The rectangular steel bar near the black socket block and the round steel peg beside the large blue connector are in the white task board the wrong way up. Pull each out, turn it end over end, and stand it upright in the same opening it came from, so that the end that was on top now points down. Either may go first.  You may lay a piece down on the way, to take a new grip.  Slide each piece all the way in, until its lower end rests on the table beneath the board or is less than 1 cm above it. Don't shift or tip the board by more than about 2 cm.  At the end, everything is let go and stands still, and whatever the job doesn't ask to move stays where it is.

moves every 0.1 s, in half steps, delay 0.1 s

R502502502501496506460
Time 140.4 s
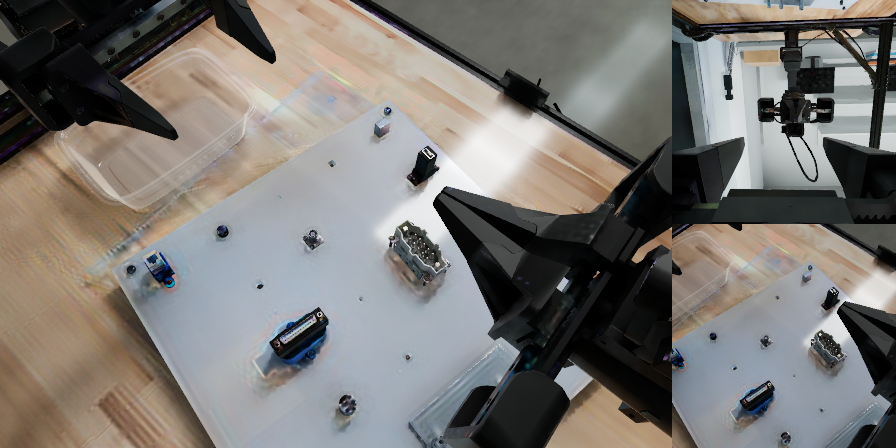C563 R479566308572511432569498573080

R504504504499492512460
R514516513501484522462
R519530522501478530481
R530546537500468538492
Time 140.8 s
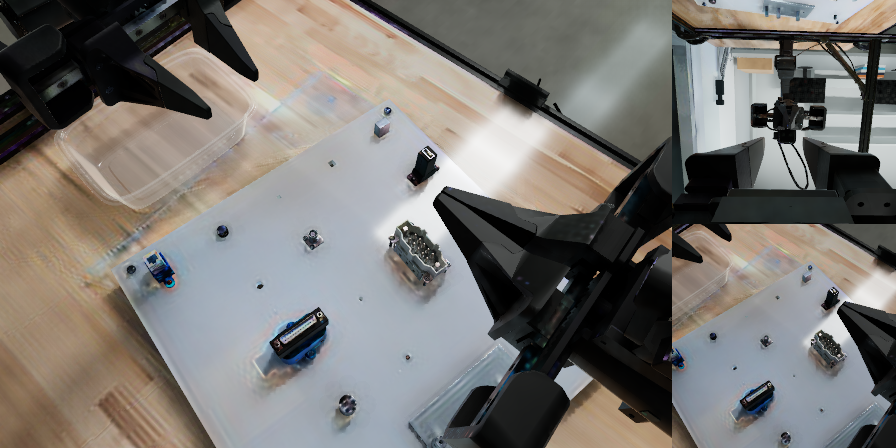C563 R481567309576519437563505578035

R540558548501460544500
R547568555501456542500
R549572559501454540500
R549574559502454536500
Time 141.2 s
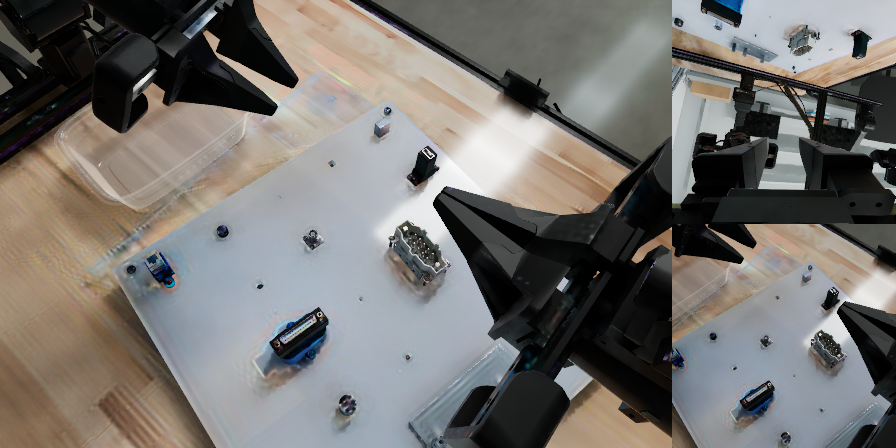C563 R489579319582542460536518592031

R549572561504452534500
R549574561504450532500
R549572561505450530500
R550572563507448525500
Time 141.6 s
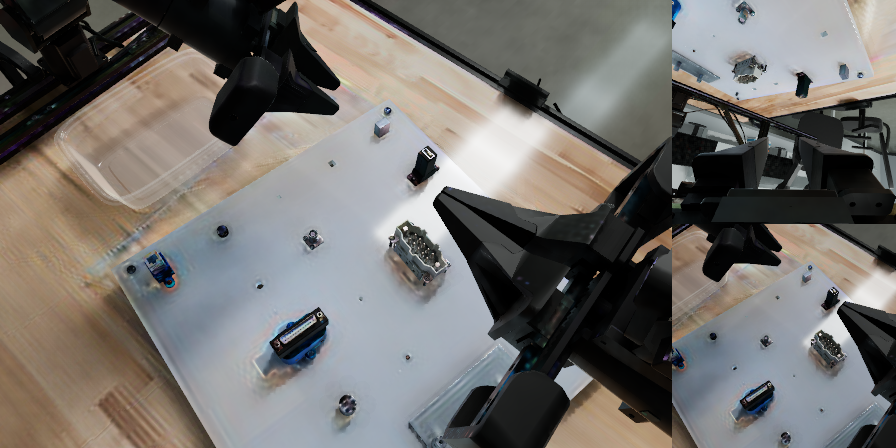C563 R498594331578561489498520598031

R550570563509446521500
R547568559510446517500
R543564555512448515500
R531552543512454513500
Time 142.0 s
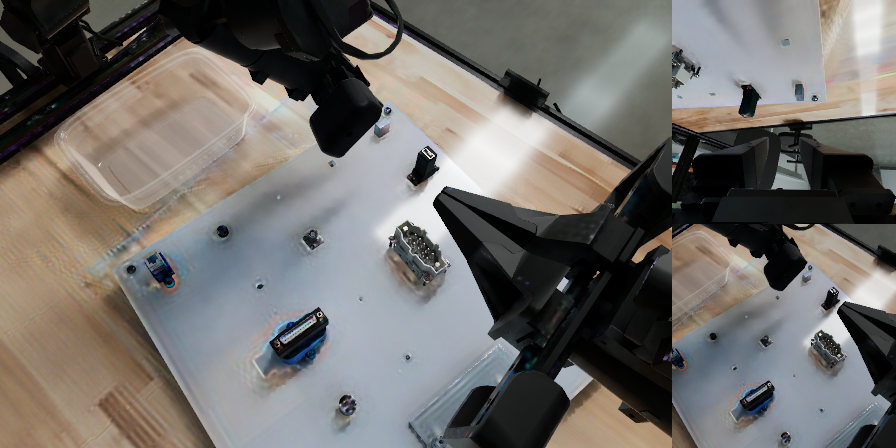C563 R508608344567571521460510591031

R522542532511458511500
R510528515509474505500
R503520506504488502500
R500510500
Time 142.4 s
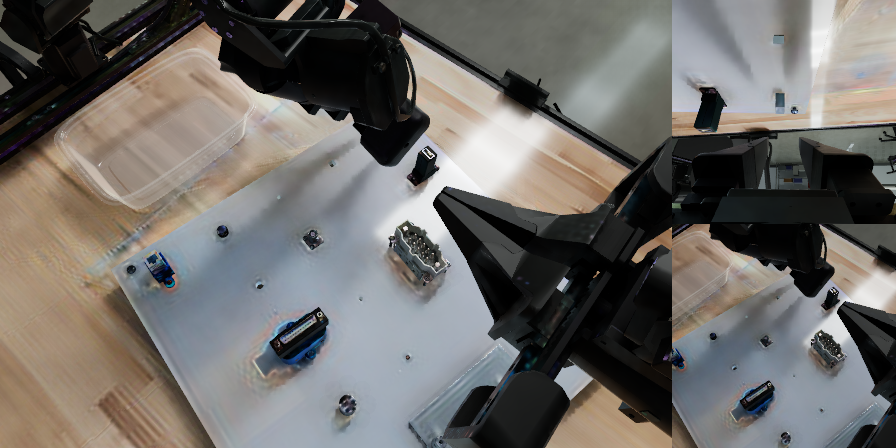C563 R511615349555572541439502579031

hold
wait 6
R500506498
R500510498
R500512500
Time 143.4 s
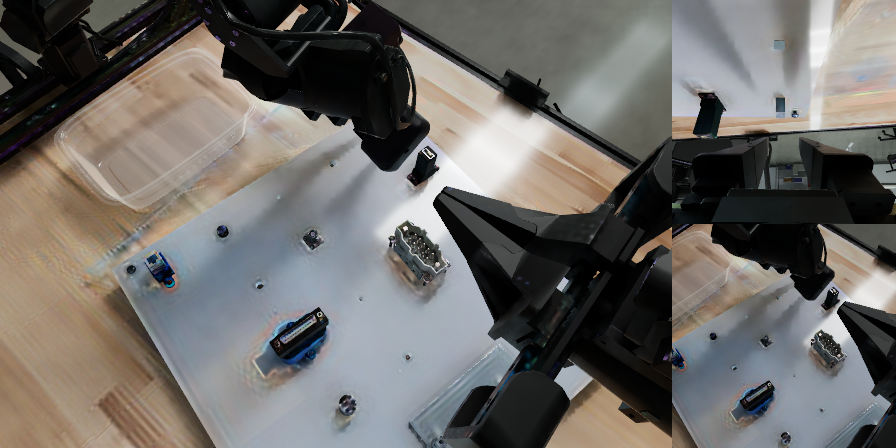C563 R511617349555572542439501579031

R500512498
R500512498
R500512498
R500510498
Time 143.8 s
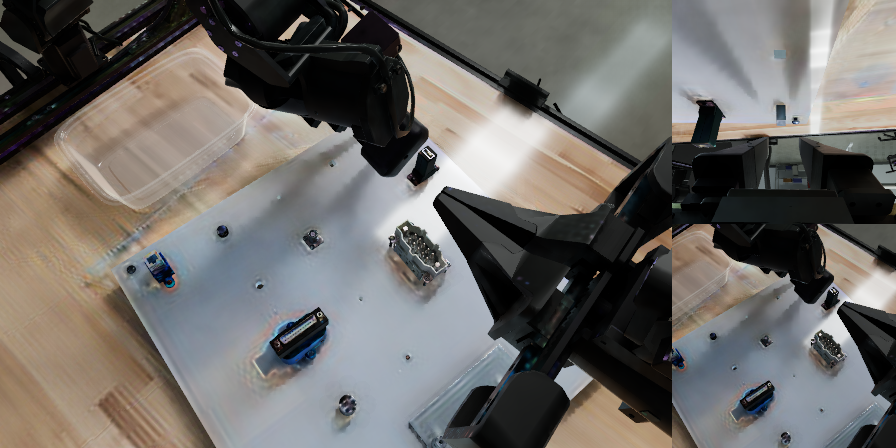C563 R511619349555572542439501579031

R500512498
R502512498
R500512498
R500512498
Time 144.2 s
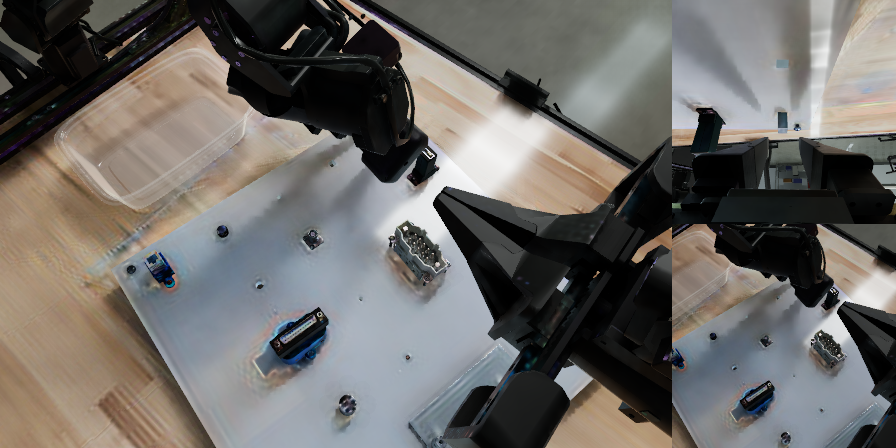C563 R512621348555572542439501579031

R500510498
R500510498
R500512498
R500512500
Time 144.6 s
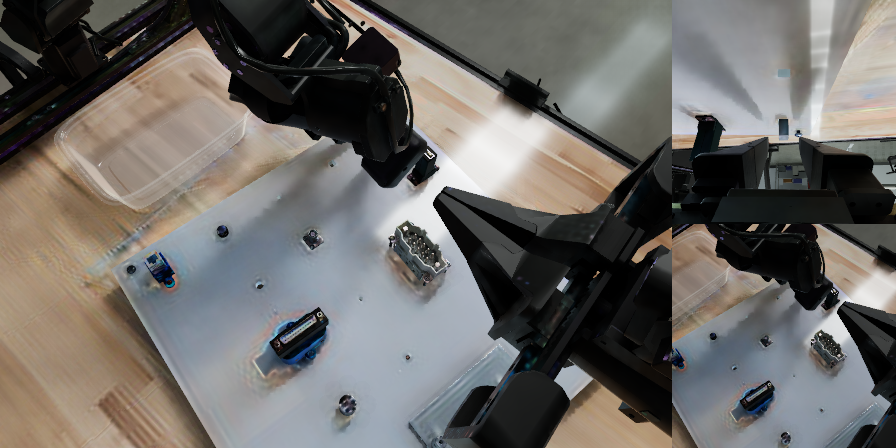C563 R512623348555572542439501579031

R500512500
R498512500
R498512500
R498512498
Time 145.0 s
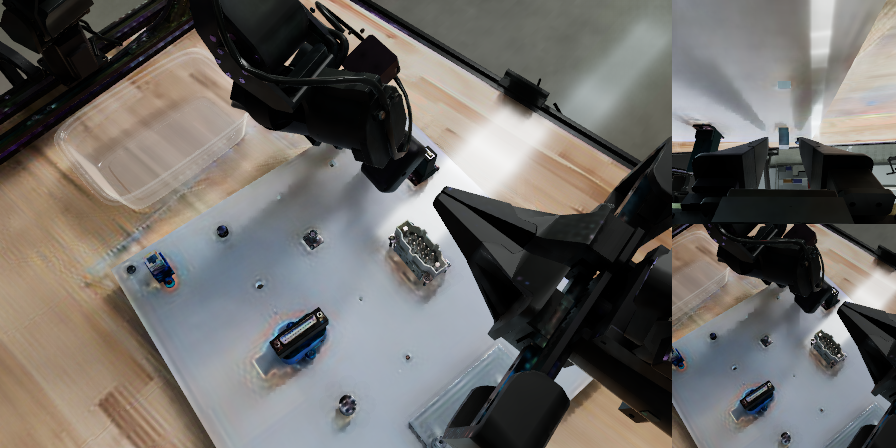C563 R512625348555572542439501579031

R500510498
R500510500
R500510500
R498514500
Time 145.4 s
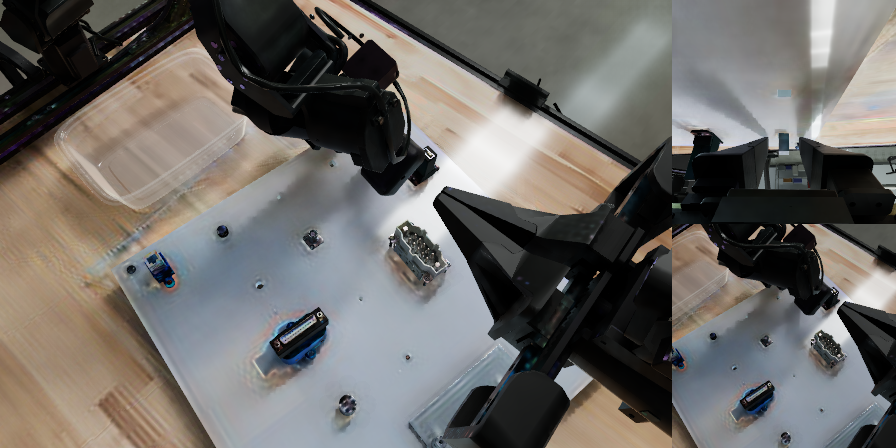C563 R512626348556572542439501579031

R500500500
R500500500500500500500
R500500500
R496500498
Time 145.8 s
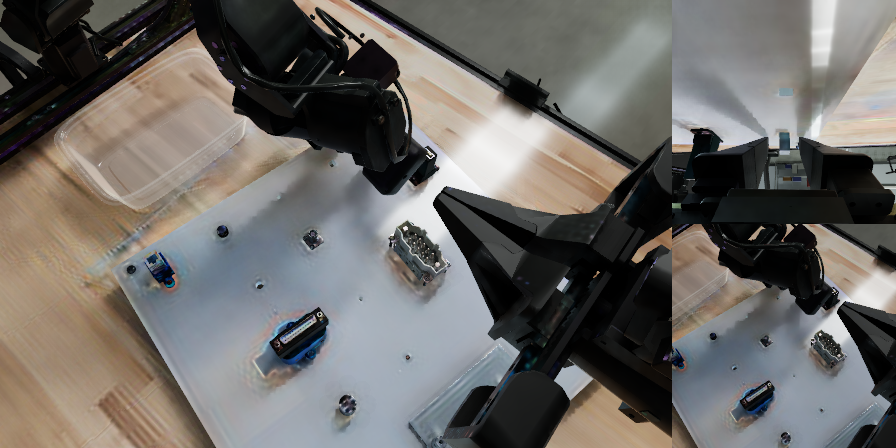C563 R512626348556571542439502579030

R498500498
hold
hold
hold
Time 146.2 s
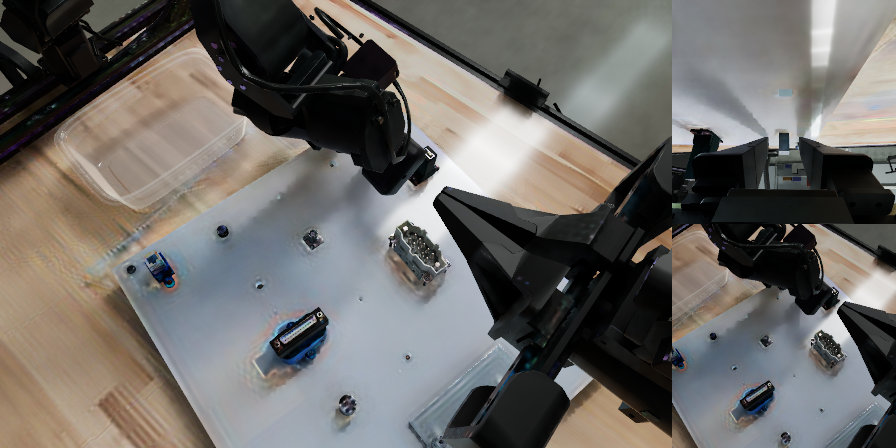C563 R512626348556571542439502579030

R500502500500500500470
R500502500500500500470
R500502500500500500482
R500502502500500500491
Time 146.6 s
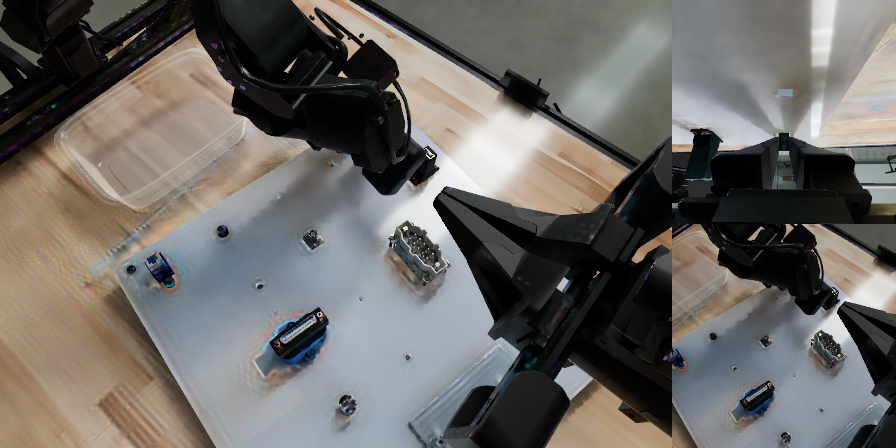C563 R512626348556571542439502579010

R498502498500500502491
R498502500500500502491
hold
hold
hold
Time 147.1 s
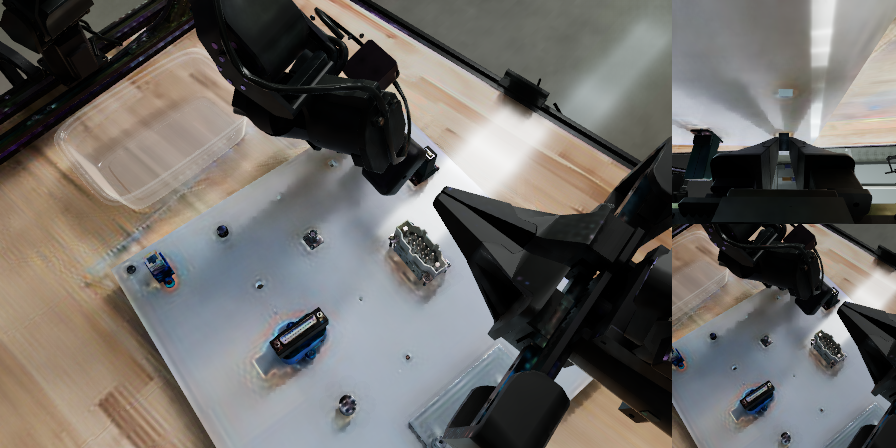C563 R512626348556571542438502579010

hold
R500496500
R500490500
R500474500
R500460500
R500452498495504507491
R502452500489506513491
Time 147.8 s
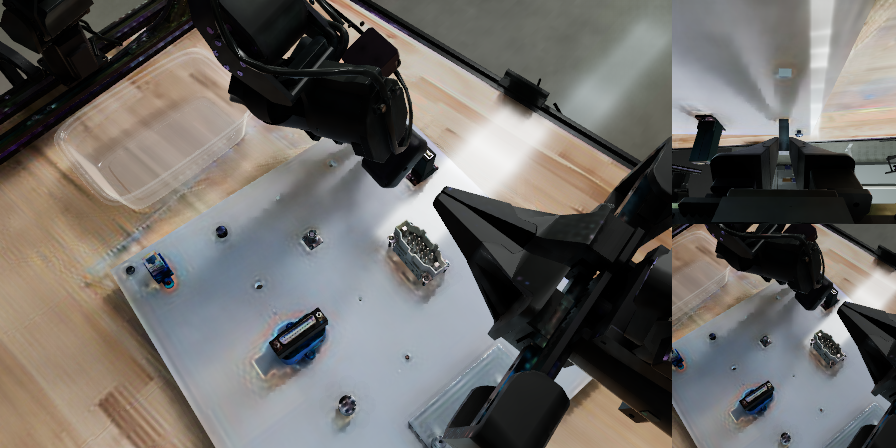C563 R512623348555572542439501579010

R492466487477510531491
R481478472469514544491
R464484446464514551491
R447488426464512553491
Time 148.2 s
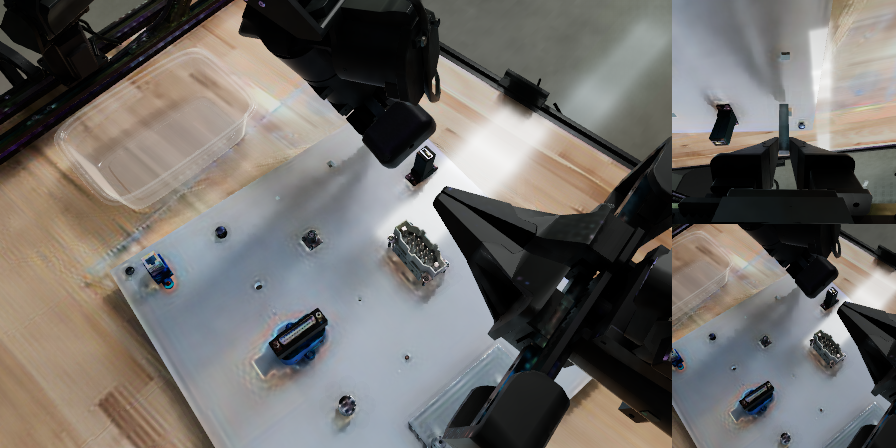C563 R509616344538589525444501583010

R437496411464508551491
R435502409466504550491
R433506405467502548491
R433508405467502548491
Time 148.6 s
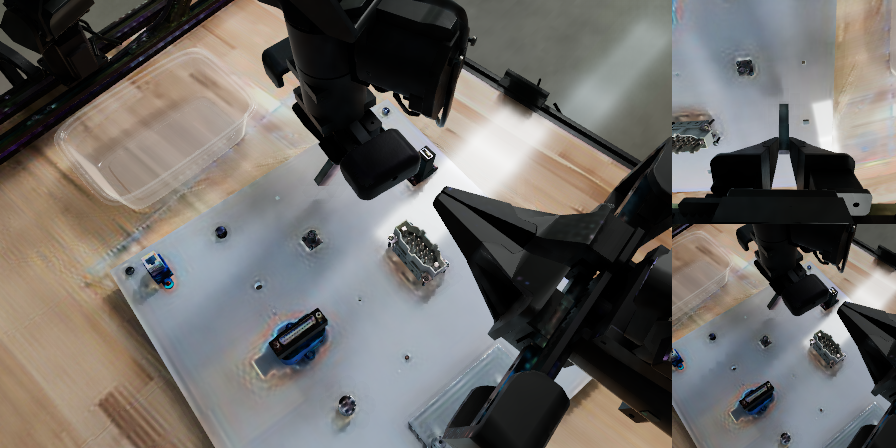C563 R499616330509600503447502585010

R433516405467498548491
R435518409467496548491
R437522413467494548491
R442524416467492548491
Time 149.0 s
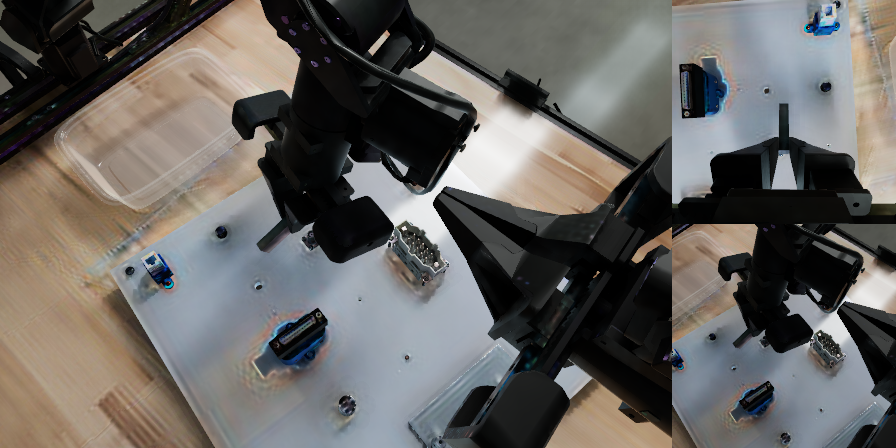C563 R483620309472593478444502583010

R459522438471490546491
R473518461475490543491
R492512483481492528491
R497510494488494518491
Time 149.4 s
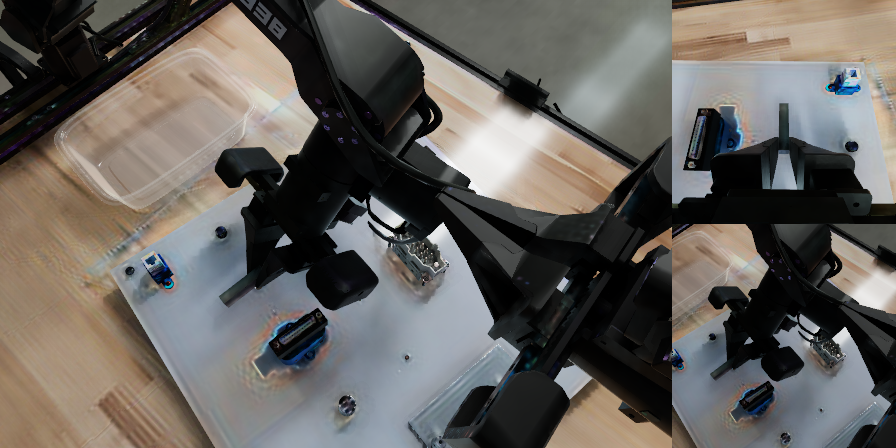C563 R476624298448575459437500578010

R502506498495496507491
hold
hold
hold
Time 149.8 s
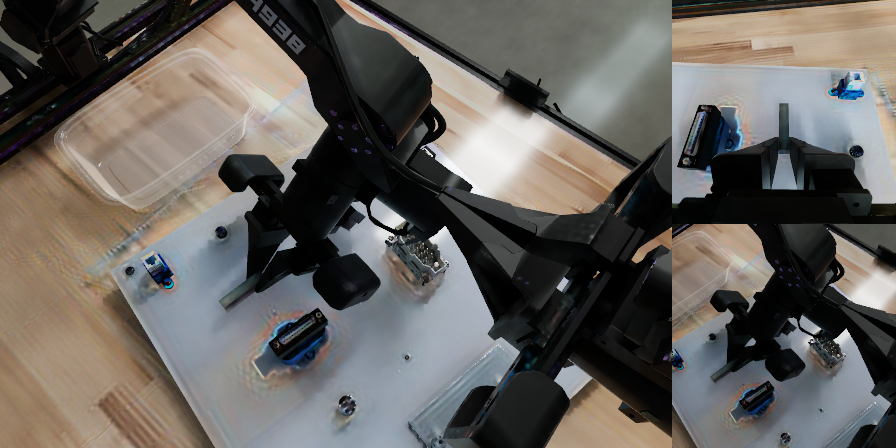C563 R476626297445571455436499577010

hold
R500502500
R500508500
R502512502
R502510500
R500510500
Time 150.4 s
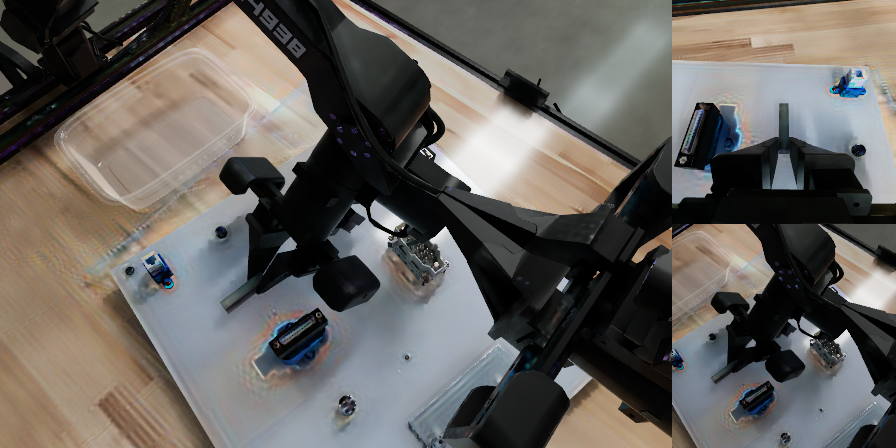C563 R476627297446571455436500577010

R500512500
R500500500
R500500500
hold
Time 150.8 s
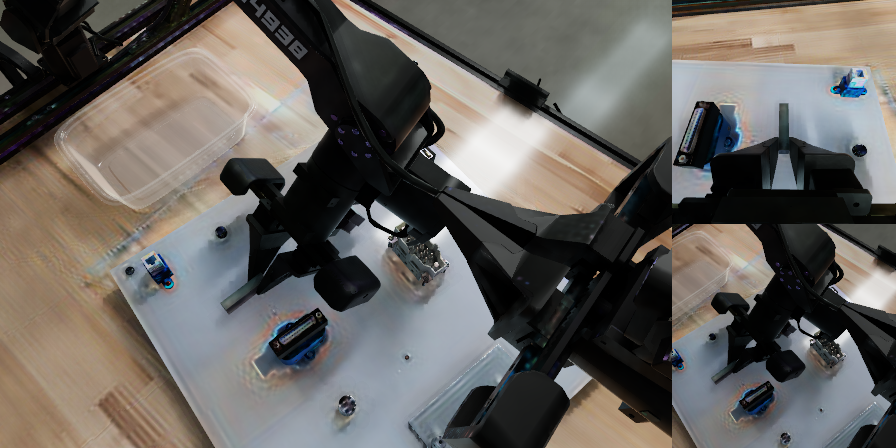C563 R476627297445570454435500576010

hold
hold
R500502500500500500521
R500502500500500500521
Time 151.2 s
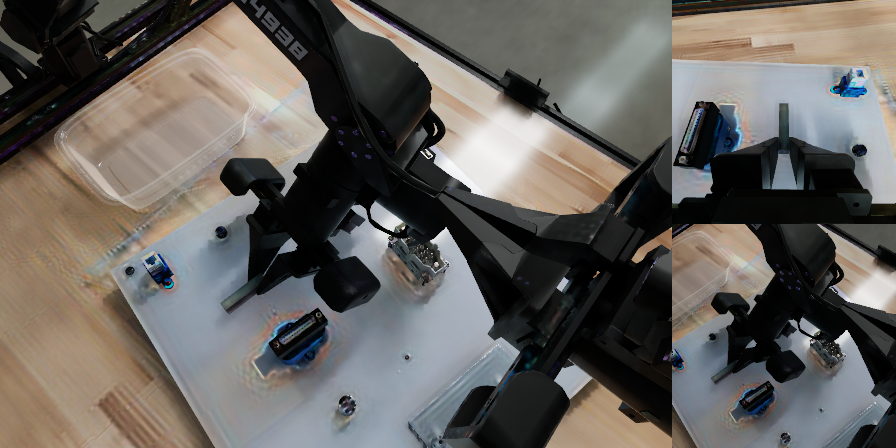C563 R476627297445570455436499577011

R500504502500500500517
hold
R498504502
hold
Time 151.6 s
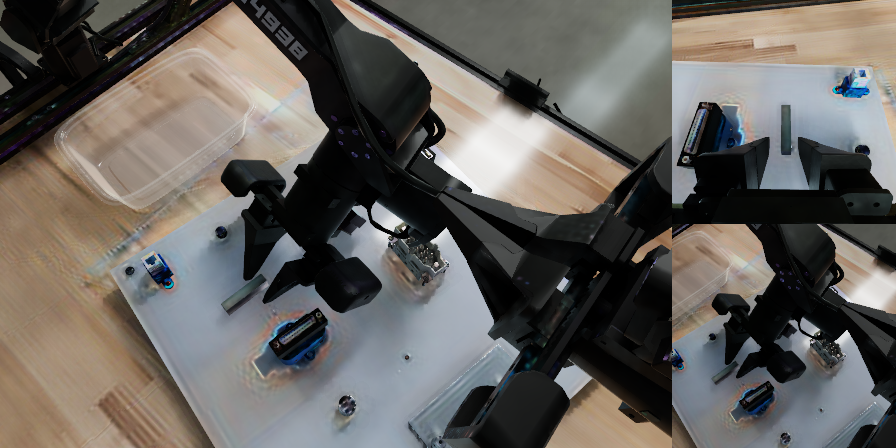C563 R476627297446570453435501576029

hold
R498504502
R500504502
R498500500505502495500
R498498502511502493500
R502496502517504476500
R504494502519504459500
R502494498528500442500
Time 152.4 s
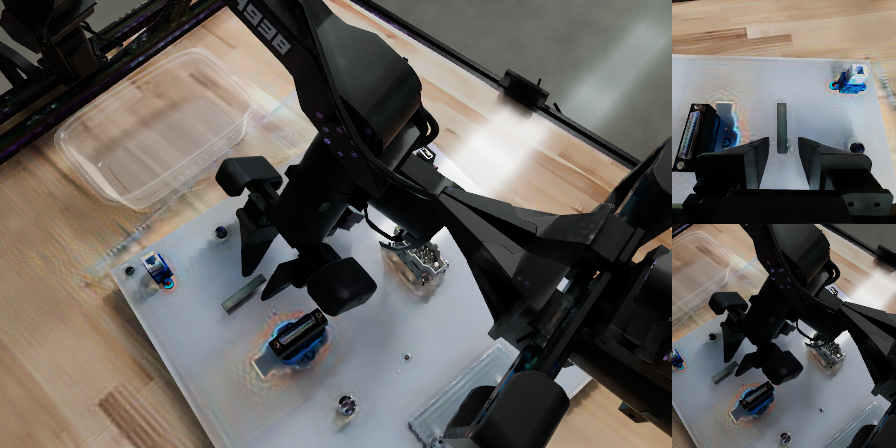C563 R476627298453579462437500578029

R499496494535494434500
R493498493549488436500
R491498491560482441500
R489494491555480437500
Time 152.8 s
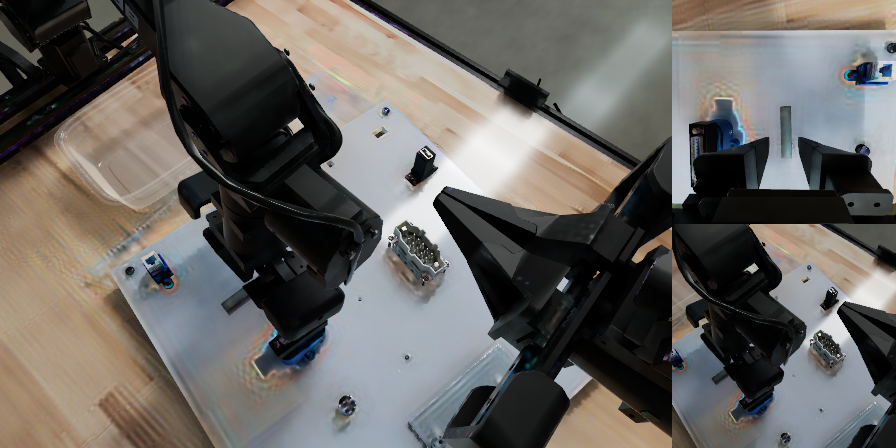C563 R476627296493599487437505577029

R489496491546480430500
R489498491549488436500
R487494491558494445500
R491494495554500460500
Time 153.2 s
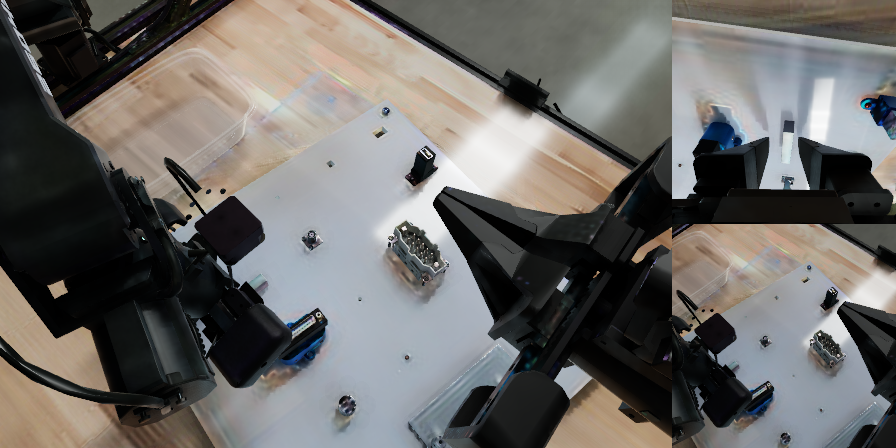C563 R473626294536590524432507573029

R494494499547506468500
R502496498527506475500
R500496496514504480500
R498498500503502492500
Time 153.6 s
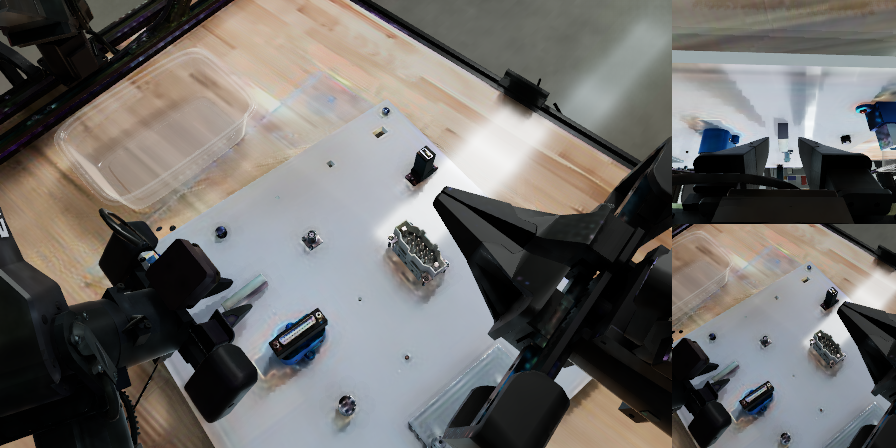C563 R472625294555570546436500577029

hold
hold
hold
hold
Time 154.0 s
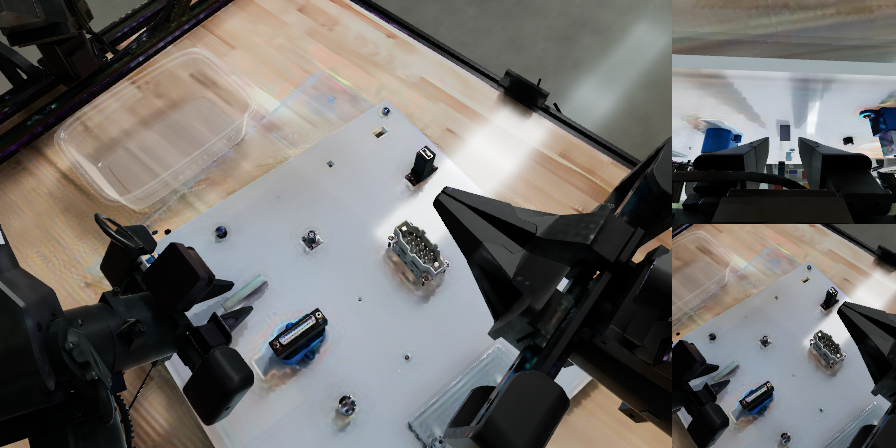C563 R473625294557568546436502577029

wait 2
R500504498
R500508498
R500510500
R498510500
R498512500
R500512500
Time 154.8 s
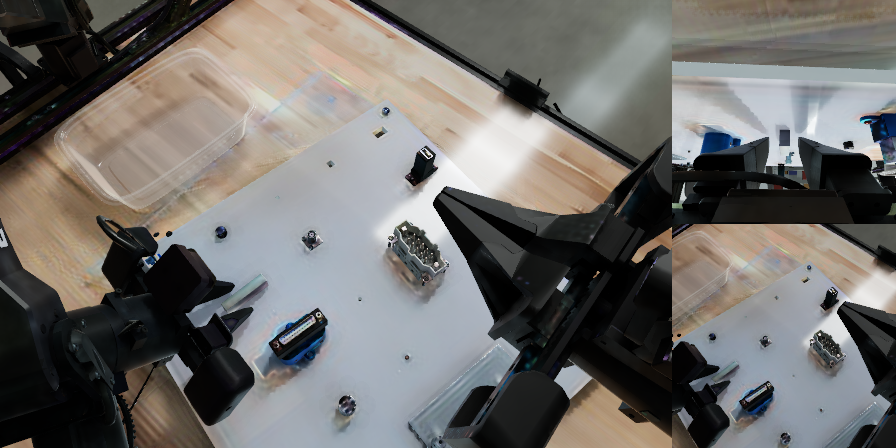C563 R472626294557569546436502577029

R502510500
R500512500
R500500500
R500500500
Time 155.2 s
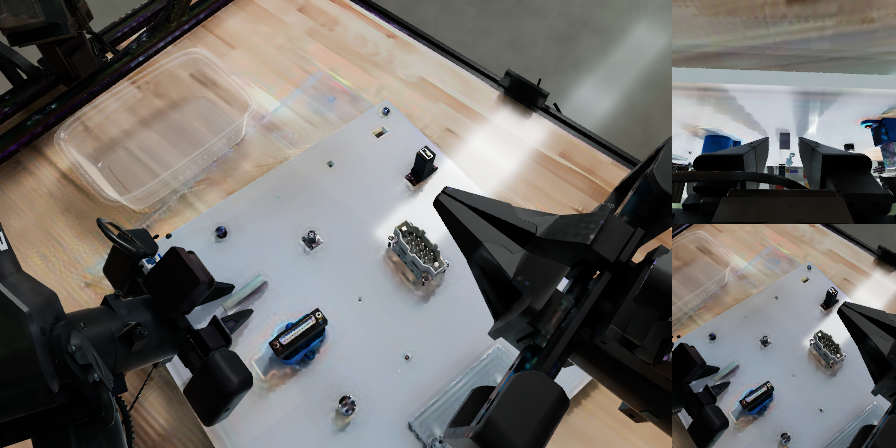C563 R472627294558568545437502577029

R500502502
R498500500
R498500500
hold
R500500500500500500471
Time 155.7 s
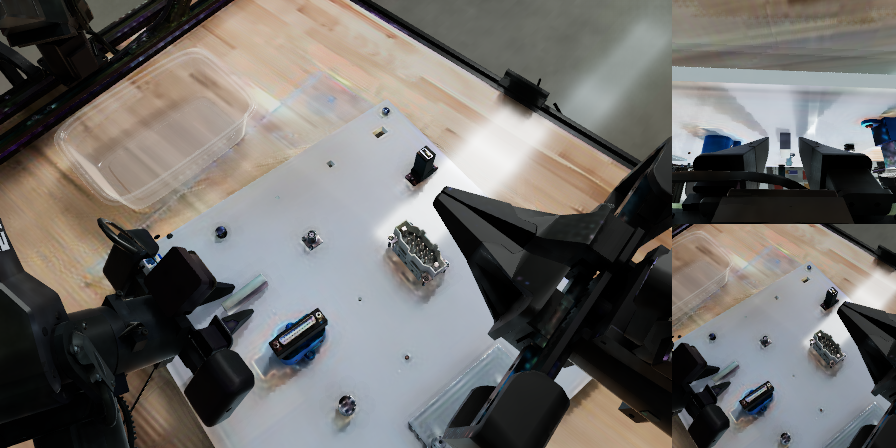C563 R472627294557568546436502577029

R500500500500500500471
R500500500500500500482
R500502500500500500491
R500500498498500500491
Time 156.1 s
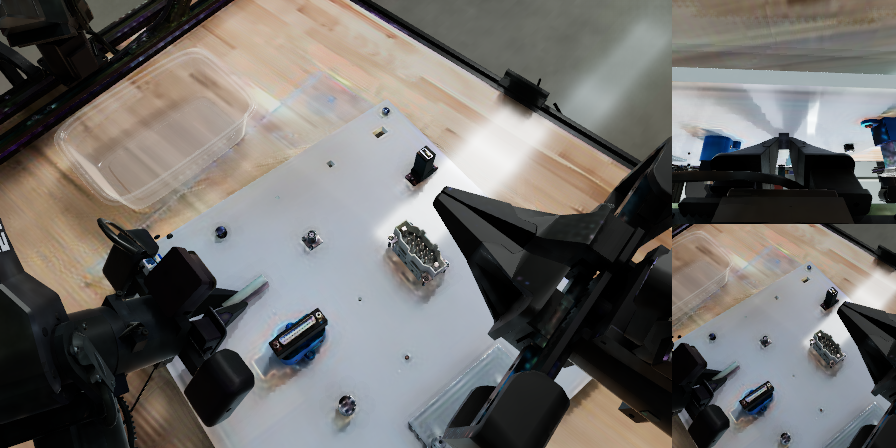C563 R472627294557568546436502577010

R500500500498500500491
hold
hold
hold
hold
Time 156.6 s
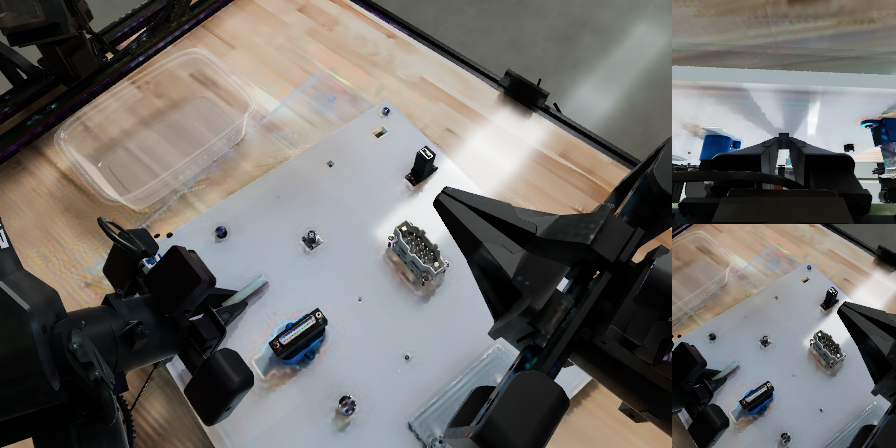C563 R472627294557569545436502577010

R500492498
R500482498496500498491
R504474504505518507491
R509470511514536520491
R526466531530556531491
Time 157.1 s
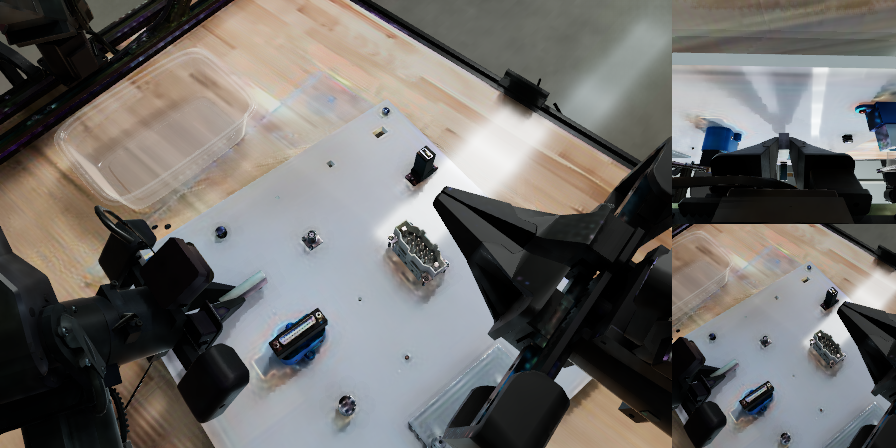C563 R472624294557570544438501579010

R538466548538568536491
R548472563547572537491
R552474568553574536491
R552478570555572536491
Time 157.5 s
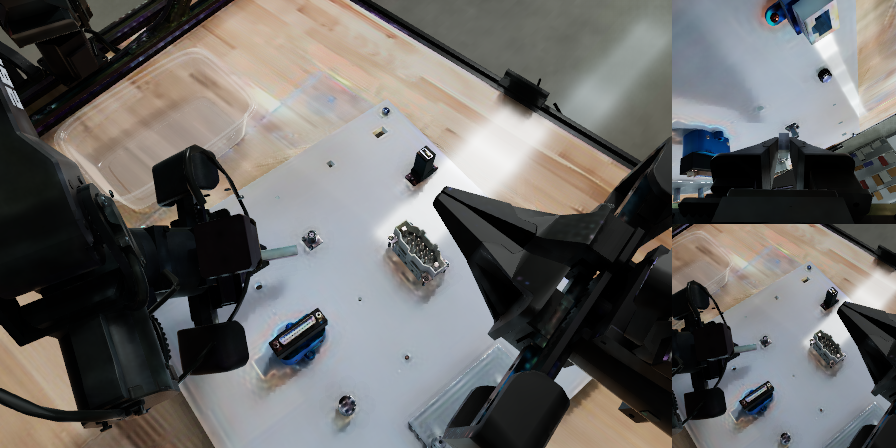C563 R480618304556575536488464593010

R555482572555572536491
R555484574555570536491
R557484574554570534491
R557490574555572536491
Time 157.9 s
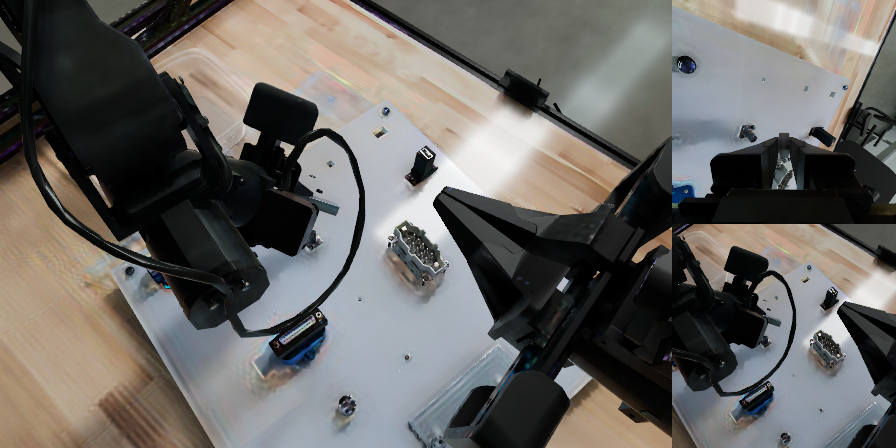C563 R490615316553576537536440571010

R557490574552570534491
R553494572555574536491
R552496570557574536491
R550502569559576539491
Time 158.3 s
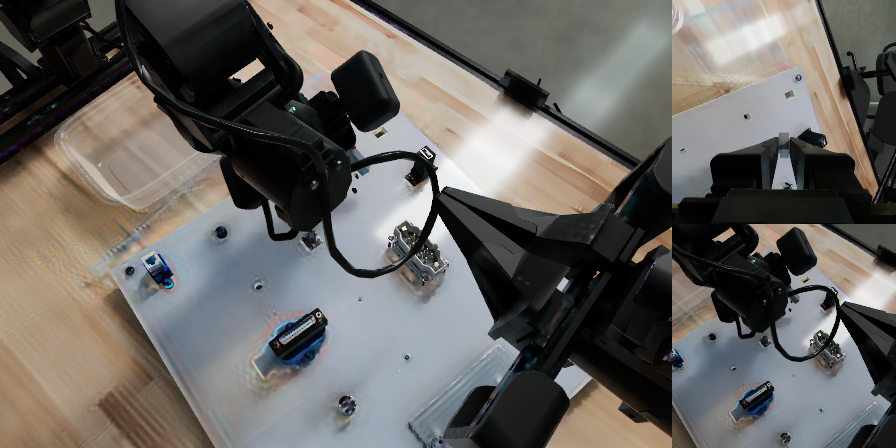C563 R501614333552576538580441511010

R548502565560576545491
R540504554560576549491
R533506544559576554491
R519508524550566549491
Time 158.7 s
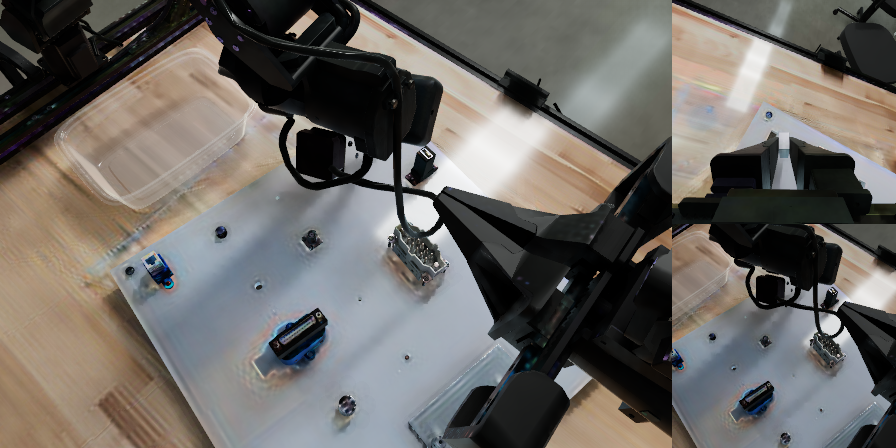C563 R510615344547578542583478448010

R507508511541554544491
R500508502525534527491
R502506500516520516491
R502504500507508507491
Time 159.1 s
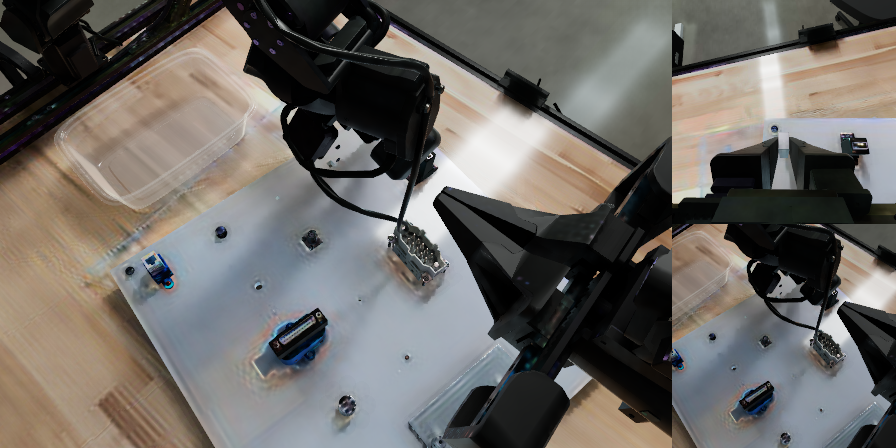C563 R511617347541579546562513423010

hold
hold
hold
hold
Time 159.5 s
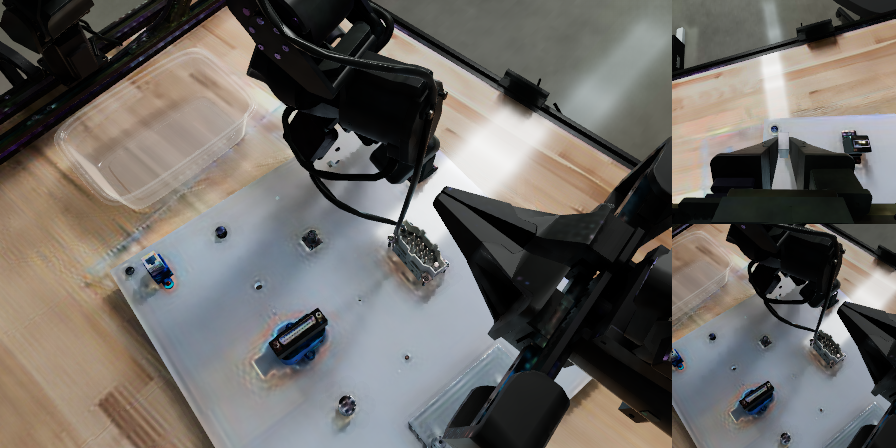C563 R511617347540579547560516422010

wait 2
R500506500
R500516500
R500522500
R500522500
R502516500
R502510502
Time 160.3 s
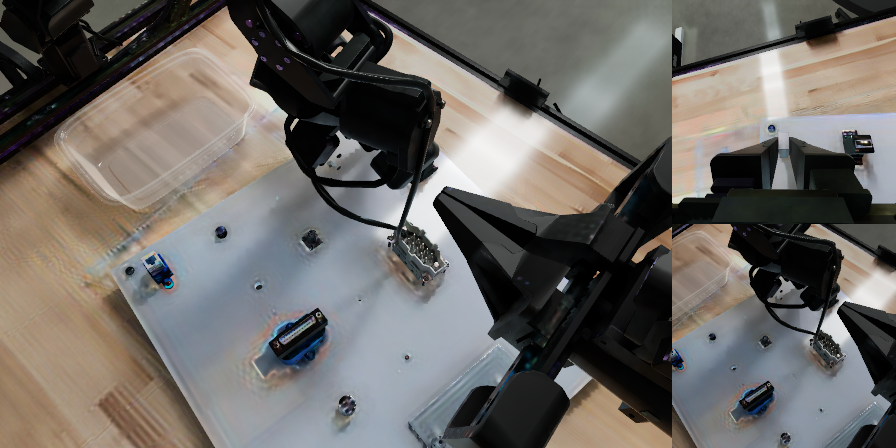C563 R511620347541578547561515422010

R502508500
R502506500
R502504500
R502508502
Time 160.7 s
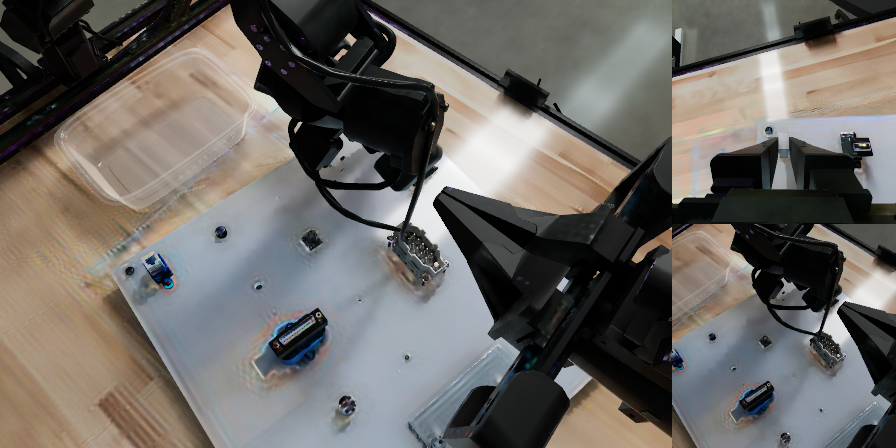C563 R512621347541579547561515422010

R504508498
R506510499
R506508499
R504506502
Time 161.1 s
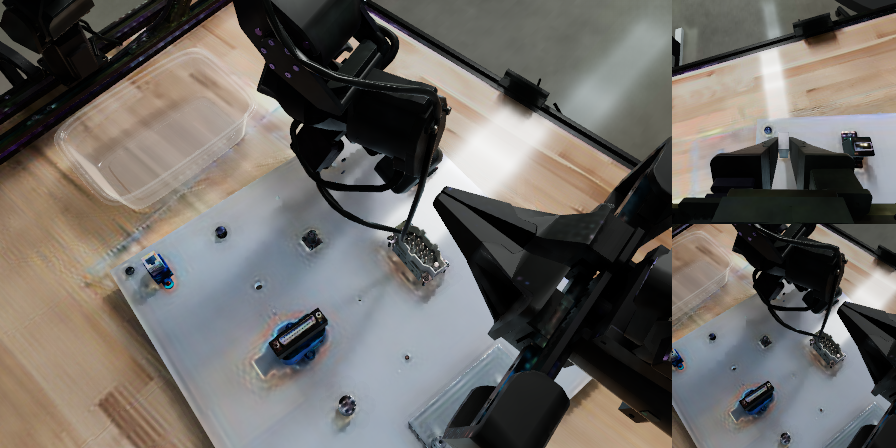C563 R512622347540579547560516422010

R500506500497500494491
R496506500497500488491
R494510501496500486491
R494508501496498486491
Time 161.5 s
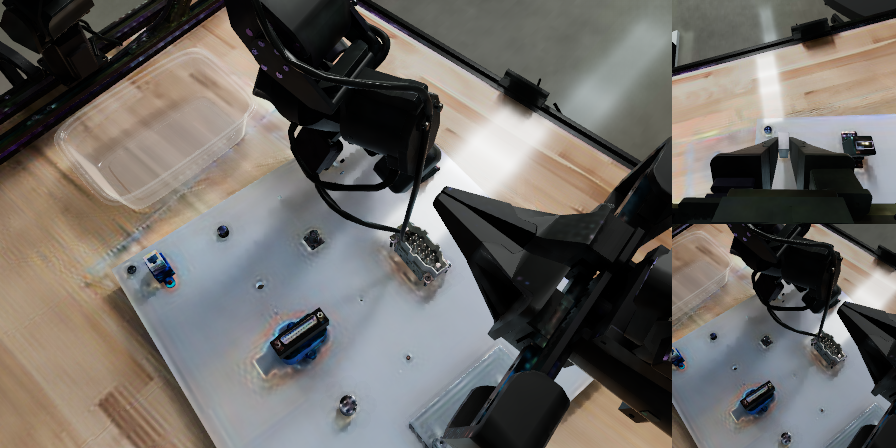C563 R513622347545577546560512421010

R494506501494498487491
R492506503494500487491
R492510503496500486491
R492514501497500488491
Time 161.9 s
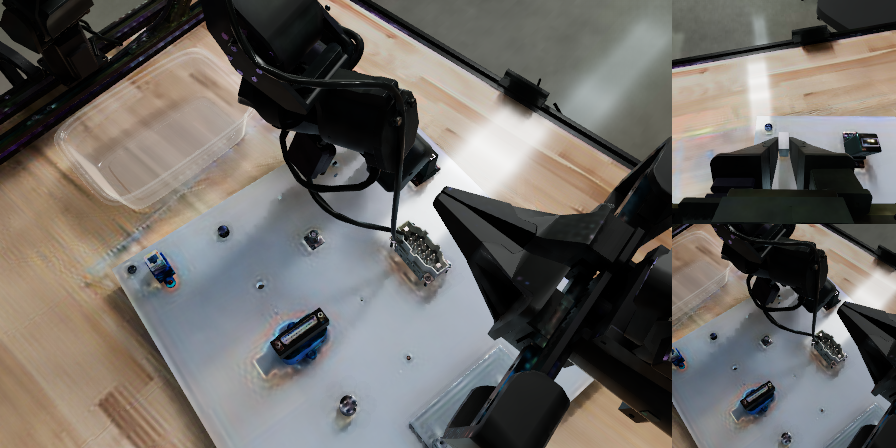C563 R512624347552574543562503421010

R496510500497500492491
R496508500
R498508500
R498508500
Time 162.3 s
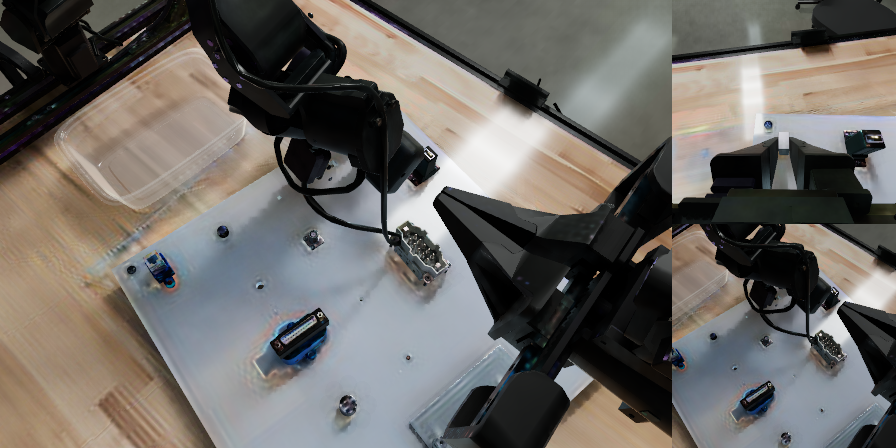C563 R511625347556572542562499421010

R500500500
R500500500
hold
hold
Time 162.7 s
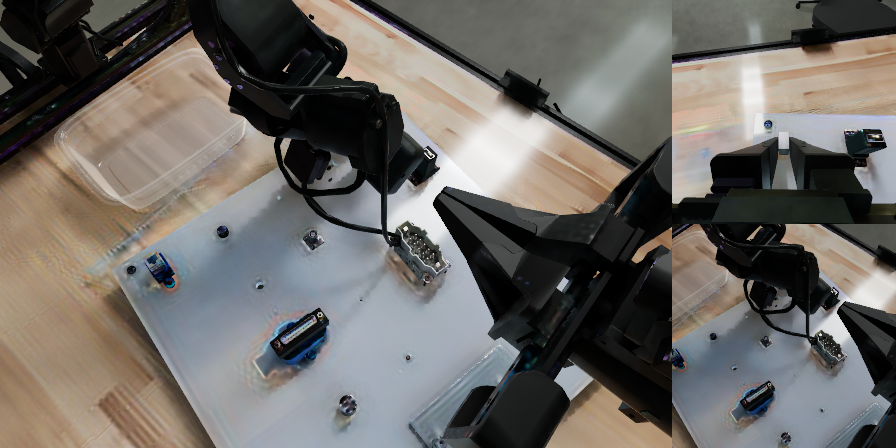C563 R511626347555572542562499421010

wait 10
R500504500
R500504500
R500504500
hold
hold
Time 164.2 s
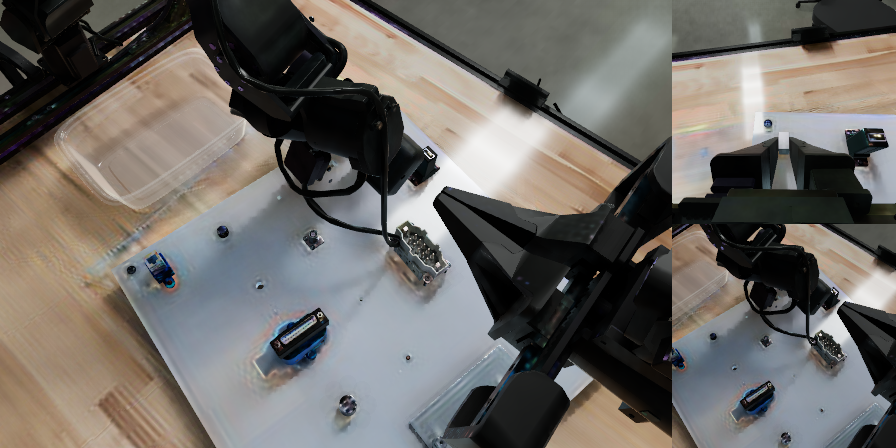C563 R511626347555572542562499421010

hold
hold
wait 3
R500500498500500498525
R500500498500500498525
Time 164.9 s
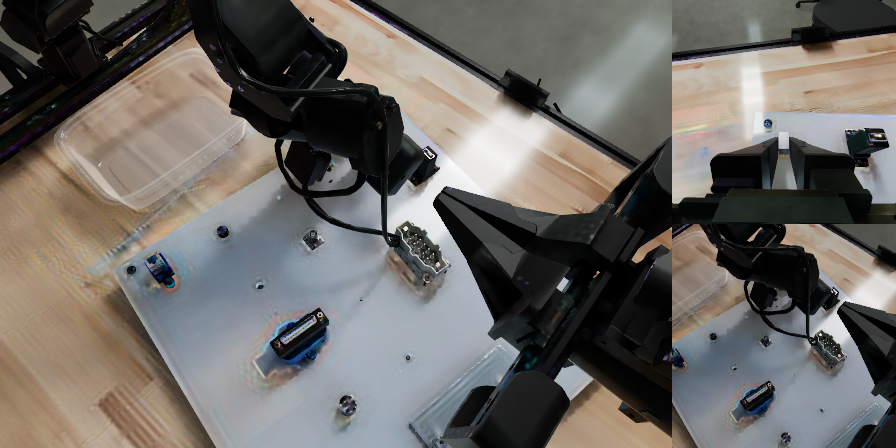C563 R511626347555572542562499421010

R500500500500500500520
hold
hold
hold
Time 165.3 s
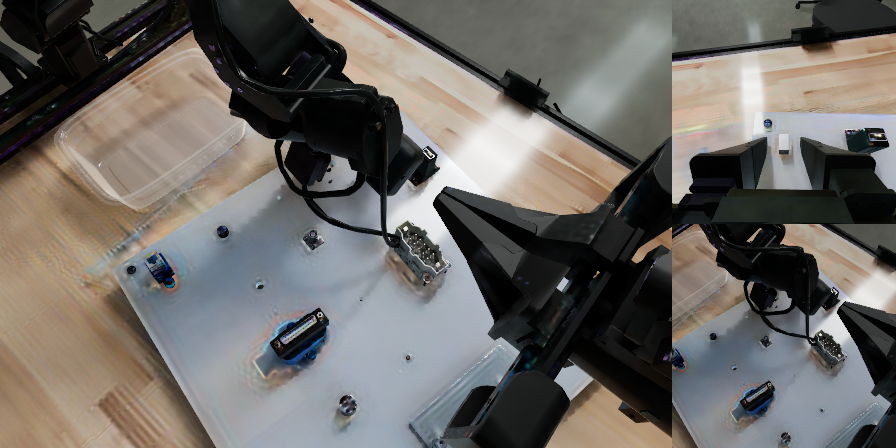C563 R511626347555572542562499421033

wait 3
R498490498
R500480502
R500456498
R500436496498498498500
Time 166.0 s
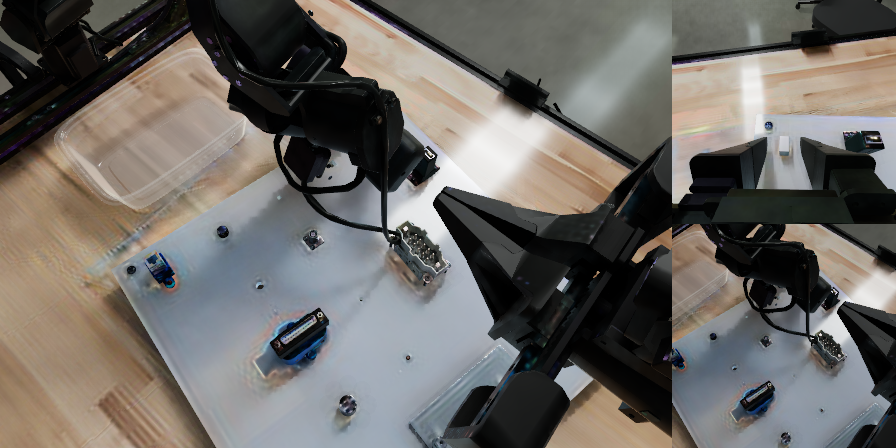C563 R511624347555572542562499421033

R494434466473488489500
R491440439452478483500
R488454411438472483500
R484464401436470485500
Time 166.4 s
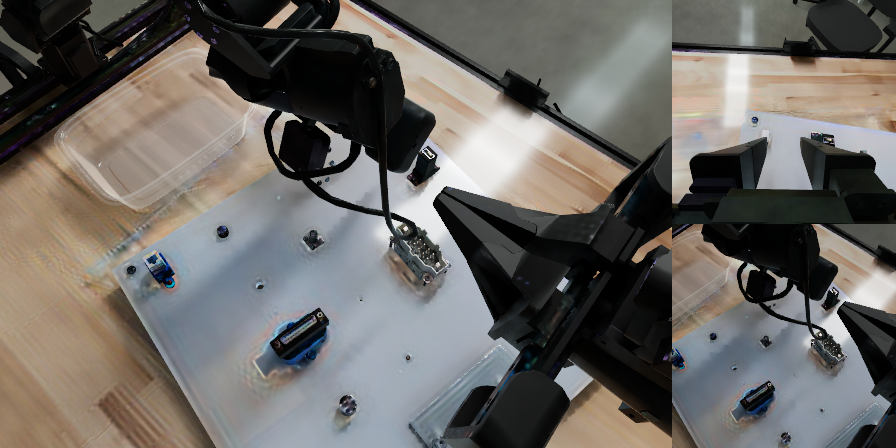C563 R510612339557575532568478430033

R482476397436468489500
R484482393437468493500
R484488393437470499500
R484492393438470501500
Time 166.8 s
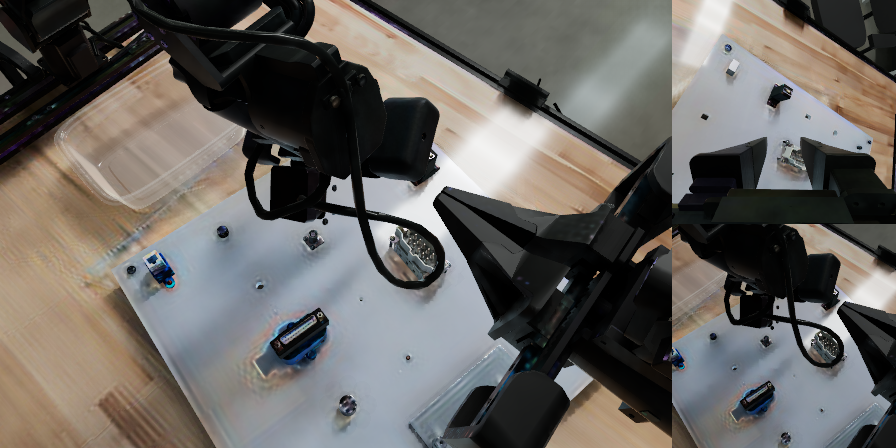C563 R508607318558581511578449464033

R483498391438470505500
R486500393439468509500
R483504391439470513500
R484510393442470517500
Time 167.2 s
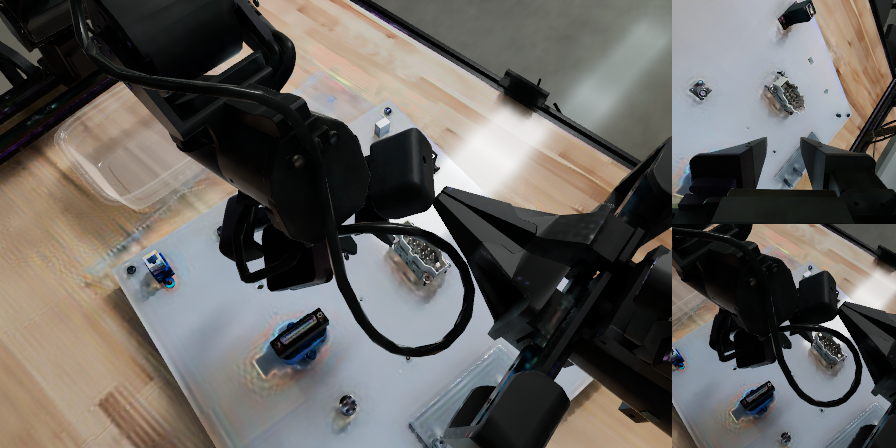C563 R505606297555583489583445505033

R484514395440468521500
R482518397440470525500
R485526405441470531500
R486534415442470535500
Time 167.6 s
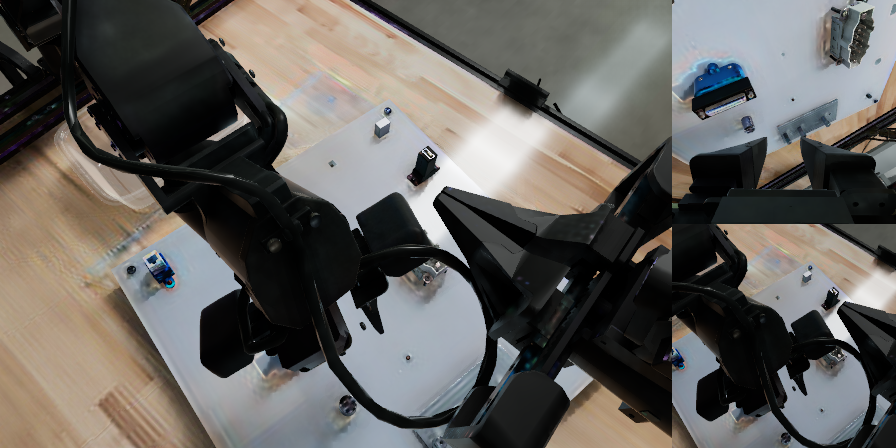C563 R502610276548581468584467543033

R494540446453476532500
R495544472465482528500
R499540490484492514500
R500532496495498505500
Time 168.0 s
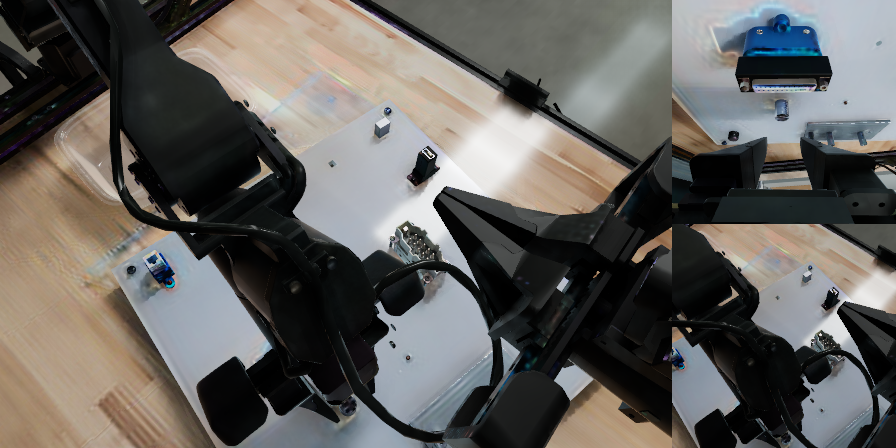C563 R501618267539578451579499562033

R500514500
R500506502
R500502500
hold
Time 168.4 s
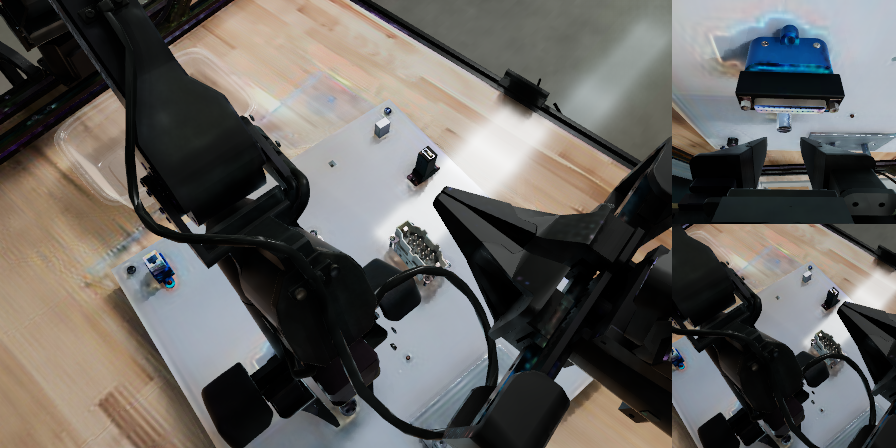C563 R500621266539578450578501562033

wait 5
R500508500
R502516500
R502524500
R502524500
R500520500
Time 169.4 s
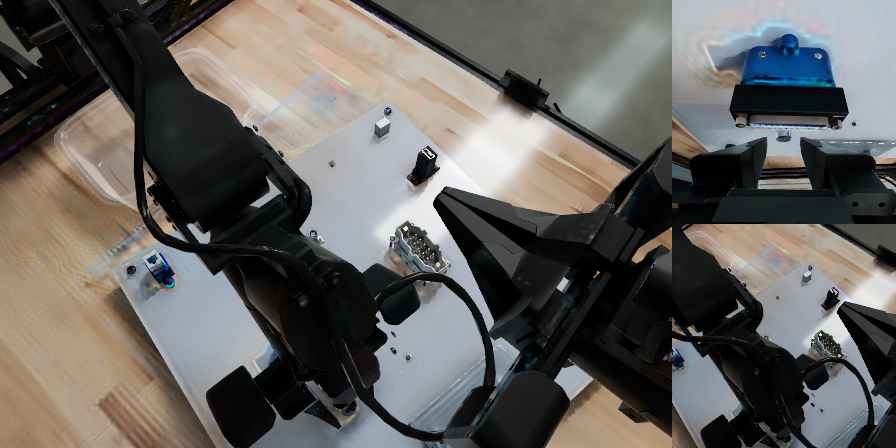C563 R501624266539578450578501562033

R498514498
R500508500
R500504502
hold
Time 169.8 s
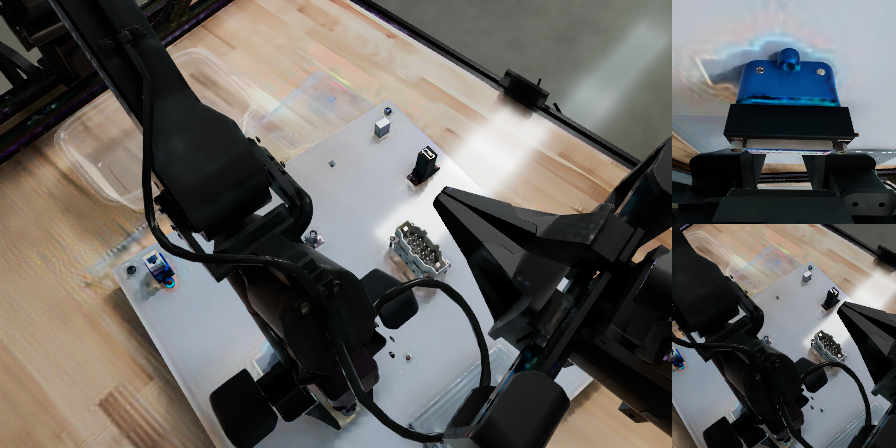C563 R501626266539578450578501562033

hold
R498500500500500500467
R498500500500500500467
R500500500502500500479
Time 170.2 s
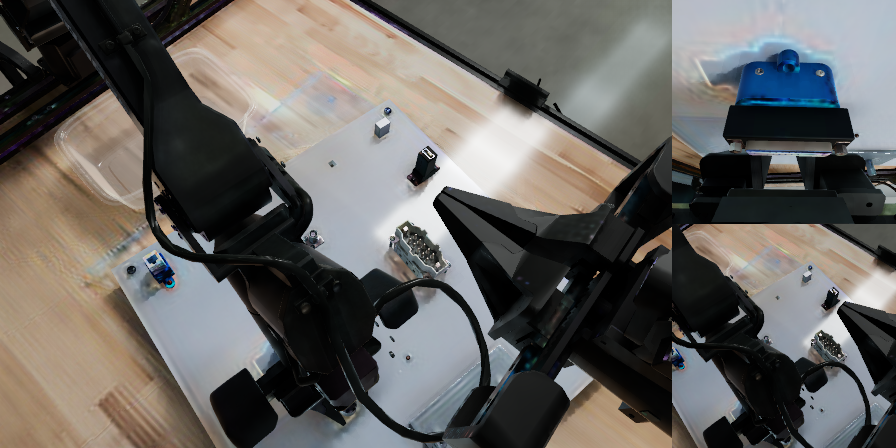C563 R501627266539578451578501562019

R500500500500500500485
R502498500500500500485
R498500498500500500485
hold
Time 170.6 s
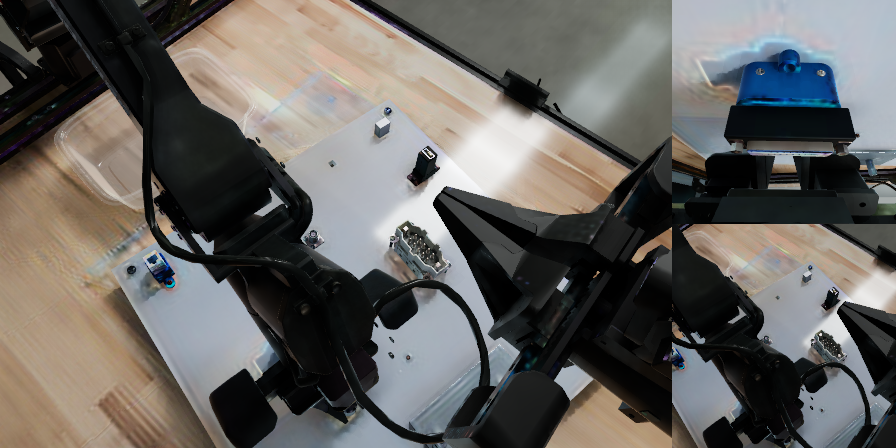C563 R501627266539578451578500562016

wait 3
R500496500
R500492500
R502478500
R502462500
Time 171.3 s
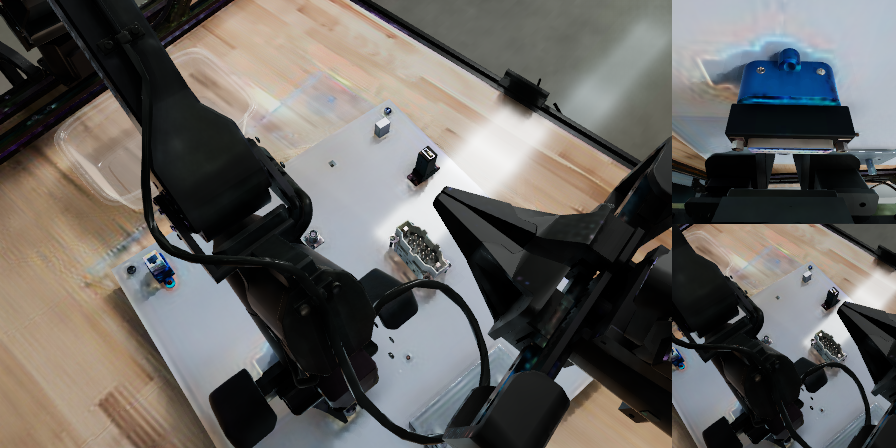C563 R501626266539578451578500562016

R488452501
R472448499
R434458508500494516490
R403472515500486534490
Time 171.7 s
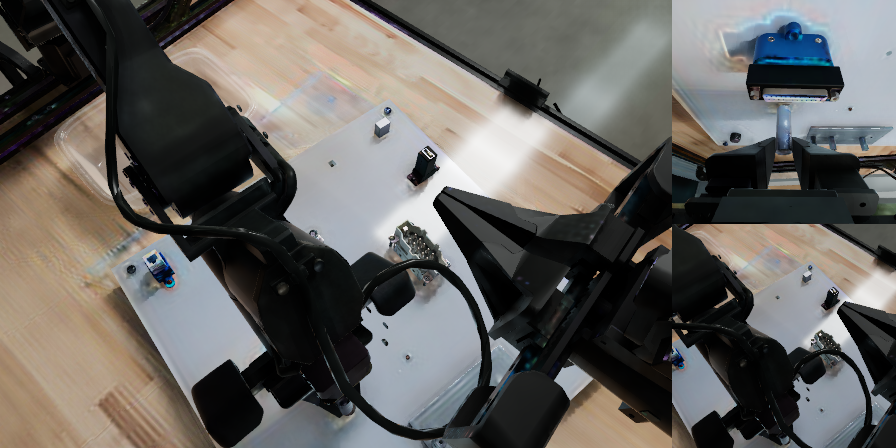C563 R497617267539578452578500563016

R409486533501472556490
R424492541500464570490
R448496552503456578490
R458502557507452580490
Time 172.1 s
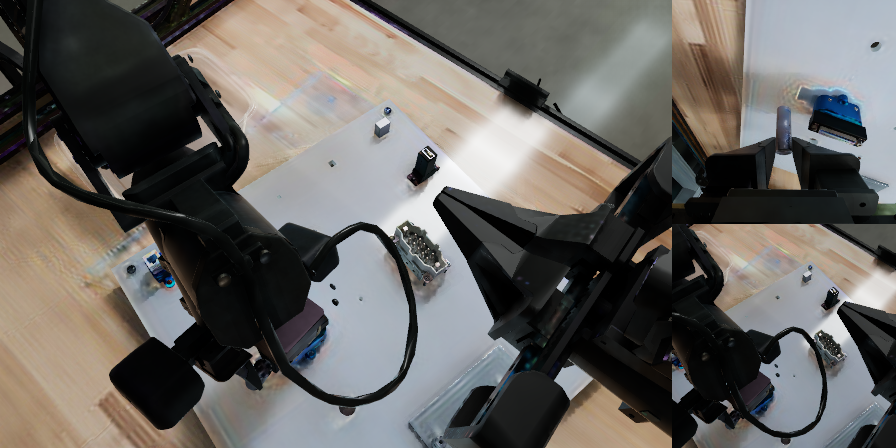C563 R480614273515589458557527577016

R477504561509446581490
R487510564513444581490
R497514565515442579490
R503518564517442579490
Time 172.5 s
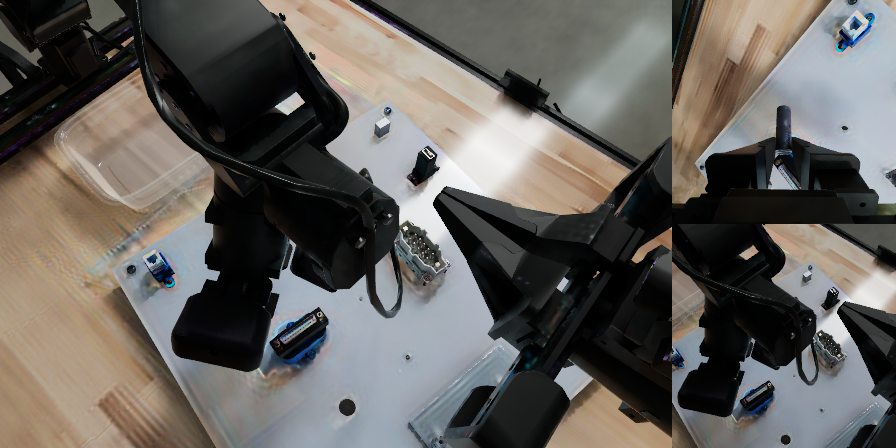C563 R476615286479591464505538592016

R508522551519440576490
R507524543523442576490
R503526522522452564490
R501524506518458552490
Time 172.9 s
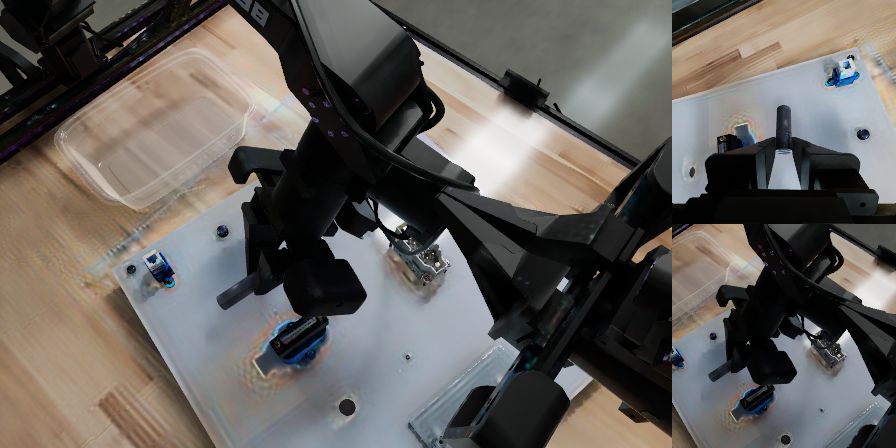C563 R477620296451578461453514587016

R498520500510476531490
R500522500503490512490
R500512500
hold
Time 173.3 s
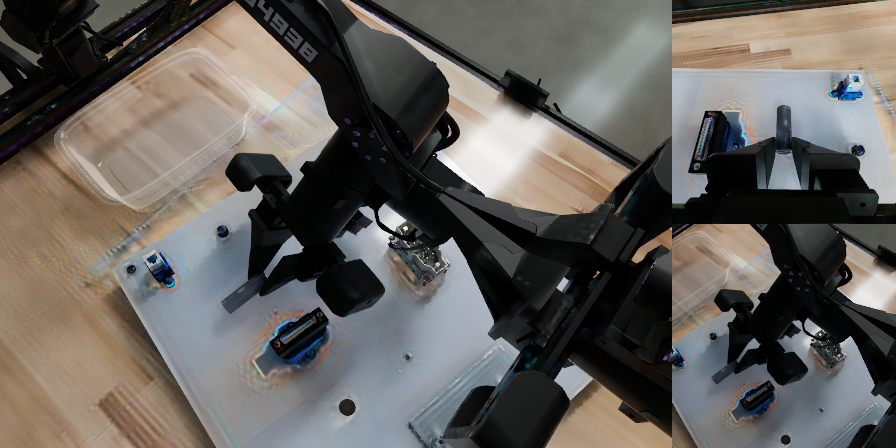C563 R477625296443571458439499580016

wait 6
R500504500
R500508500
R500510500
R502510500
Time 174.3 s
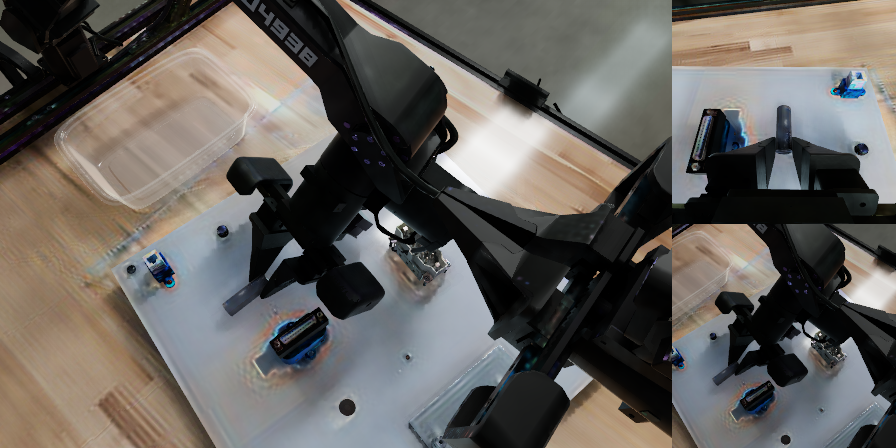C563 R477626296443571458439499580016

R502510500
R500512502
R500500500
R500500500
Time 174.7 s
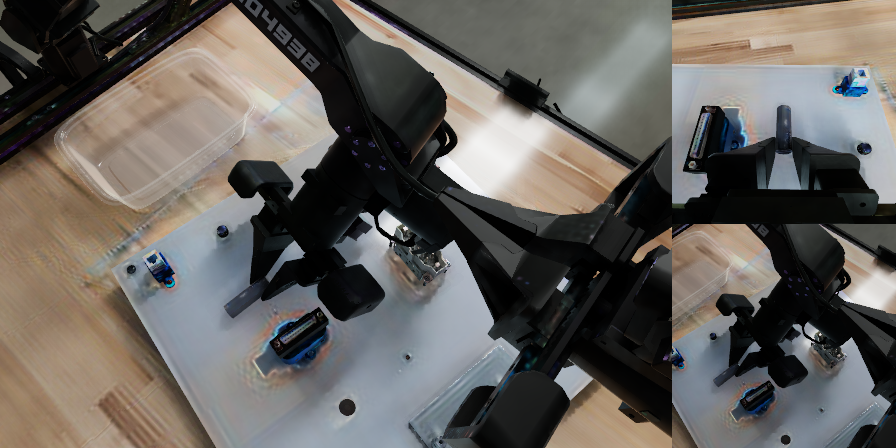C563 R477627296443570457439499579016

hold
hold
hold
hold
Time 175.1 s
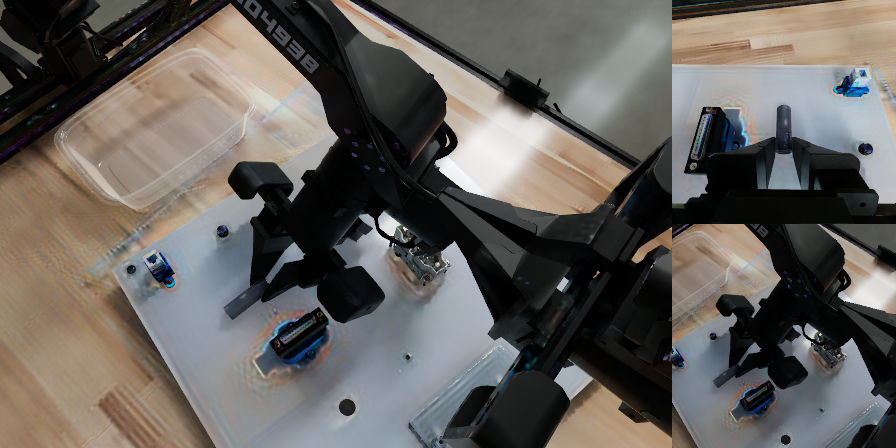C563 R477627296443570457439499580016

R500502500500500500519
R500502502500500500519
R498502500500500500516
hold
hold
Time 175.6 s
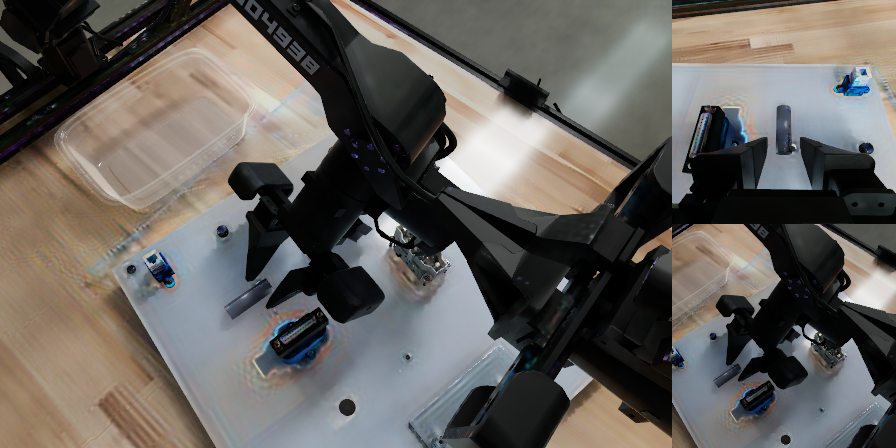C563 R477627296443570457439499579033

hold
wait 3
R502490502498500496500
R502480500495500493500
R498478502493520477500
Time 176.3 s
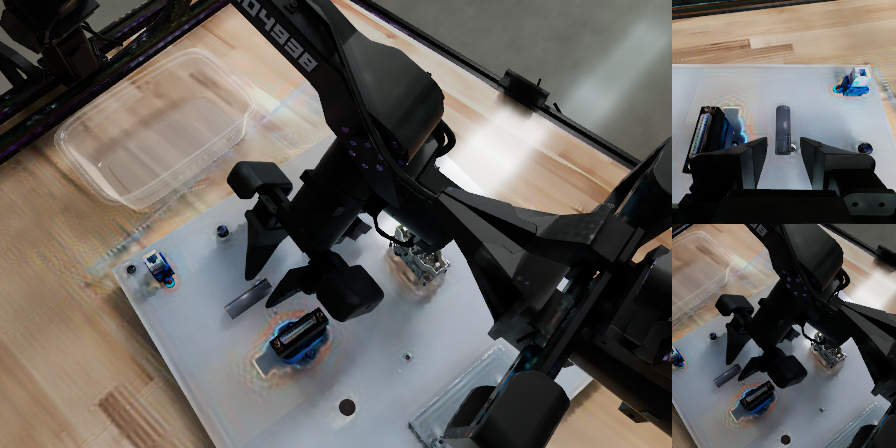C563 R477626296444571457439500579033

R493484507491540461500
R484490514492566447500
R478494521497582438500
R474498523503596441500
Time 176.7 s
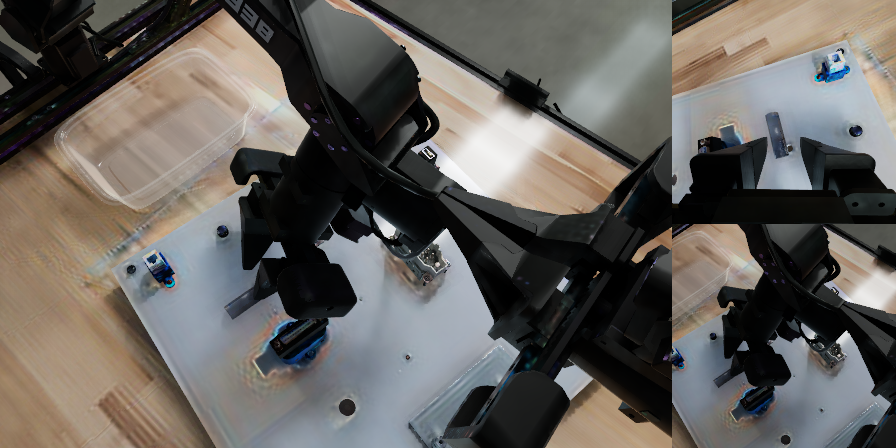C563 R475623298454583469470518594033

R474500521508602447500
R478500515511606454500
R481502510515610458500
R488502497520612463500
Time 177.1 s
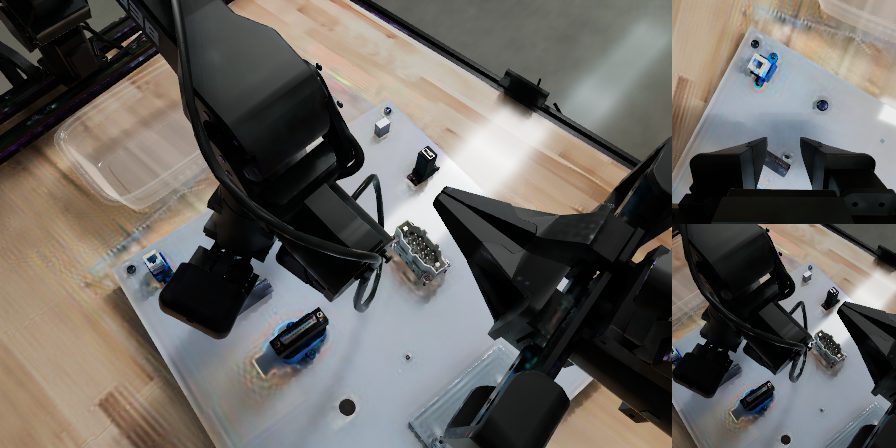C563 R470623301475597500546512588033

R495500493526612465500
R500498484531610470500
R504498479535610474500
R511498473542606477500
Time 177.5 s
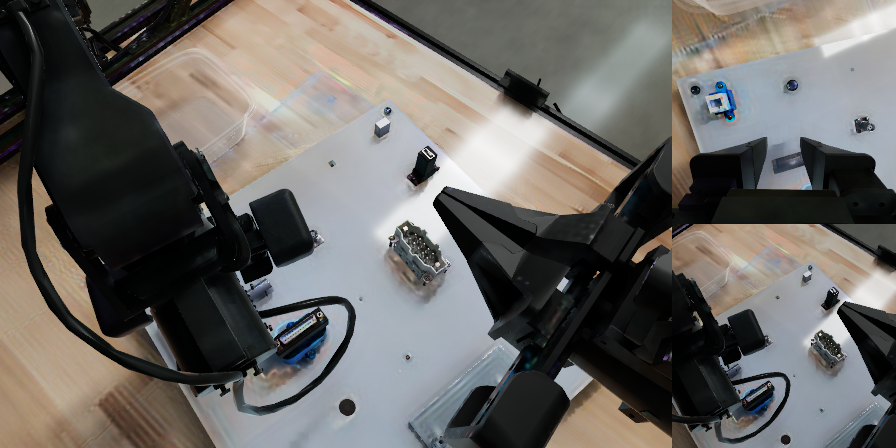C563 R469623298506597525595486529033

R515500472548604480500
R515502470557600487500
R511502477563594489500
R509502487559576491500
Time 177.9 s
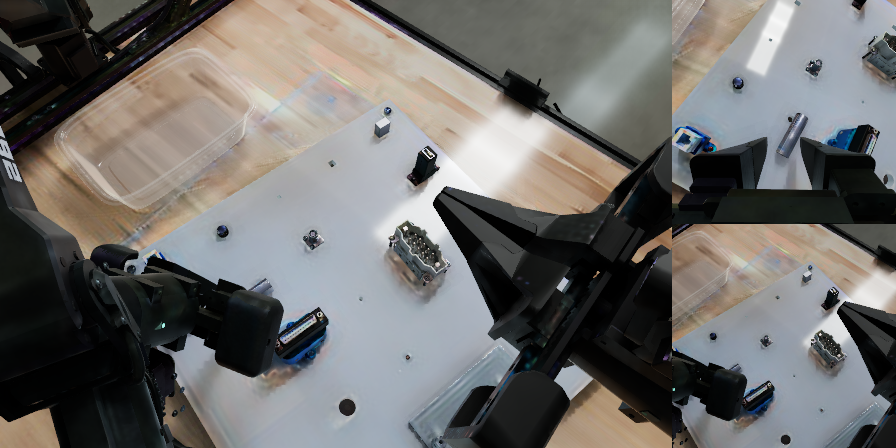C563 R471623293540582540587480454033

R503504494552560494500
R502508500534536498500
R500510500520520500500
R502506500508508499500
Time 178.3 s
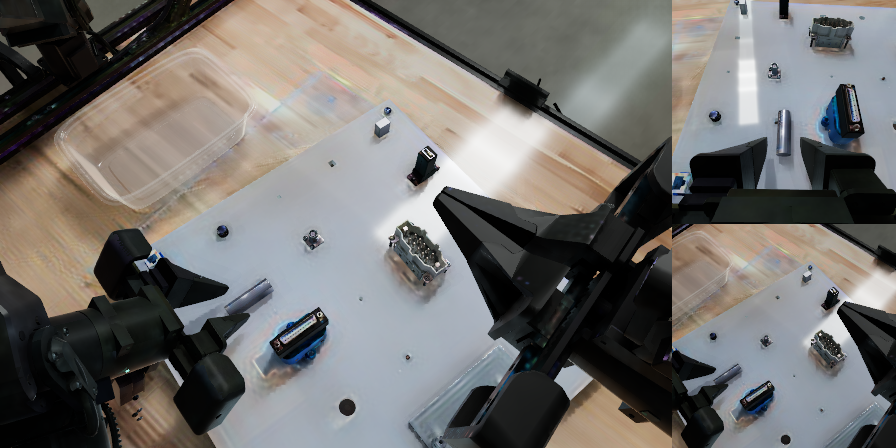C563 R472624291558568544562497422033

hold
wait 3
R500504500
R500508502
R502510500
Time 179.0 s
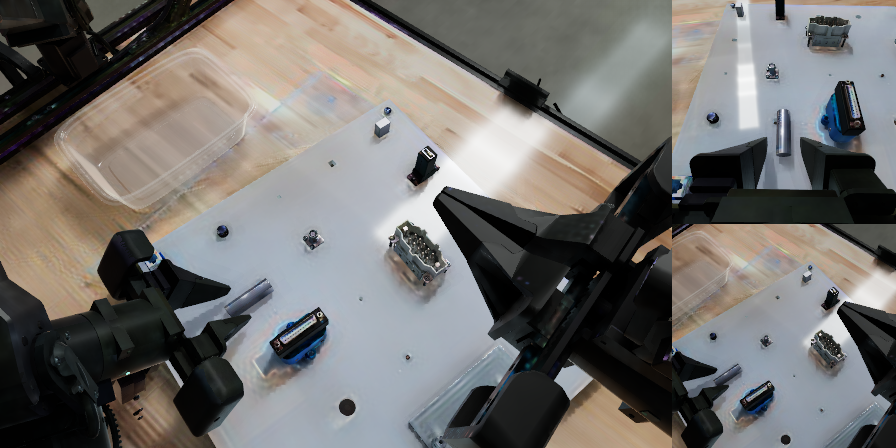C563 R472625292560567544561498421033

R502512500
R500512500
R500510500
R500510502
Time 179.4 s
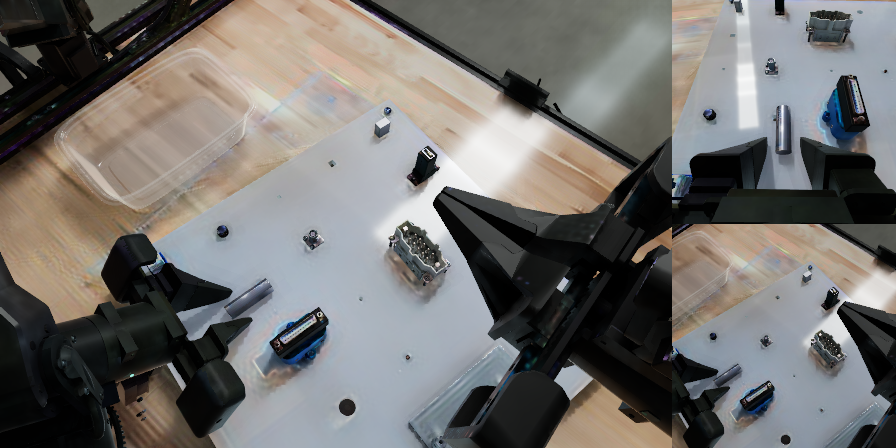C563 R472627291560567544561498420033

R500500500
R500500500
hold
hold
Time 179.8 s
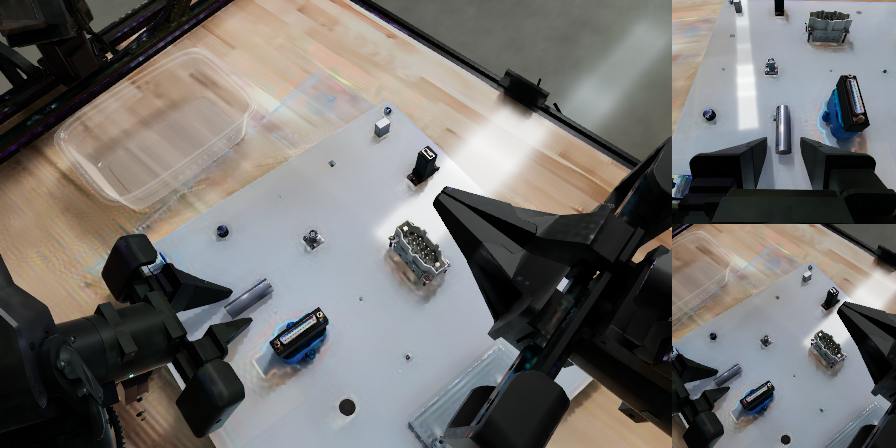C563 R472627291560567544561498420033

hold
R500502500500500500467
R500502500500500500467
R500502500500500500479
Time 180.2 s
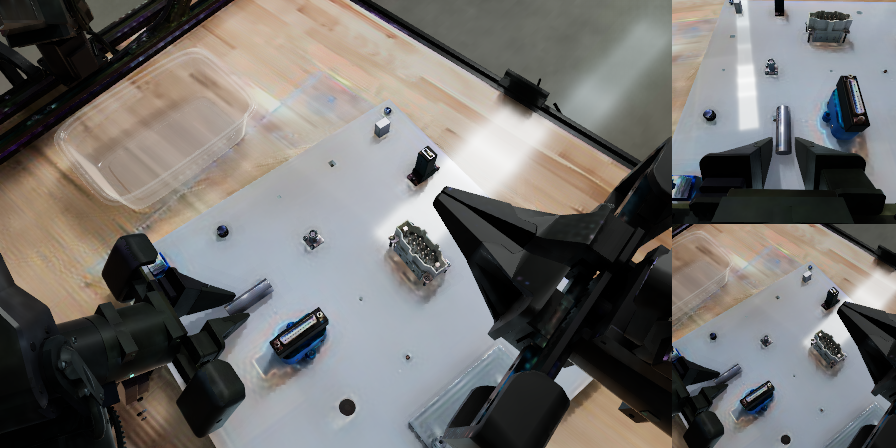C563 R472627292560566545561499420019

R500502500500500500486
R500502502500500500485
R500500500500500500485
hold
hold
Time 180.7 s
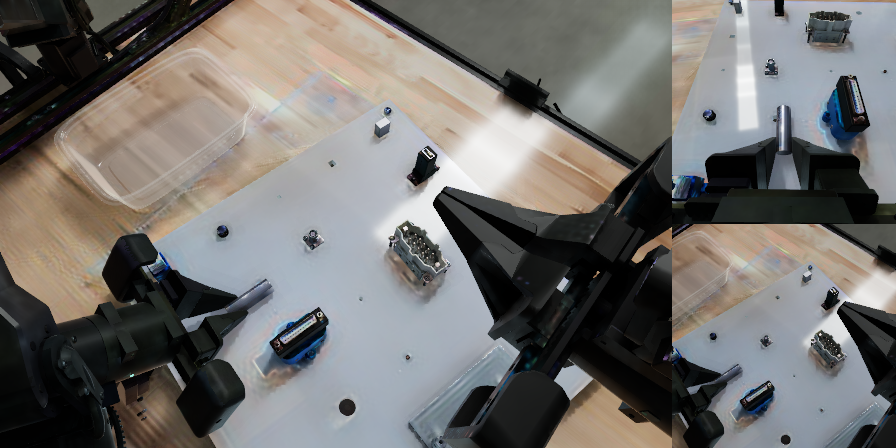C563 R472627291560566544560498420016

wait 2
R498490500
R500478500498500500490
R502460500479492496490
R506448501463484494490
R531446504441470493490
R553450508427458492490
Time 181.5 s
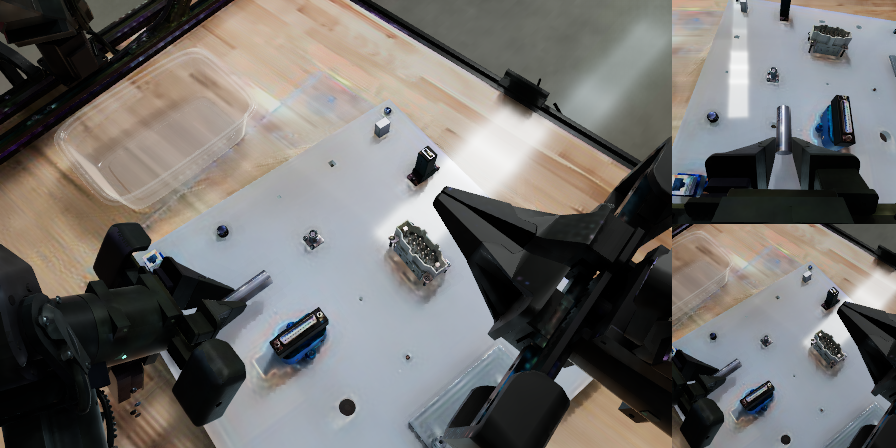C563 R473620292558572537566484427016

R573460506421448497490
R582466496419446499490
R580474477420444505490
R574482463421444509490
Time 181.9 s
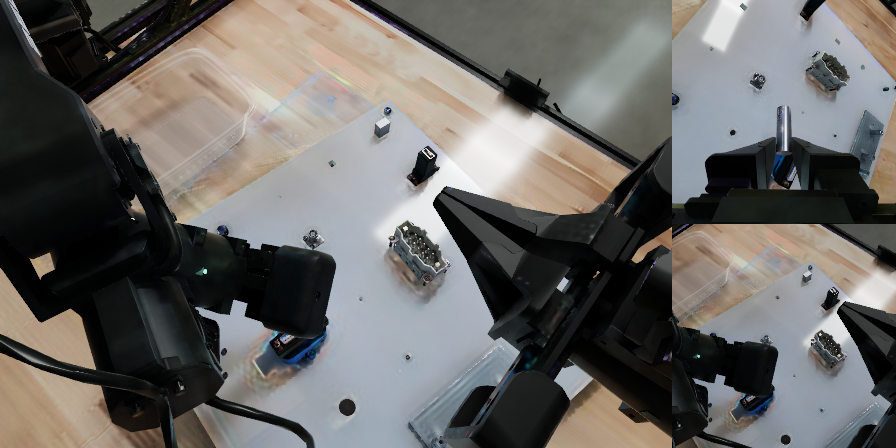C563 R488613292551585514584454472016

R557486439419446511490
R544494426419448513490
R524504415424450519490
R514508410428452524490
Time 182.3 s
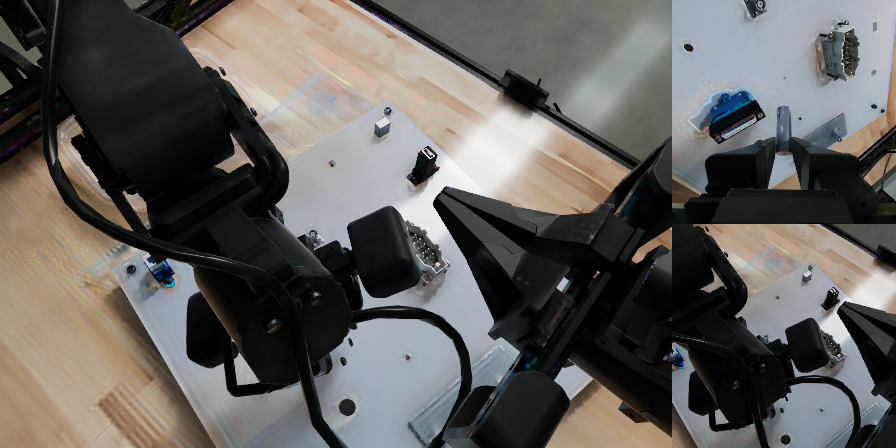C563 R499612280544588484587462531016

R504516431443458531490
R498516450453462532490
R499516478473474523490
R499516492487486514490
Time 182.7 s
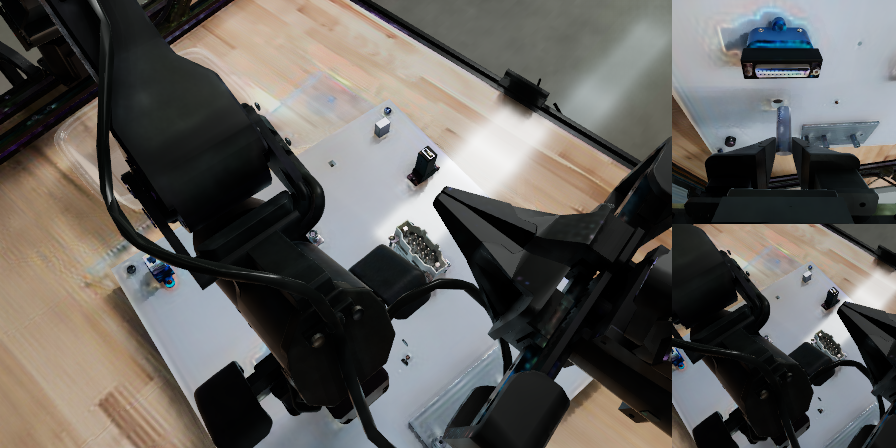C563 R500615267536586464576496565016

R498510500496496504490
hold
hold
R500496500
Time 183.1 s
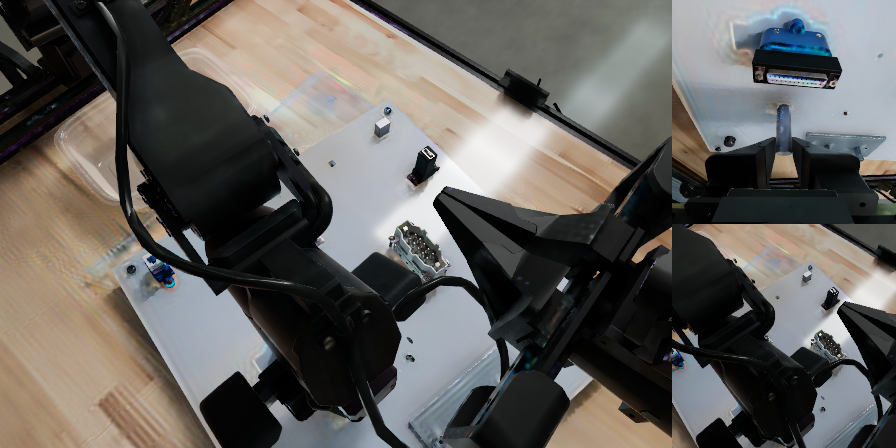C563 R500618267534586462574501567016

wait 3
R500504500
R500514498
R500520500
R500520500
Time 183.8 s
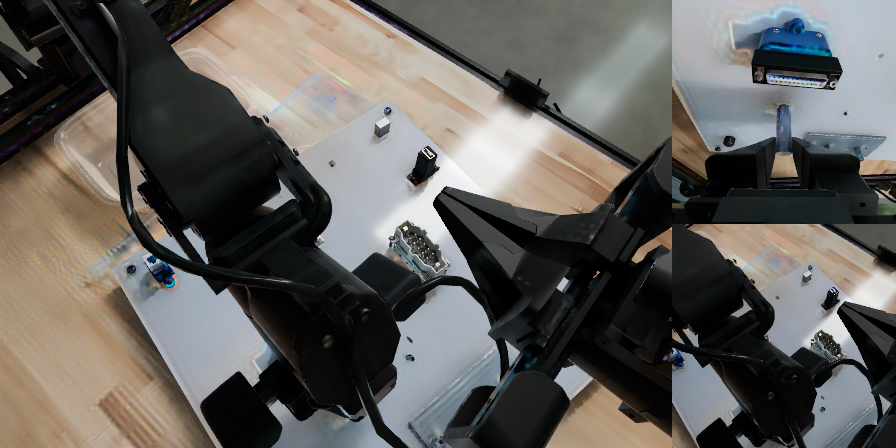C563 R500618267534586462574501567016

R500516498
R502512500
R502510500
R502510500
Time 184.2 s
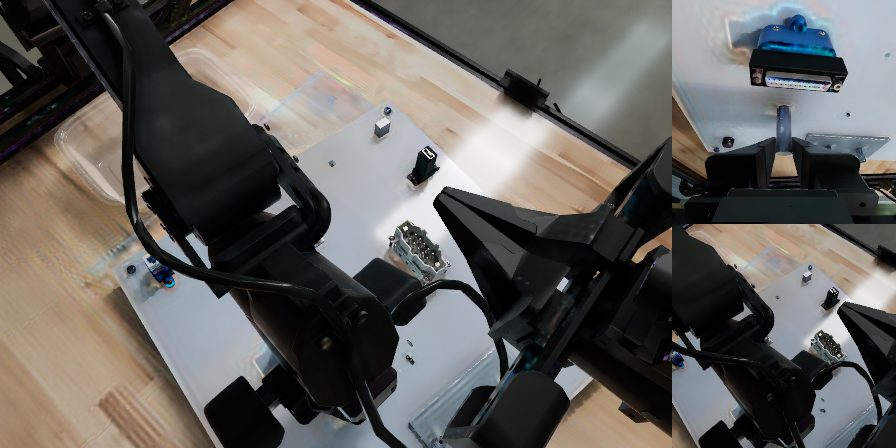C563 R501619266535585461574501567016

R502508498
R502510498
R502510498
R504508498
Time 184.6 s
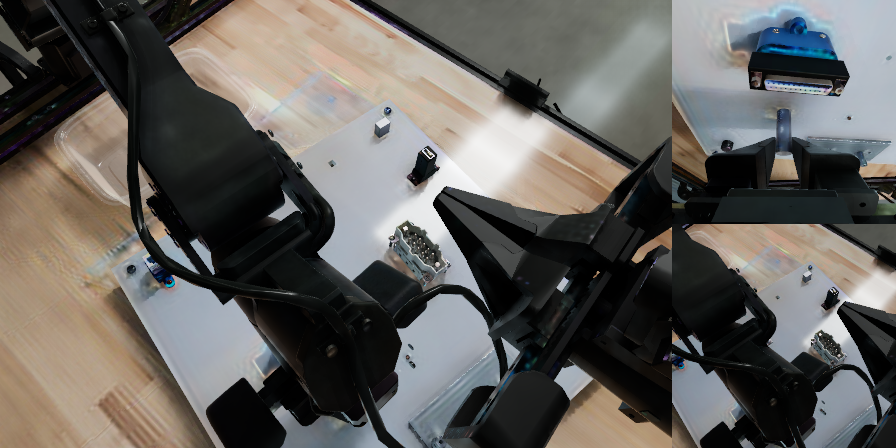C563 R501620266534586462574501567016

R504508498
R504506498
R500508498496500496490
R498512502491500493490
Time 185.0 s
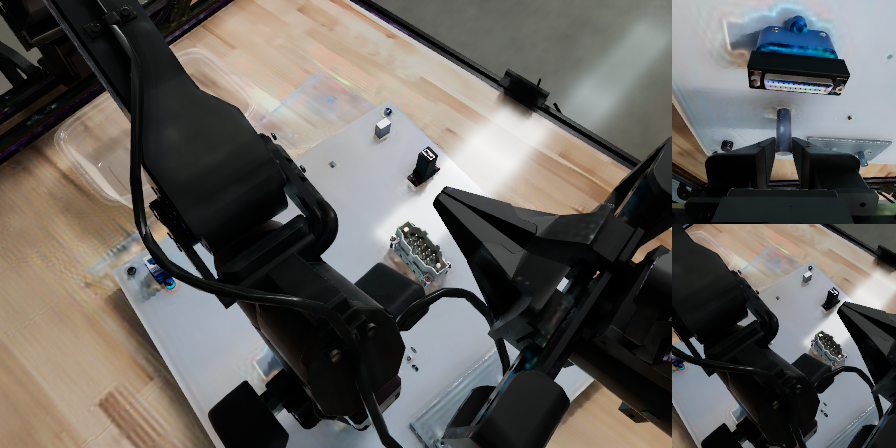C563 R501621266535585461574501568016

R495514505491500493490
R497510506491498491490
R495510505491500491490
R495510507491500493490
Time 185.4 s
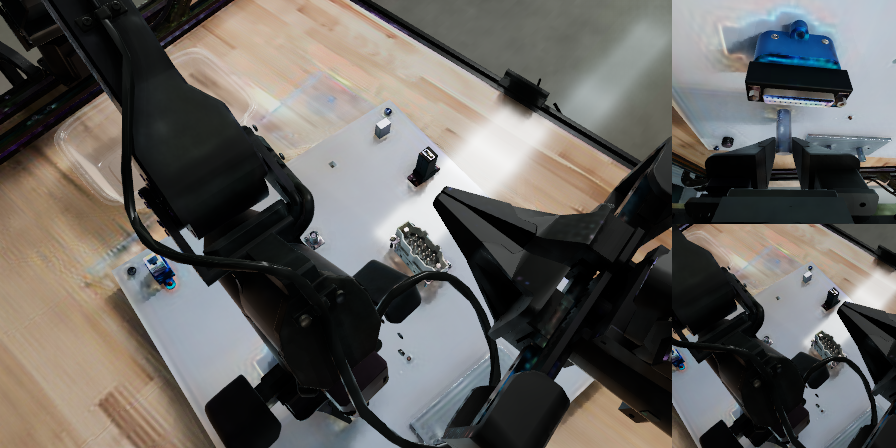C563 R501621266540580455574501568016

R495510507491500493490
R495512509491500491490
R496506504493500495490
R496506502
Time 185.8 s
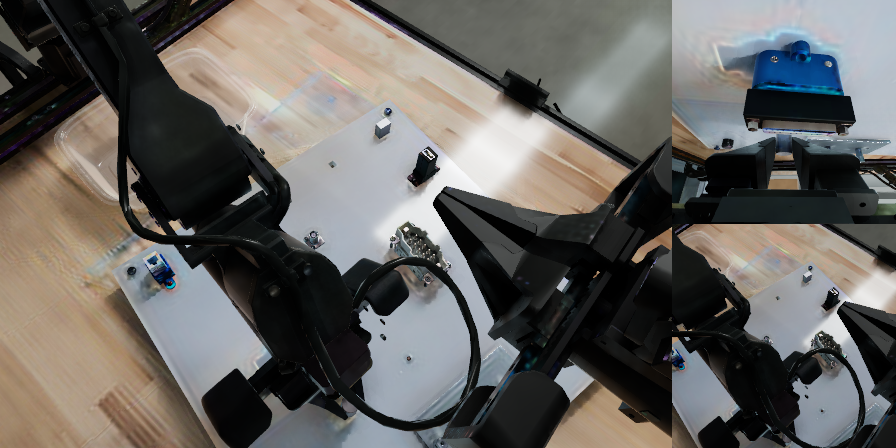C563 R500622267545574450574501568016

R500504500
R498510500
R500500500
R500500500
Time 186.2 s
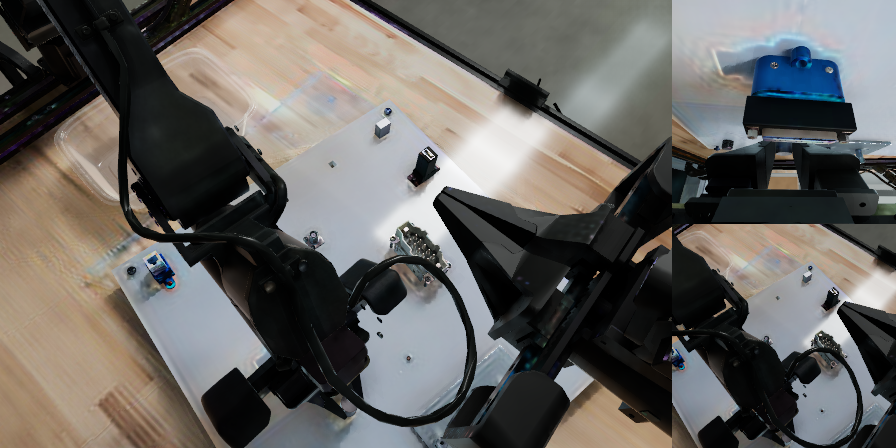C563 R500623267545573449574501568016

hold
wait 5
R500504500
R502506500
R502512500
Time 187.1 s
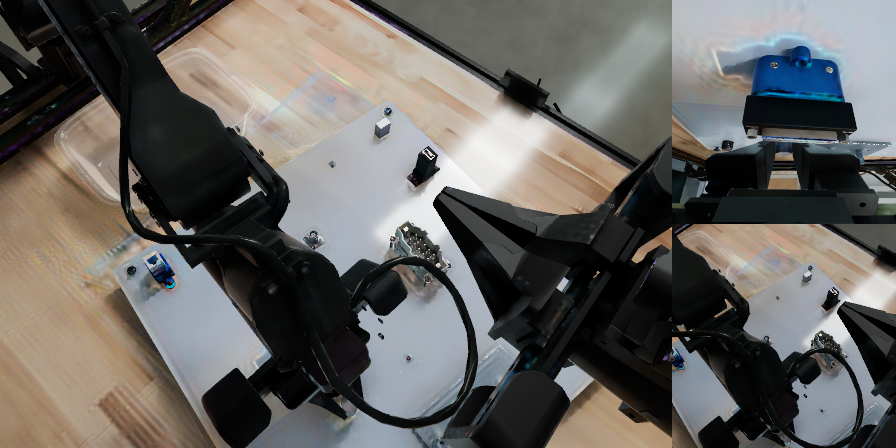C563 R500623267545574450574501568016

R500510498
R500504498
hold
hold
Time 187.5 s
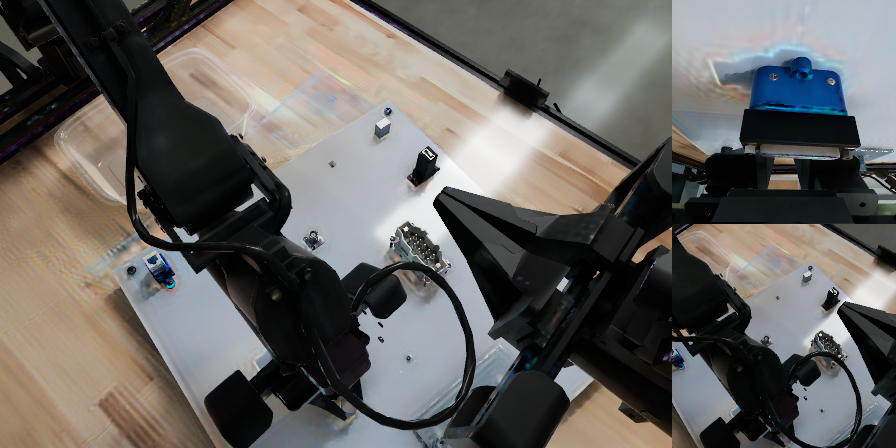C563 R500625267544574450574502567016

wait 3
R500498500498500498514
R498502500500500498513
R500500502500500500511
hold
hold
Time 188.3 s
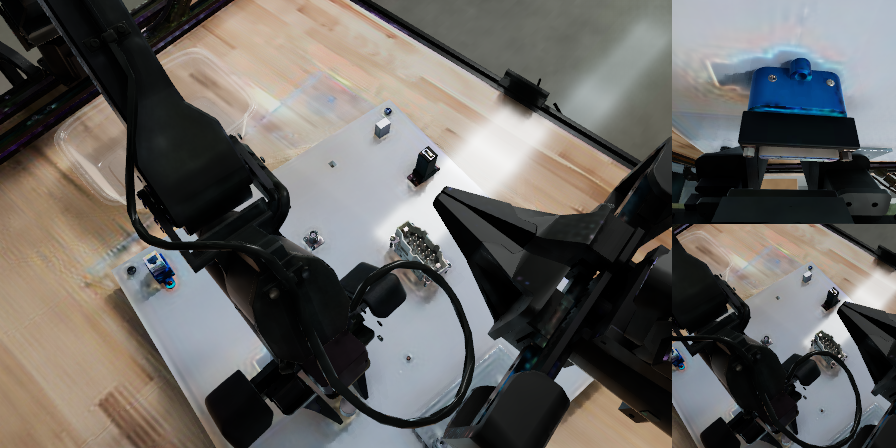C563 R500625267545574450574501568027

hold
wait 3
R500490498
R502482500
R500460500495500495500
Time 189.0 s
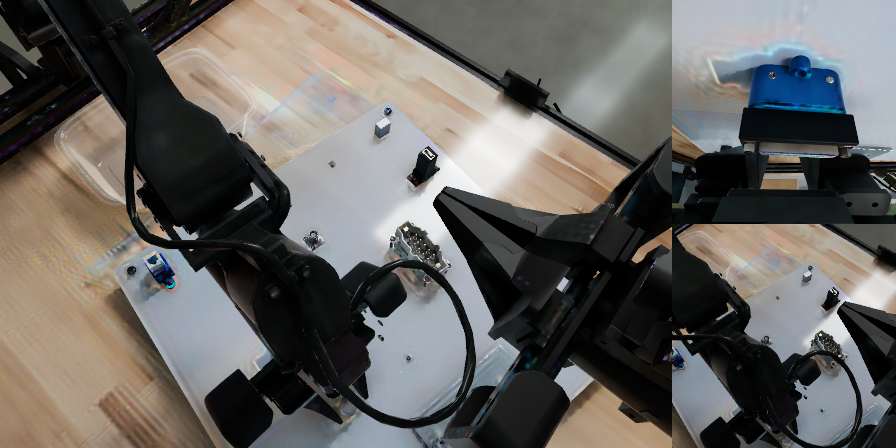C563 R500624267545574450574501568027

R498444500489500491500
R484434520482500488500
R470430536480500484500
R451450562489500491500
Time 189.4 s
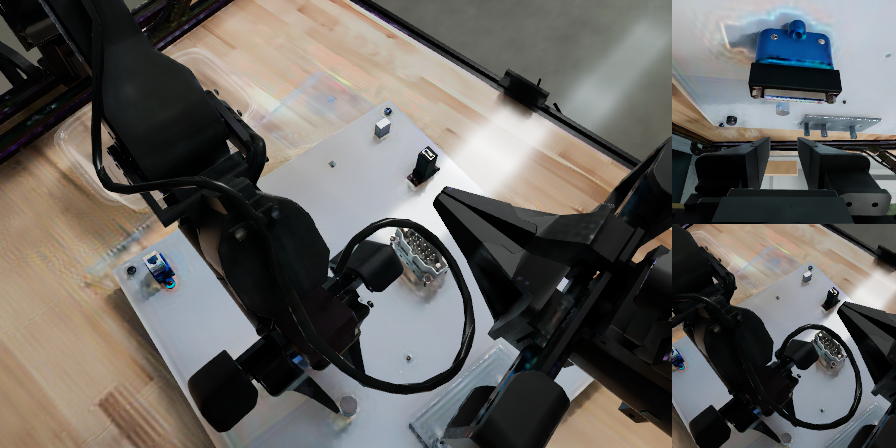C563 R499613269550566444574502567027

R436464576498500498500
R445480567511500509500
R461488549520500516500
R479490527518500514500
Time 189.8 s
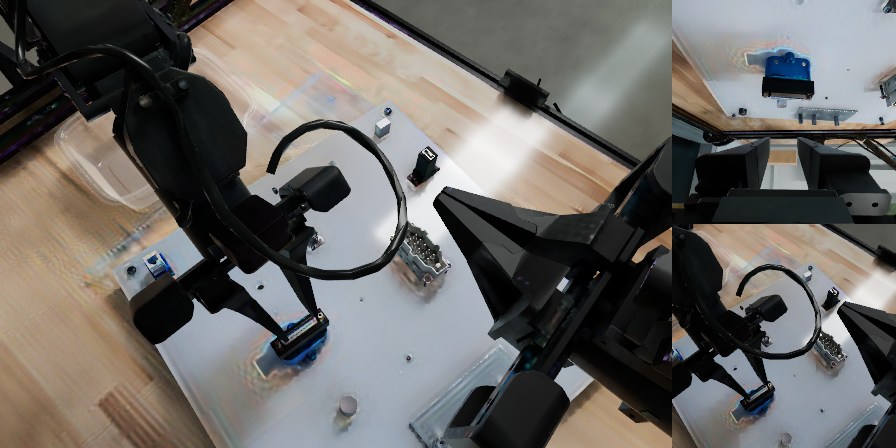C563 R489605282549567444574502567027

R490496515513500509500
R495498505506500503500
hold
hold
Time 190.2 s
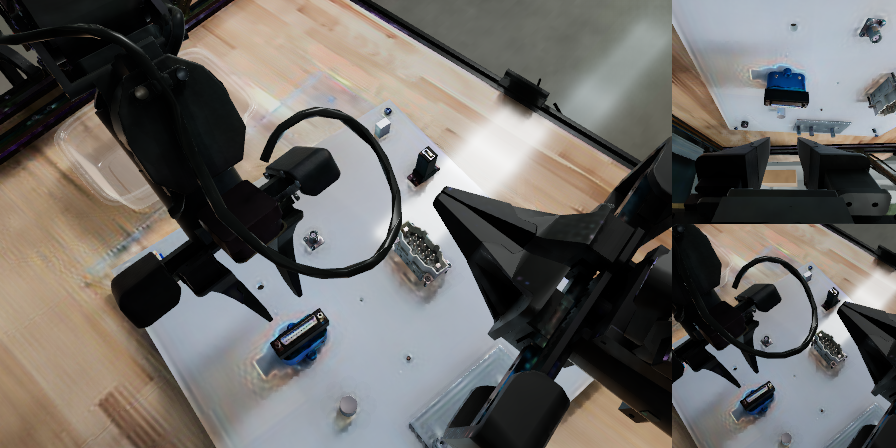C563 R486604285545574450574501568027

hold
hold
hold
hold
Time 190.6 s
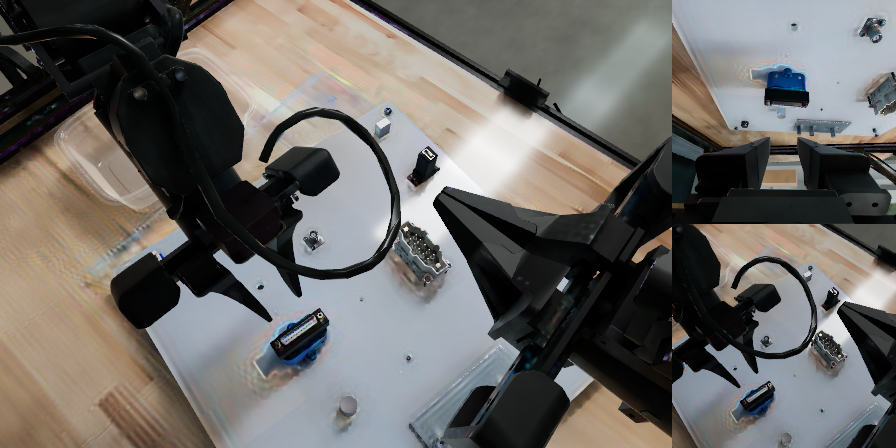C563 R486604285545574450574501568027

hold
hold
hold
hold
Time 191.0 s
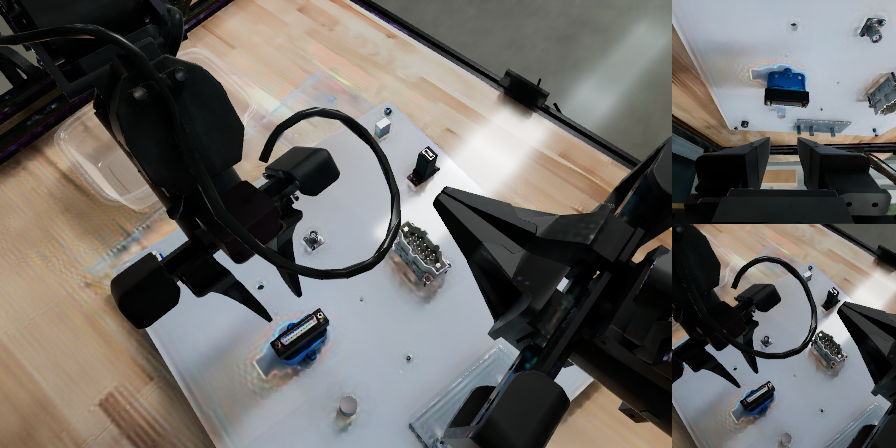C563 R486604285545574450574501568027

hold
hold
hold
hold
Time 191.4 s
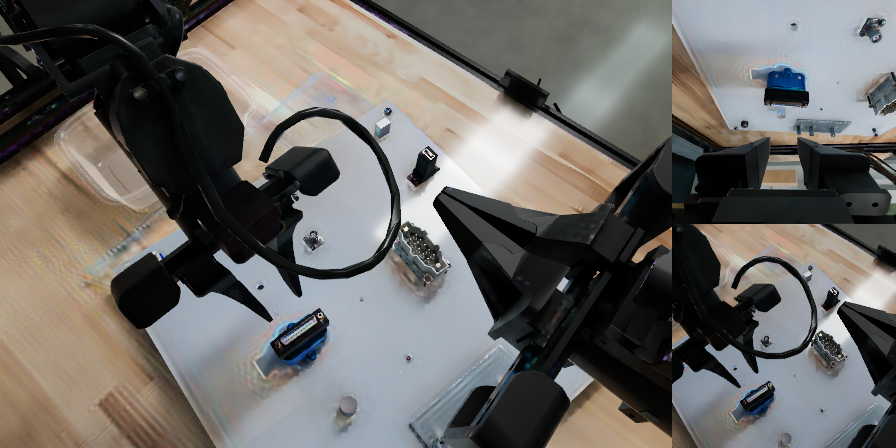C563 R486604285545574450574501568027

done
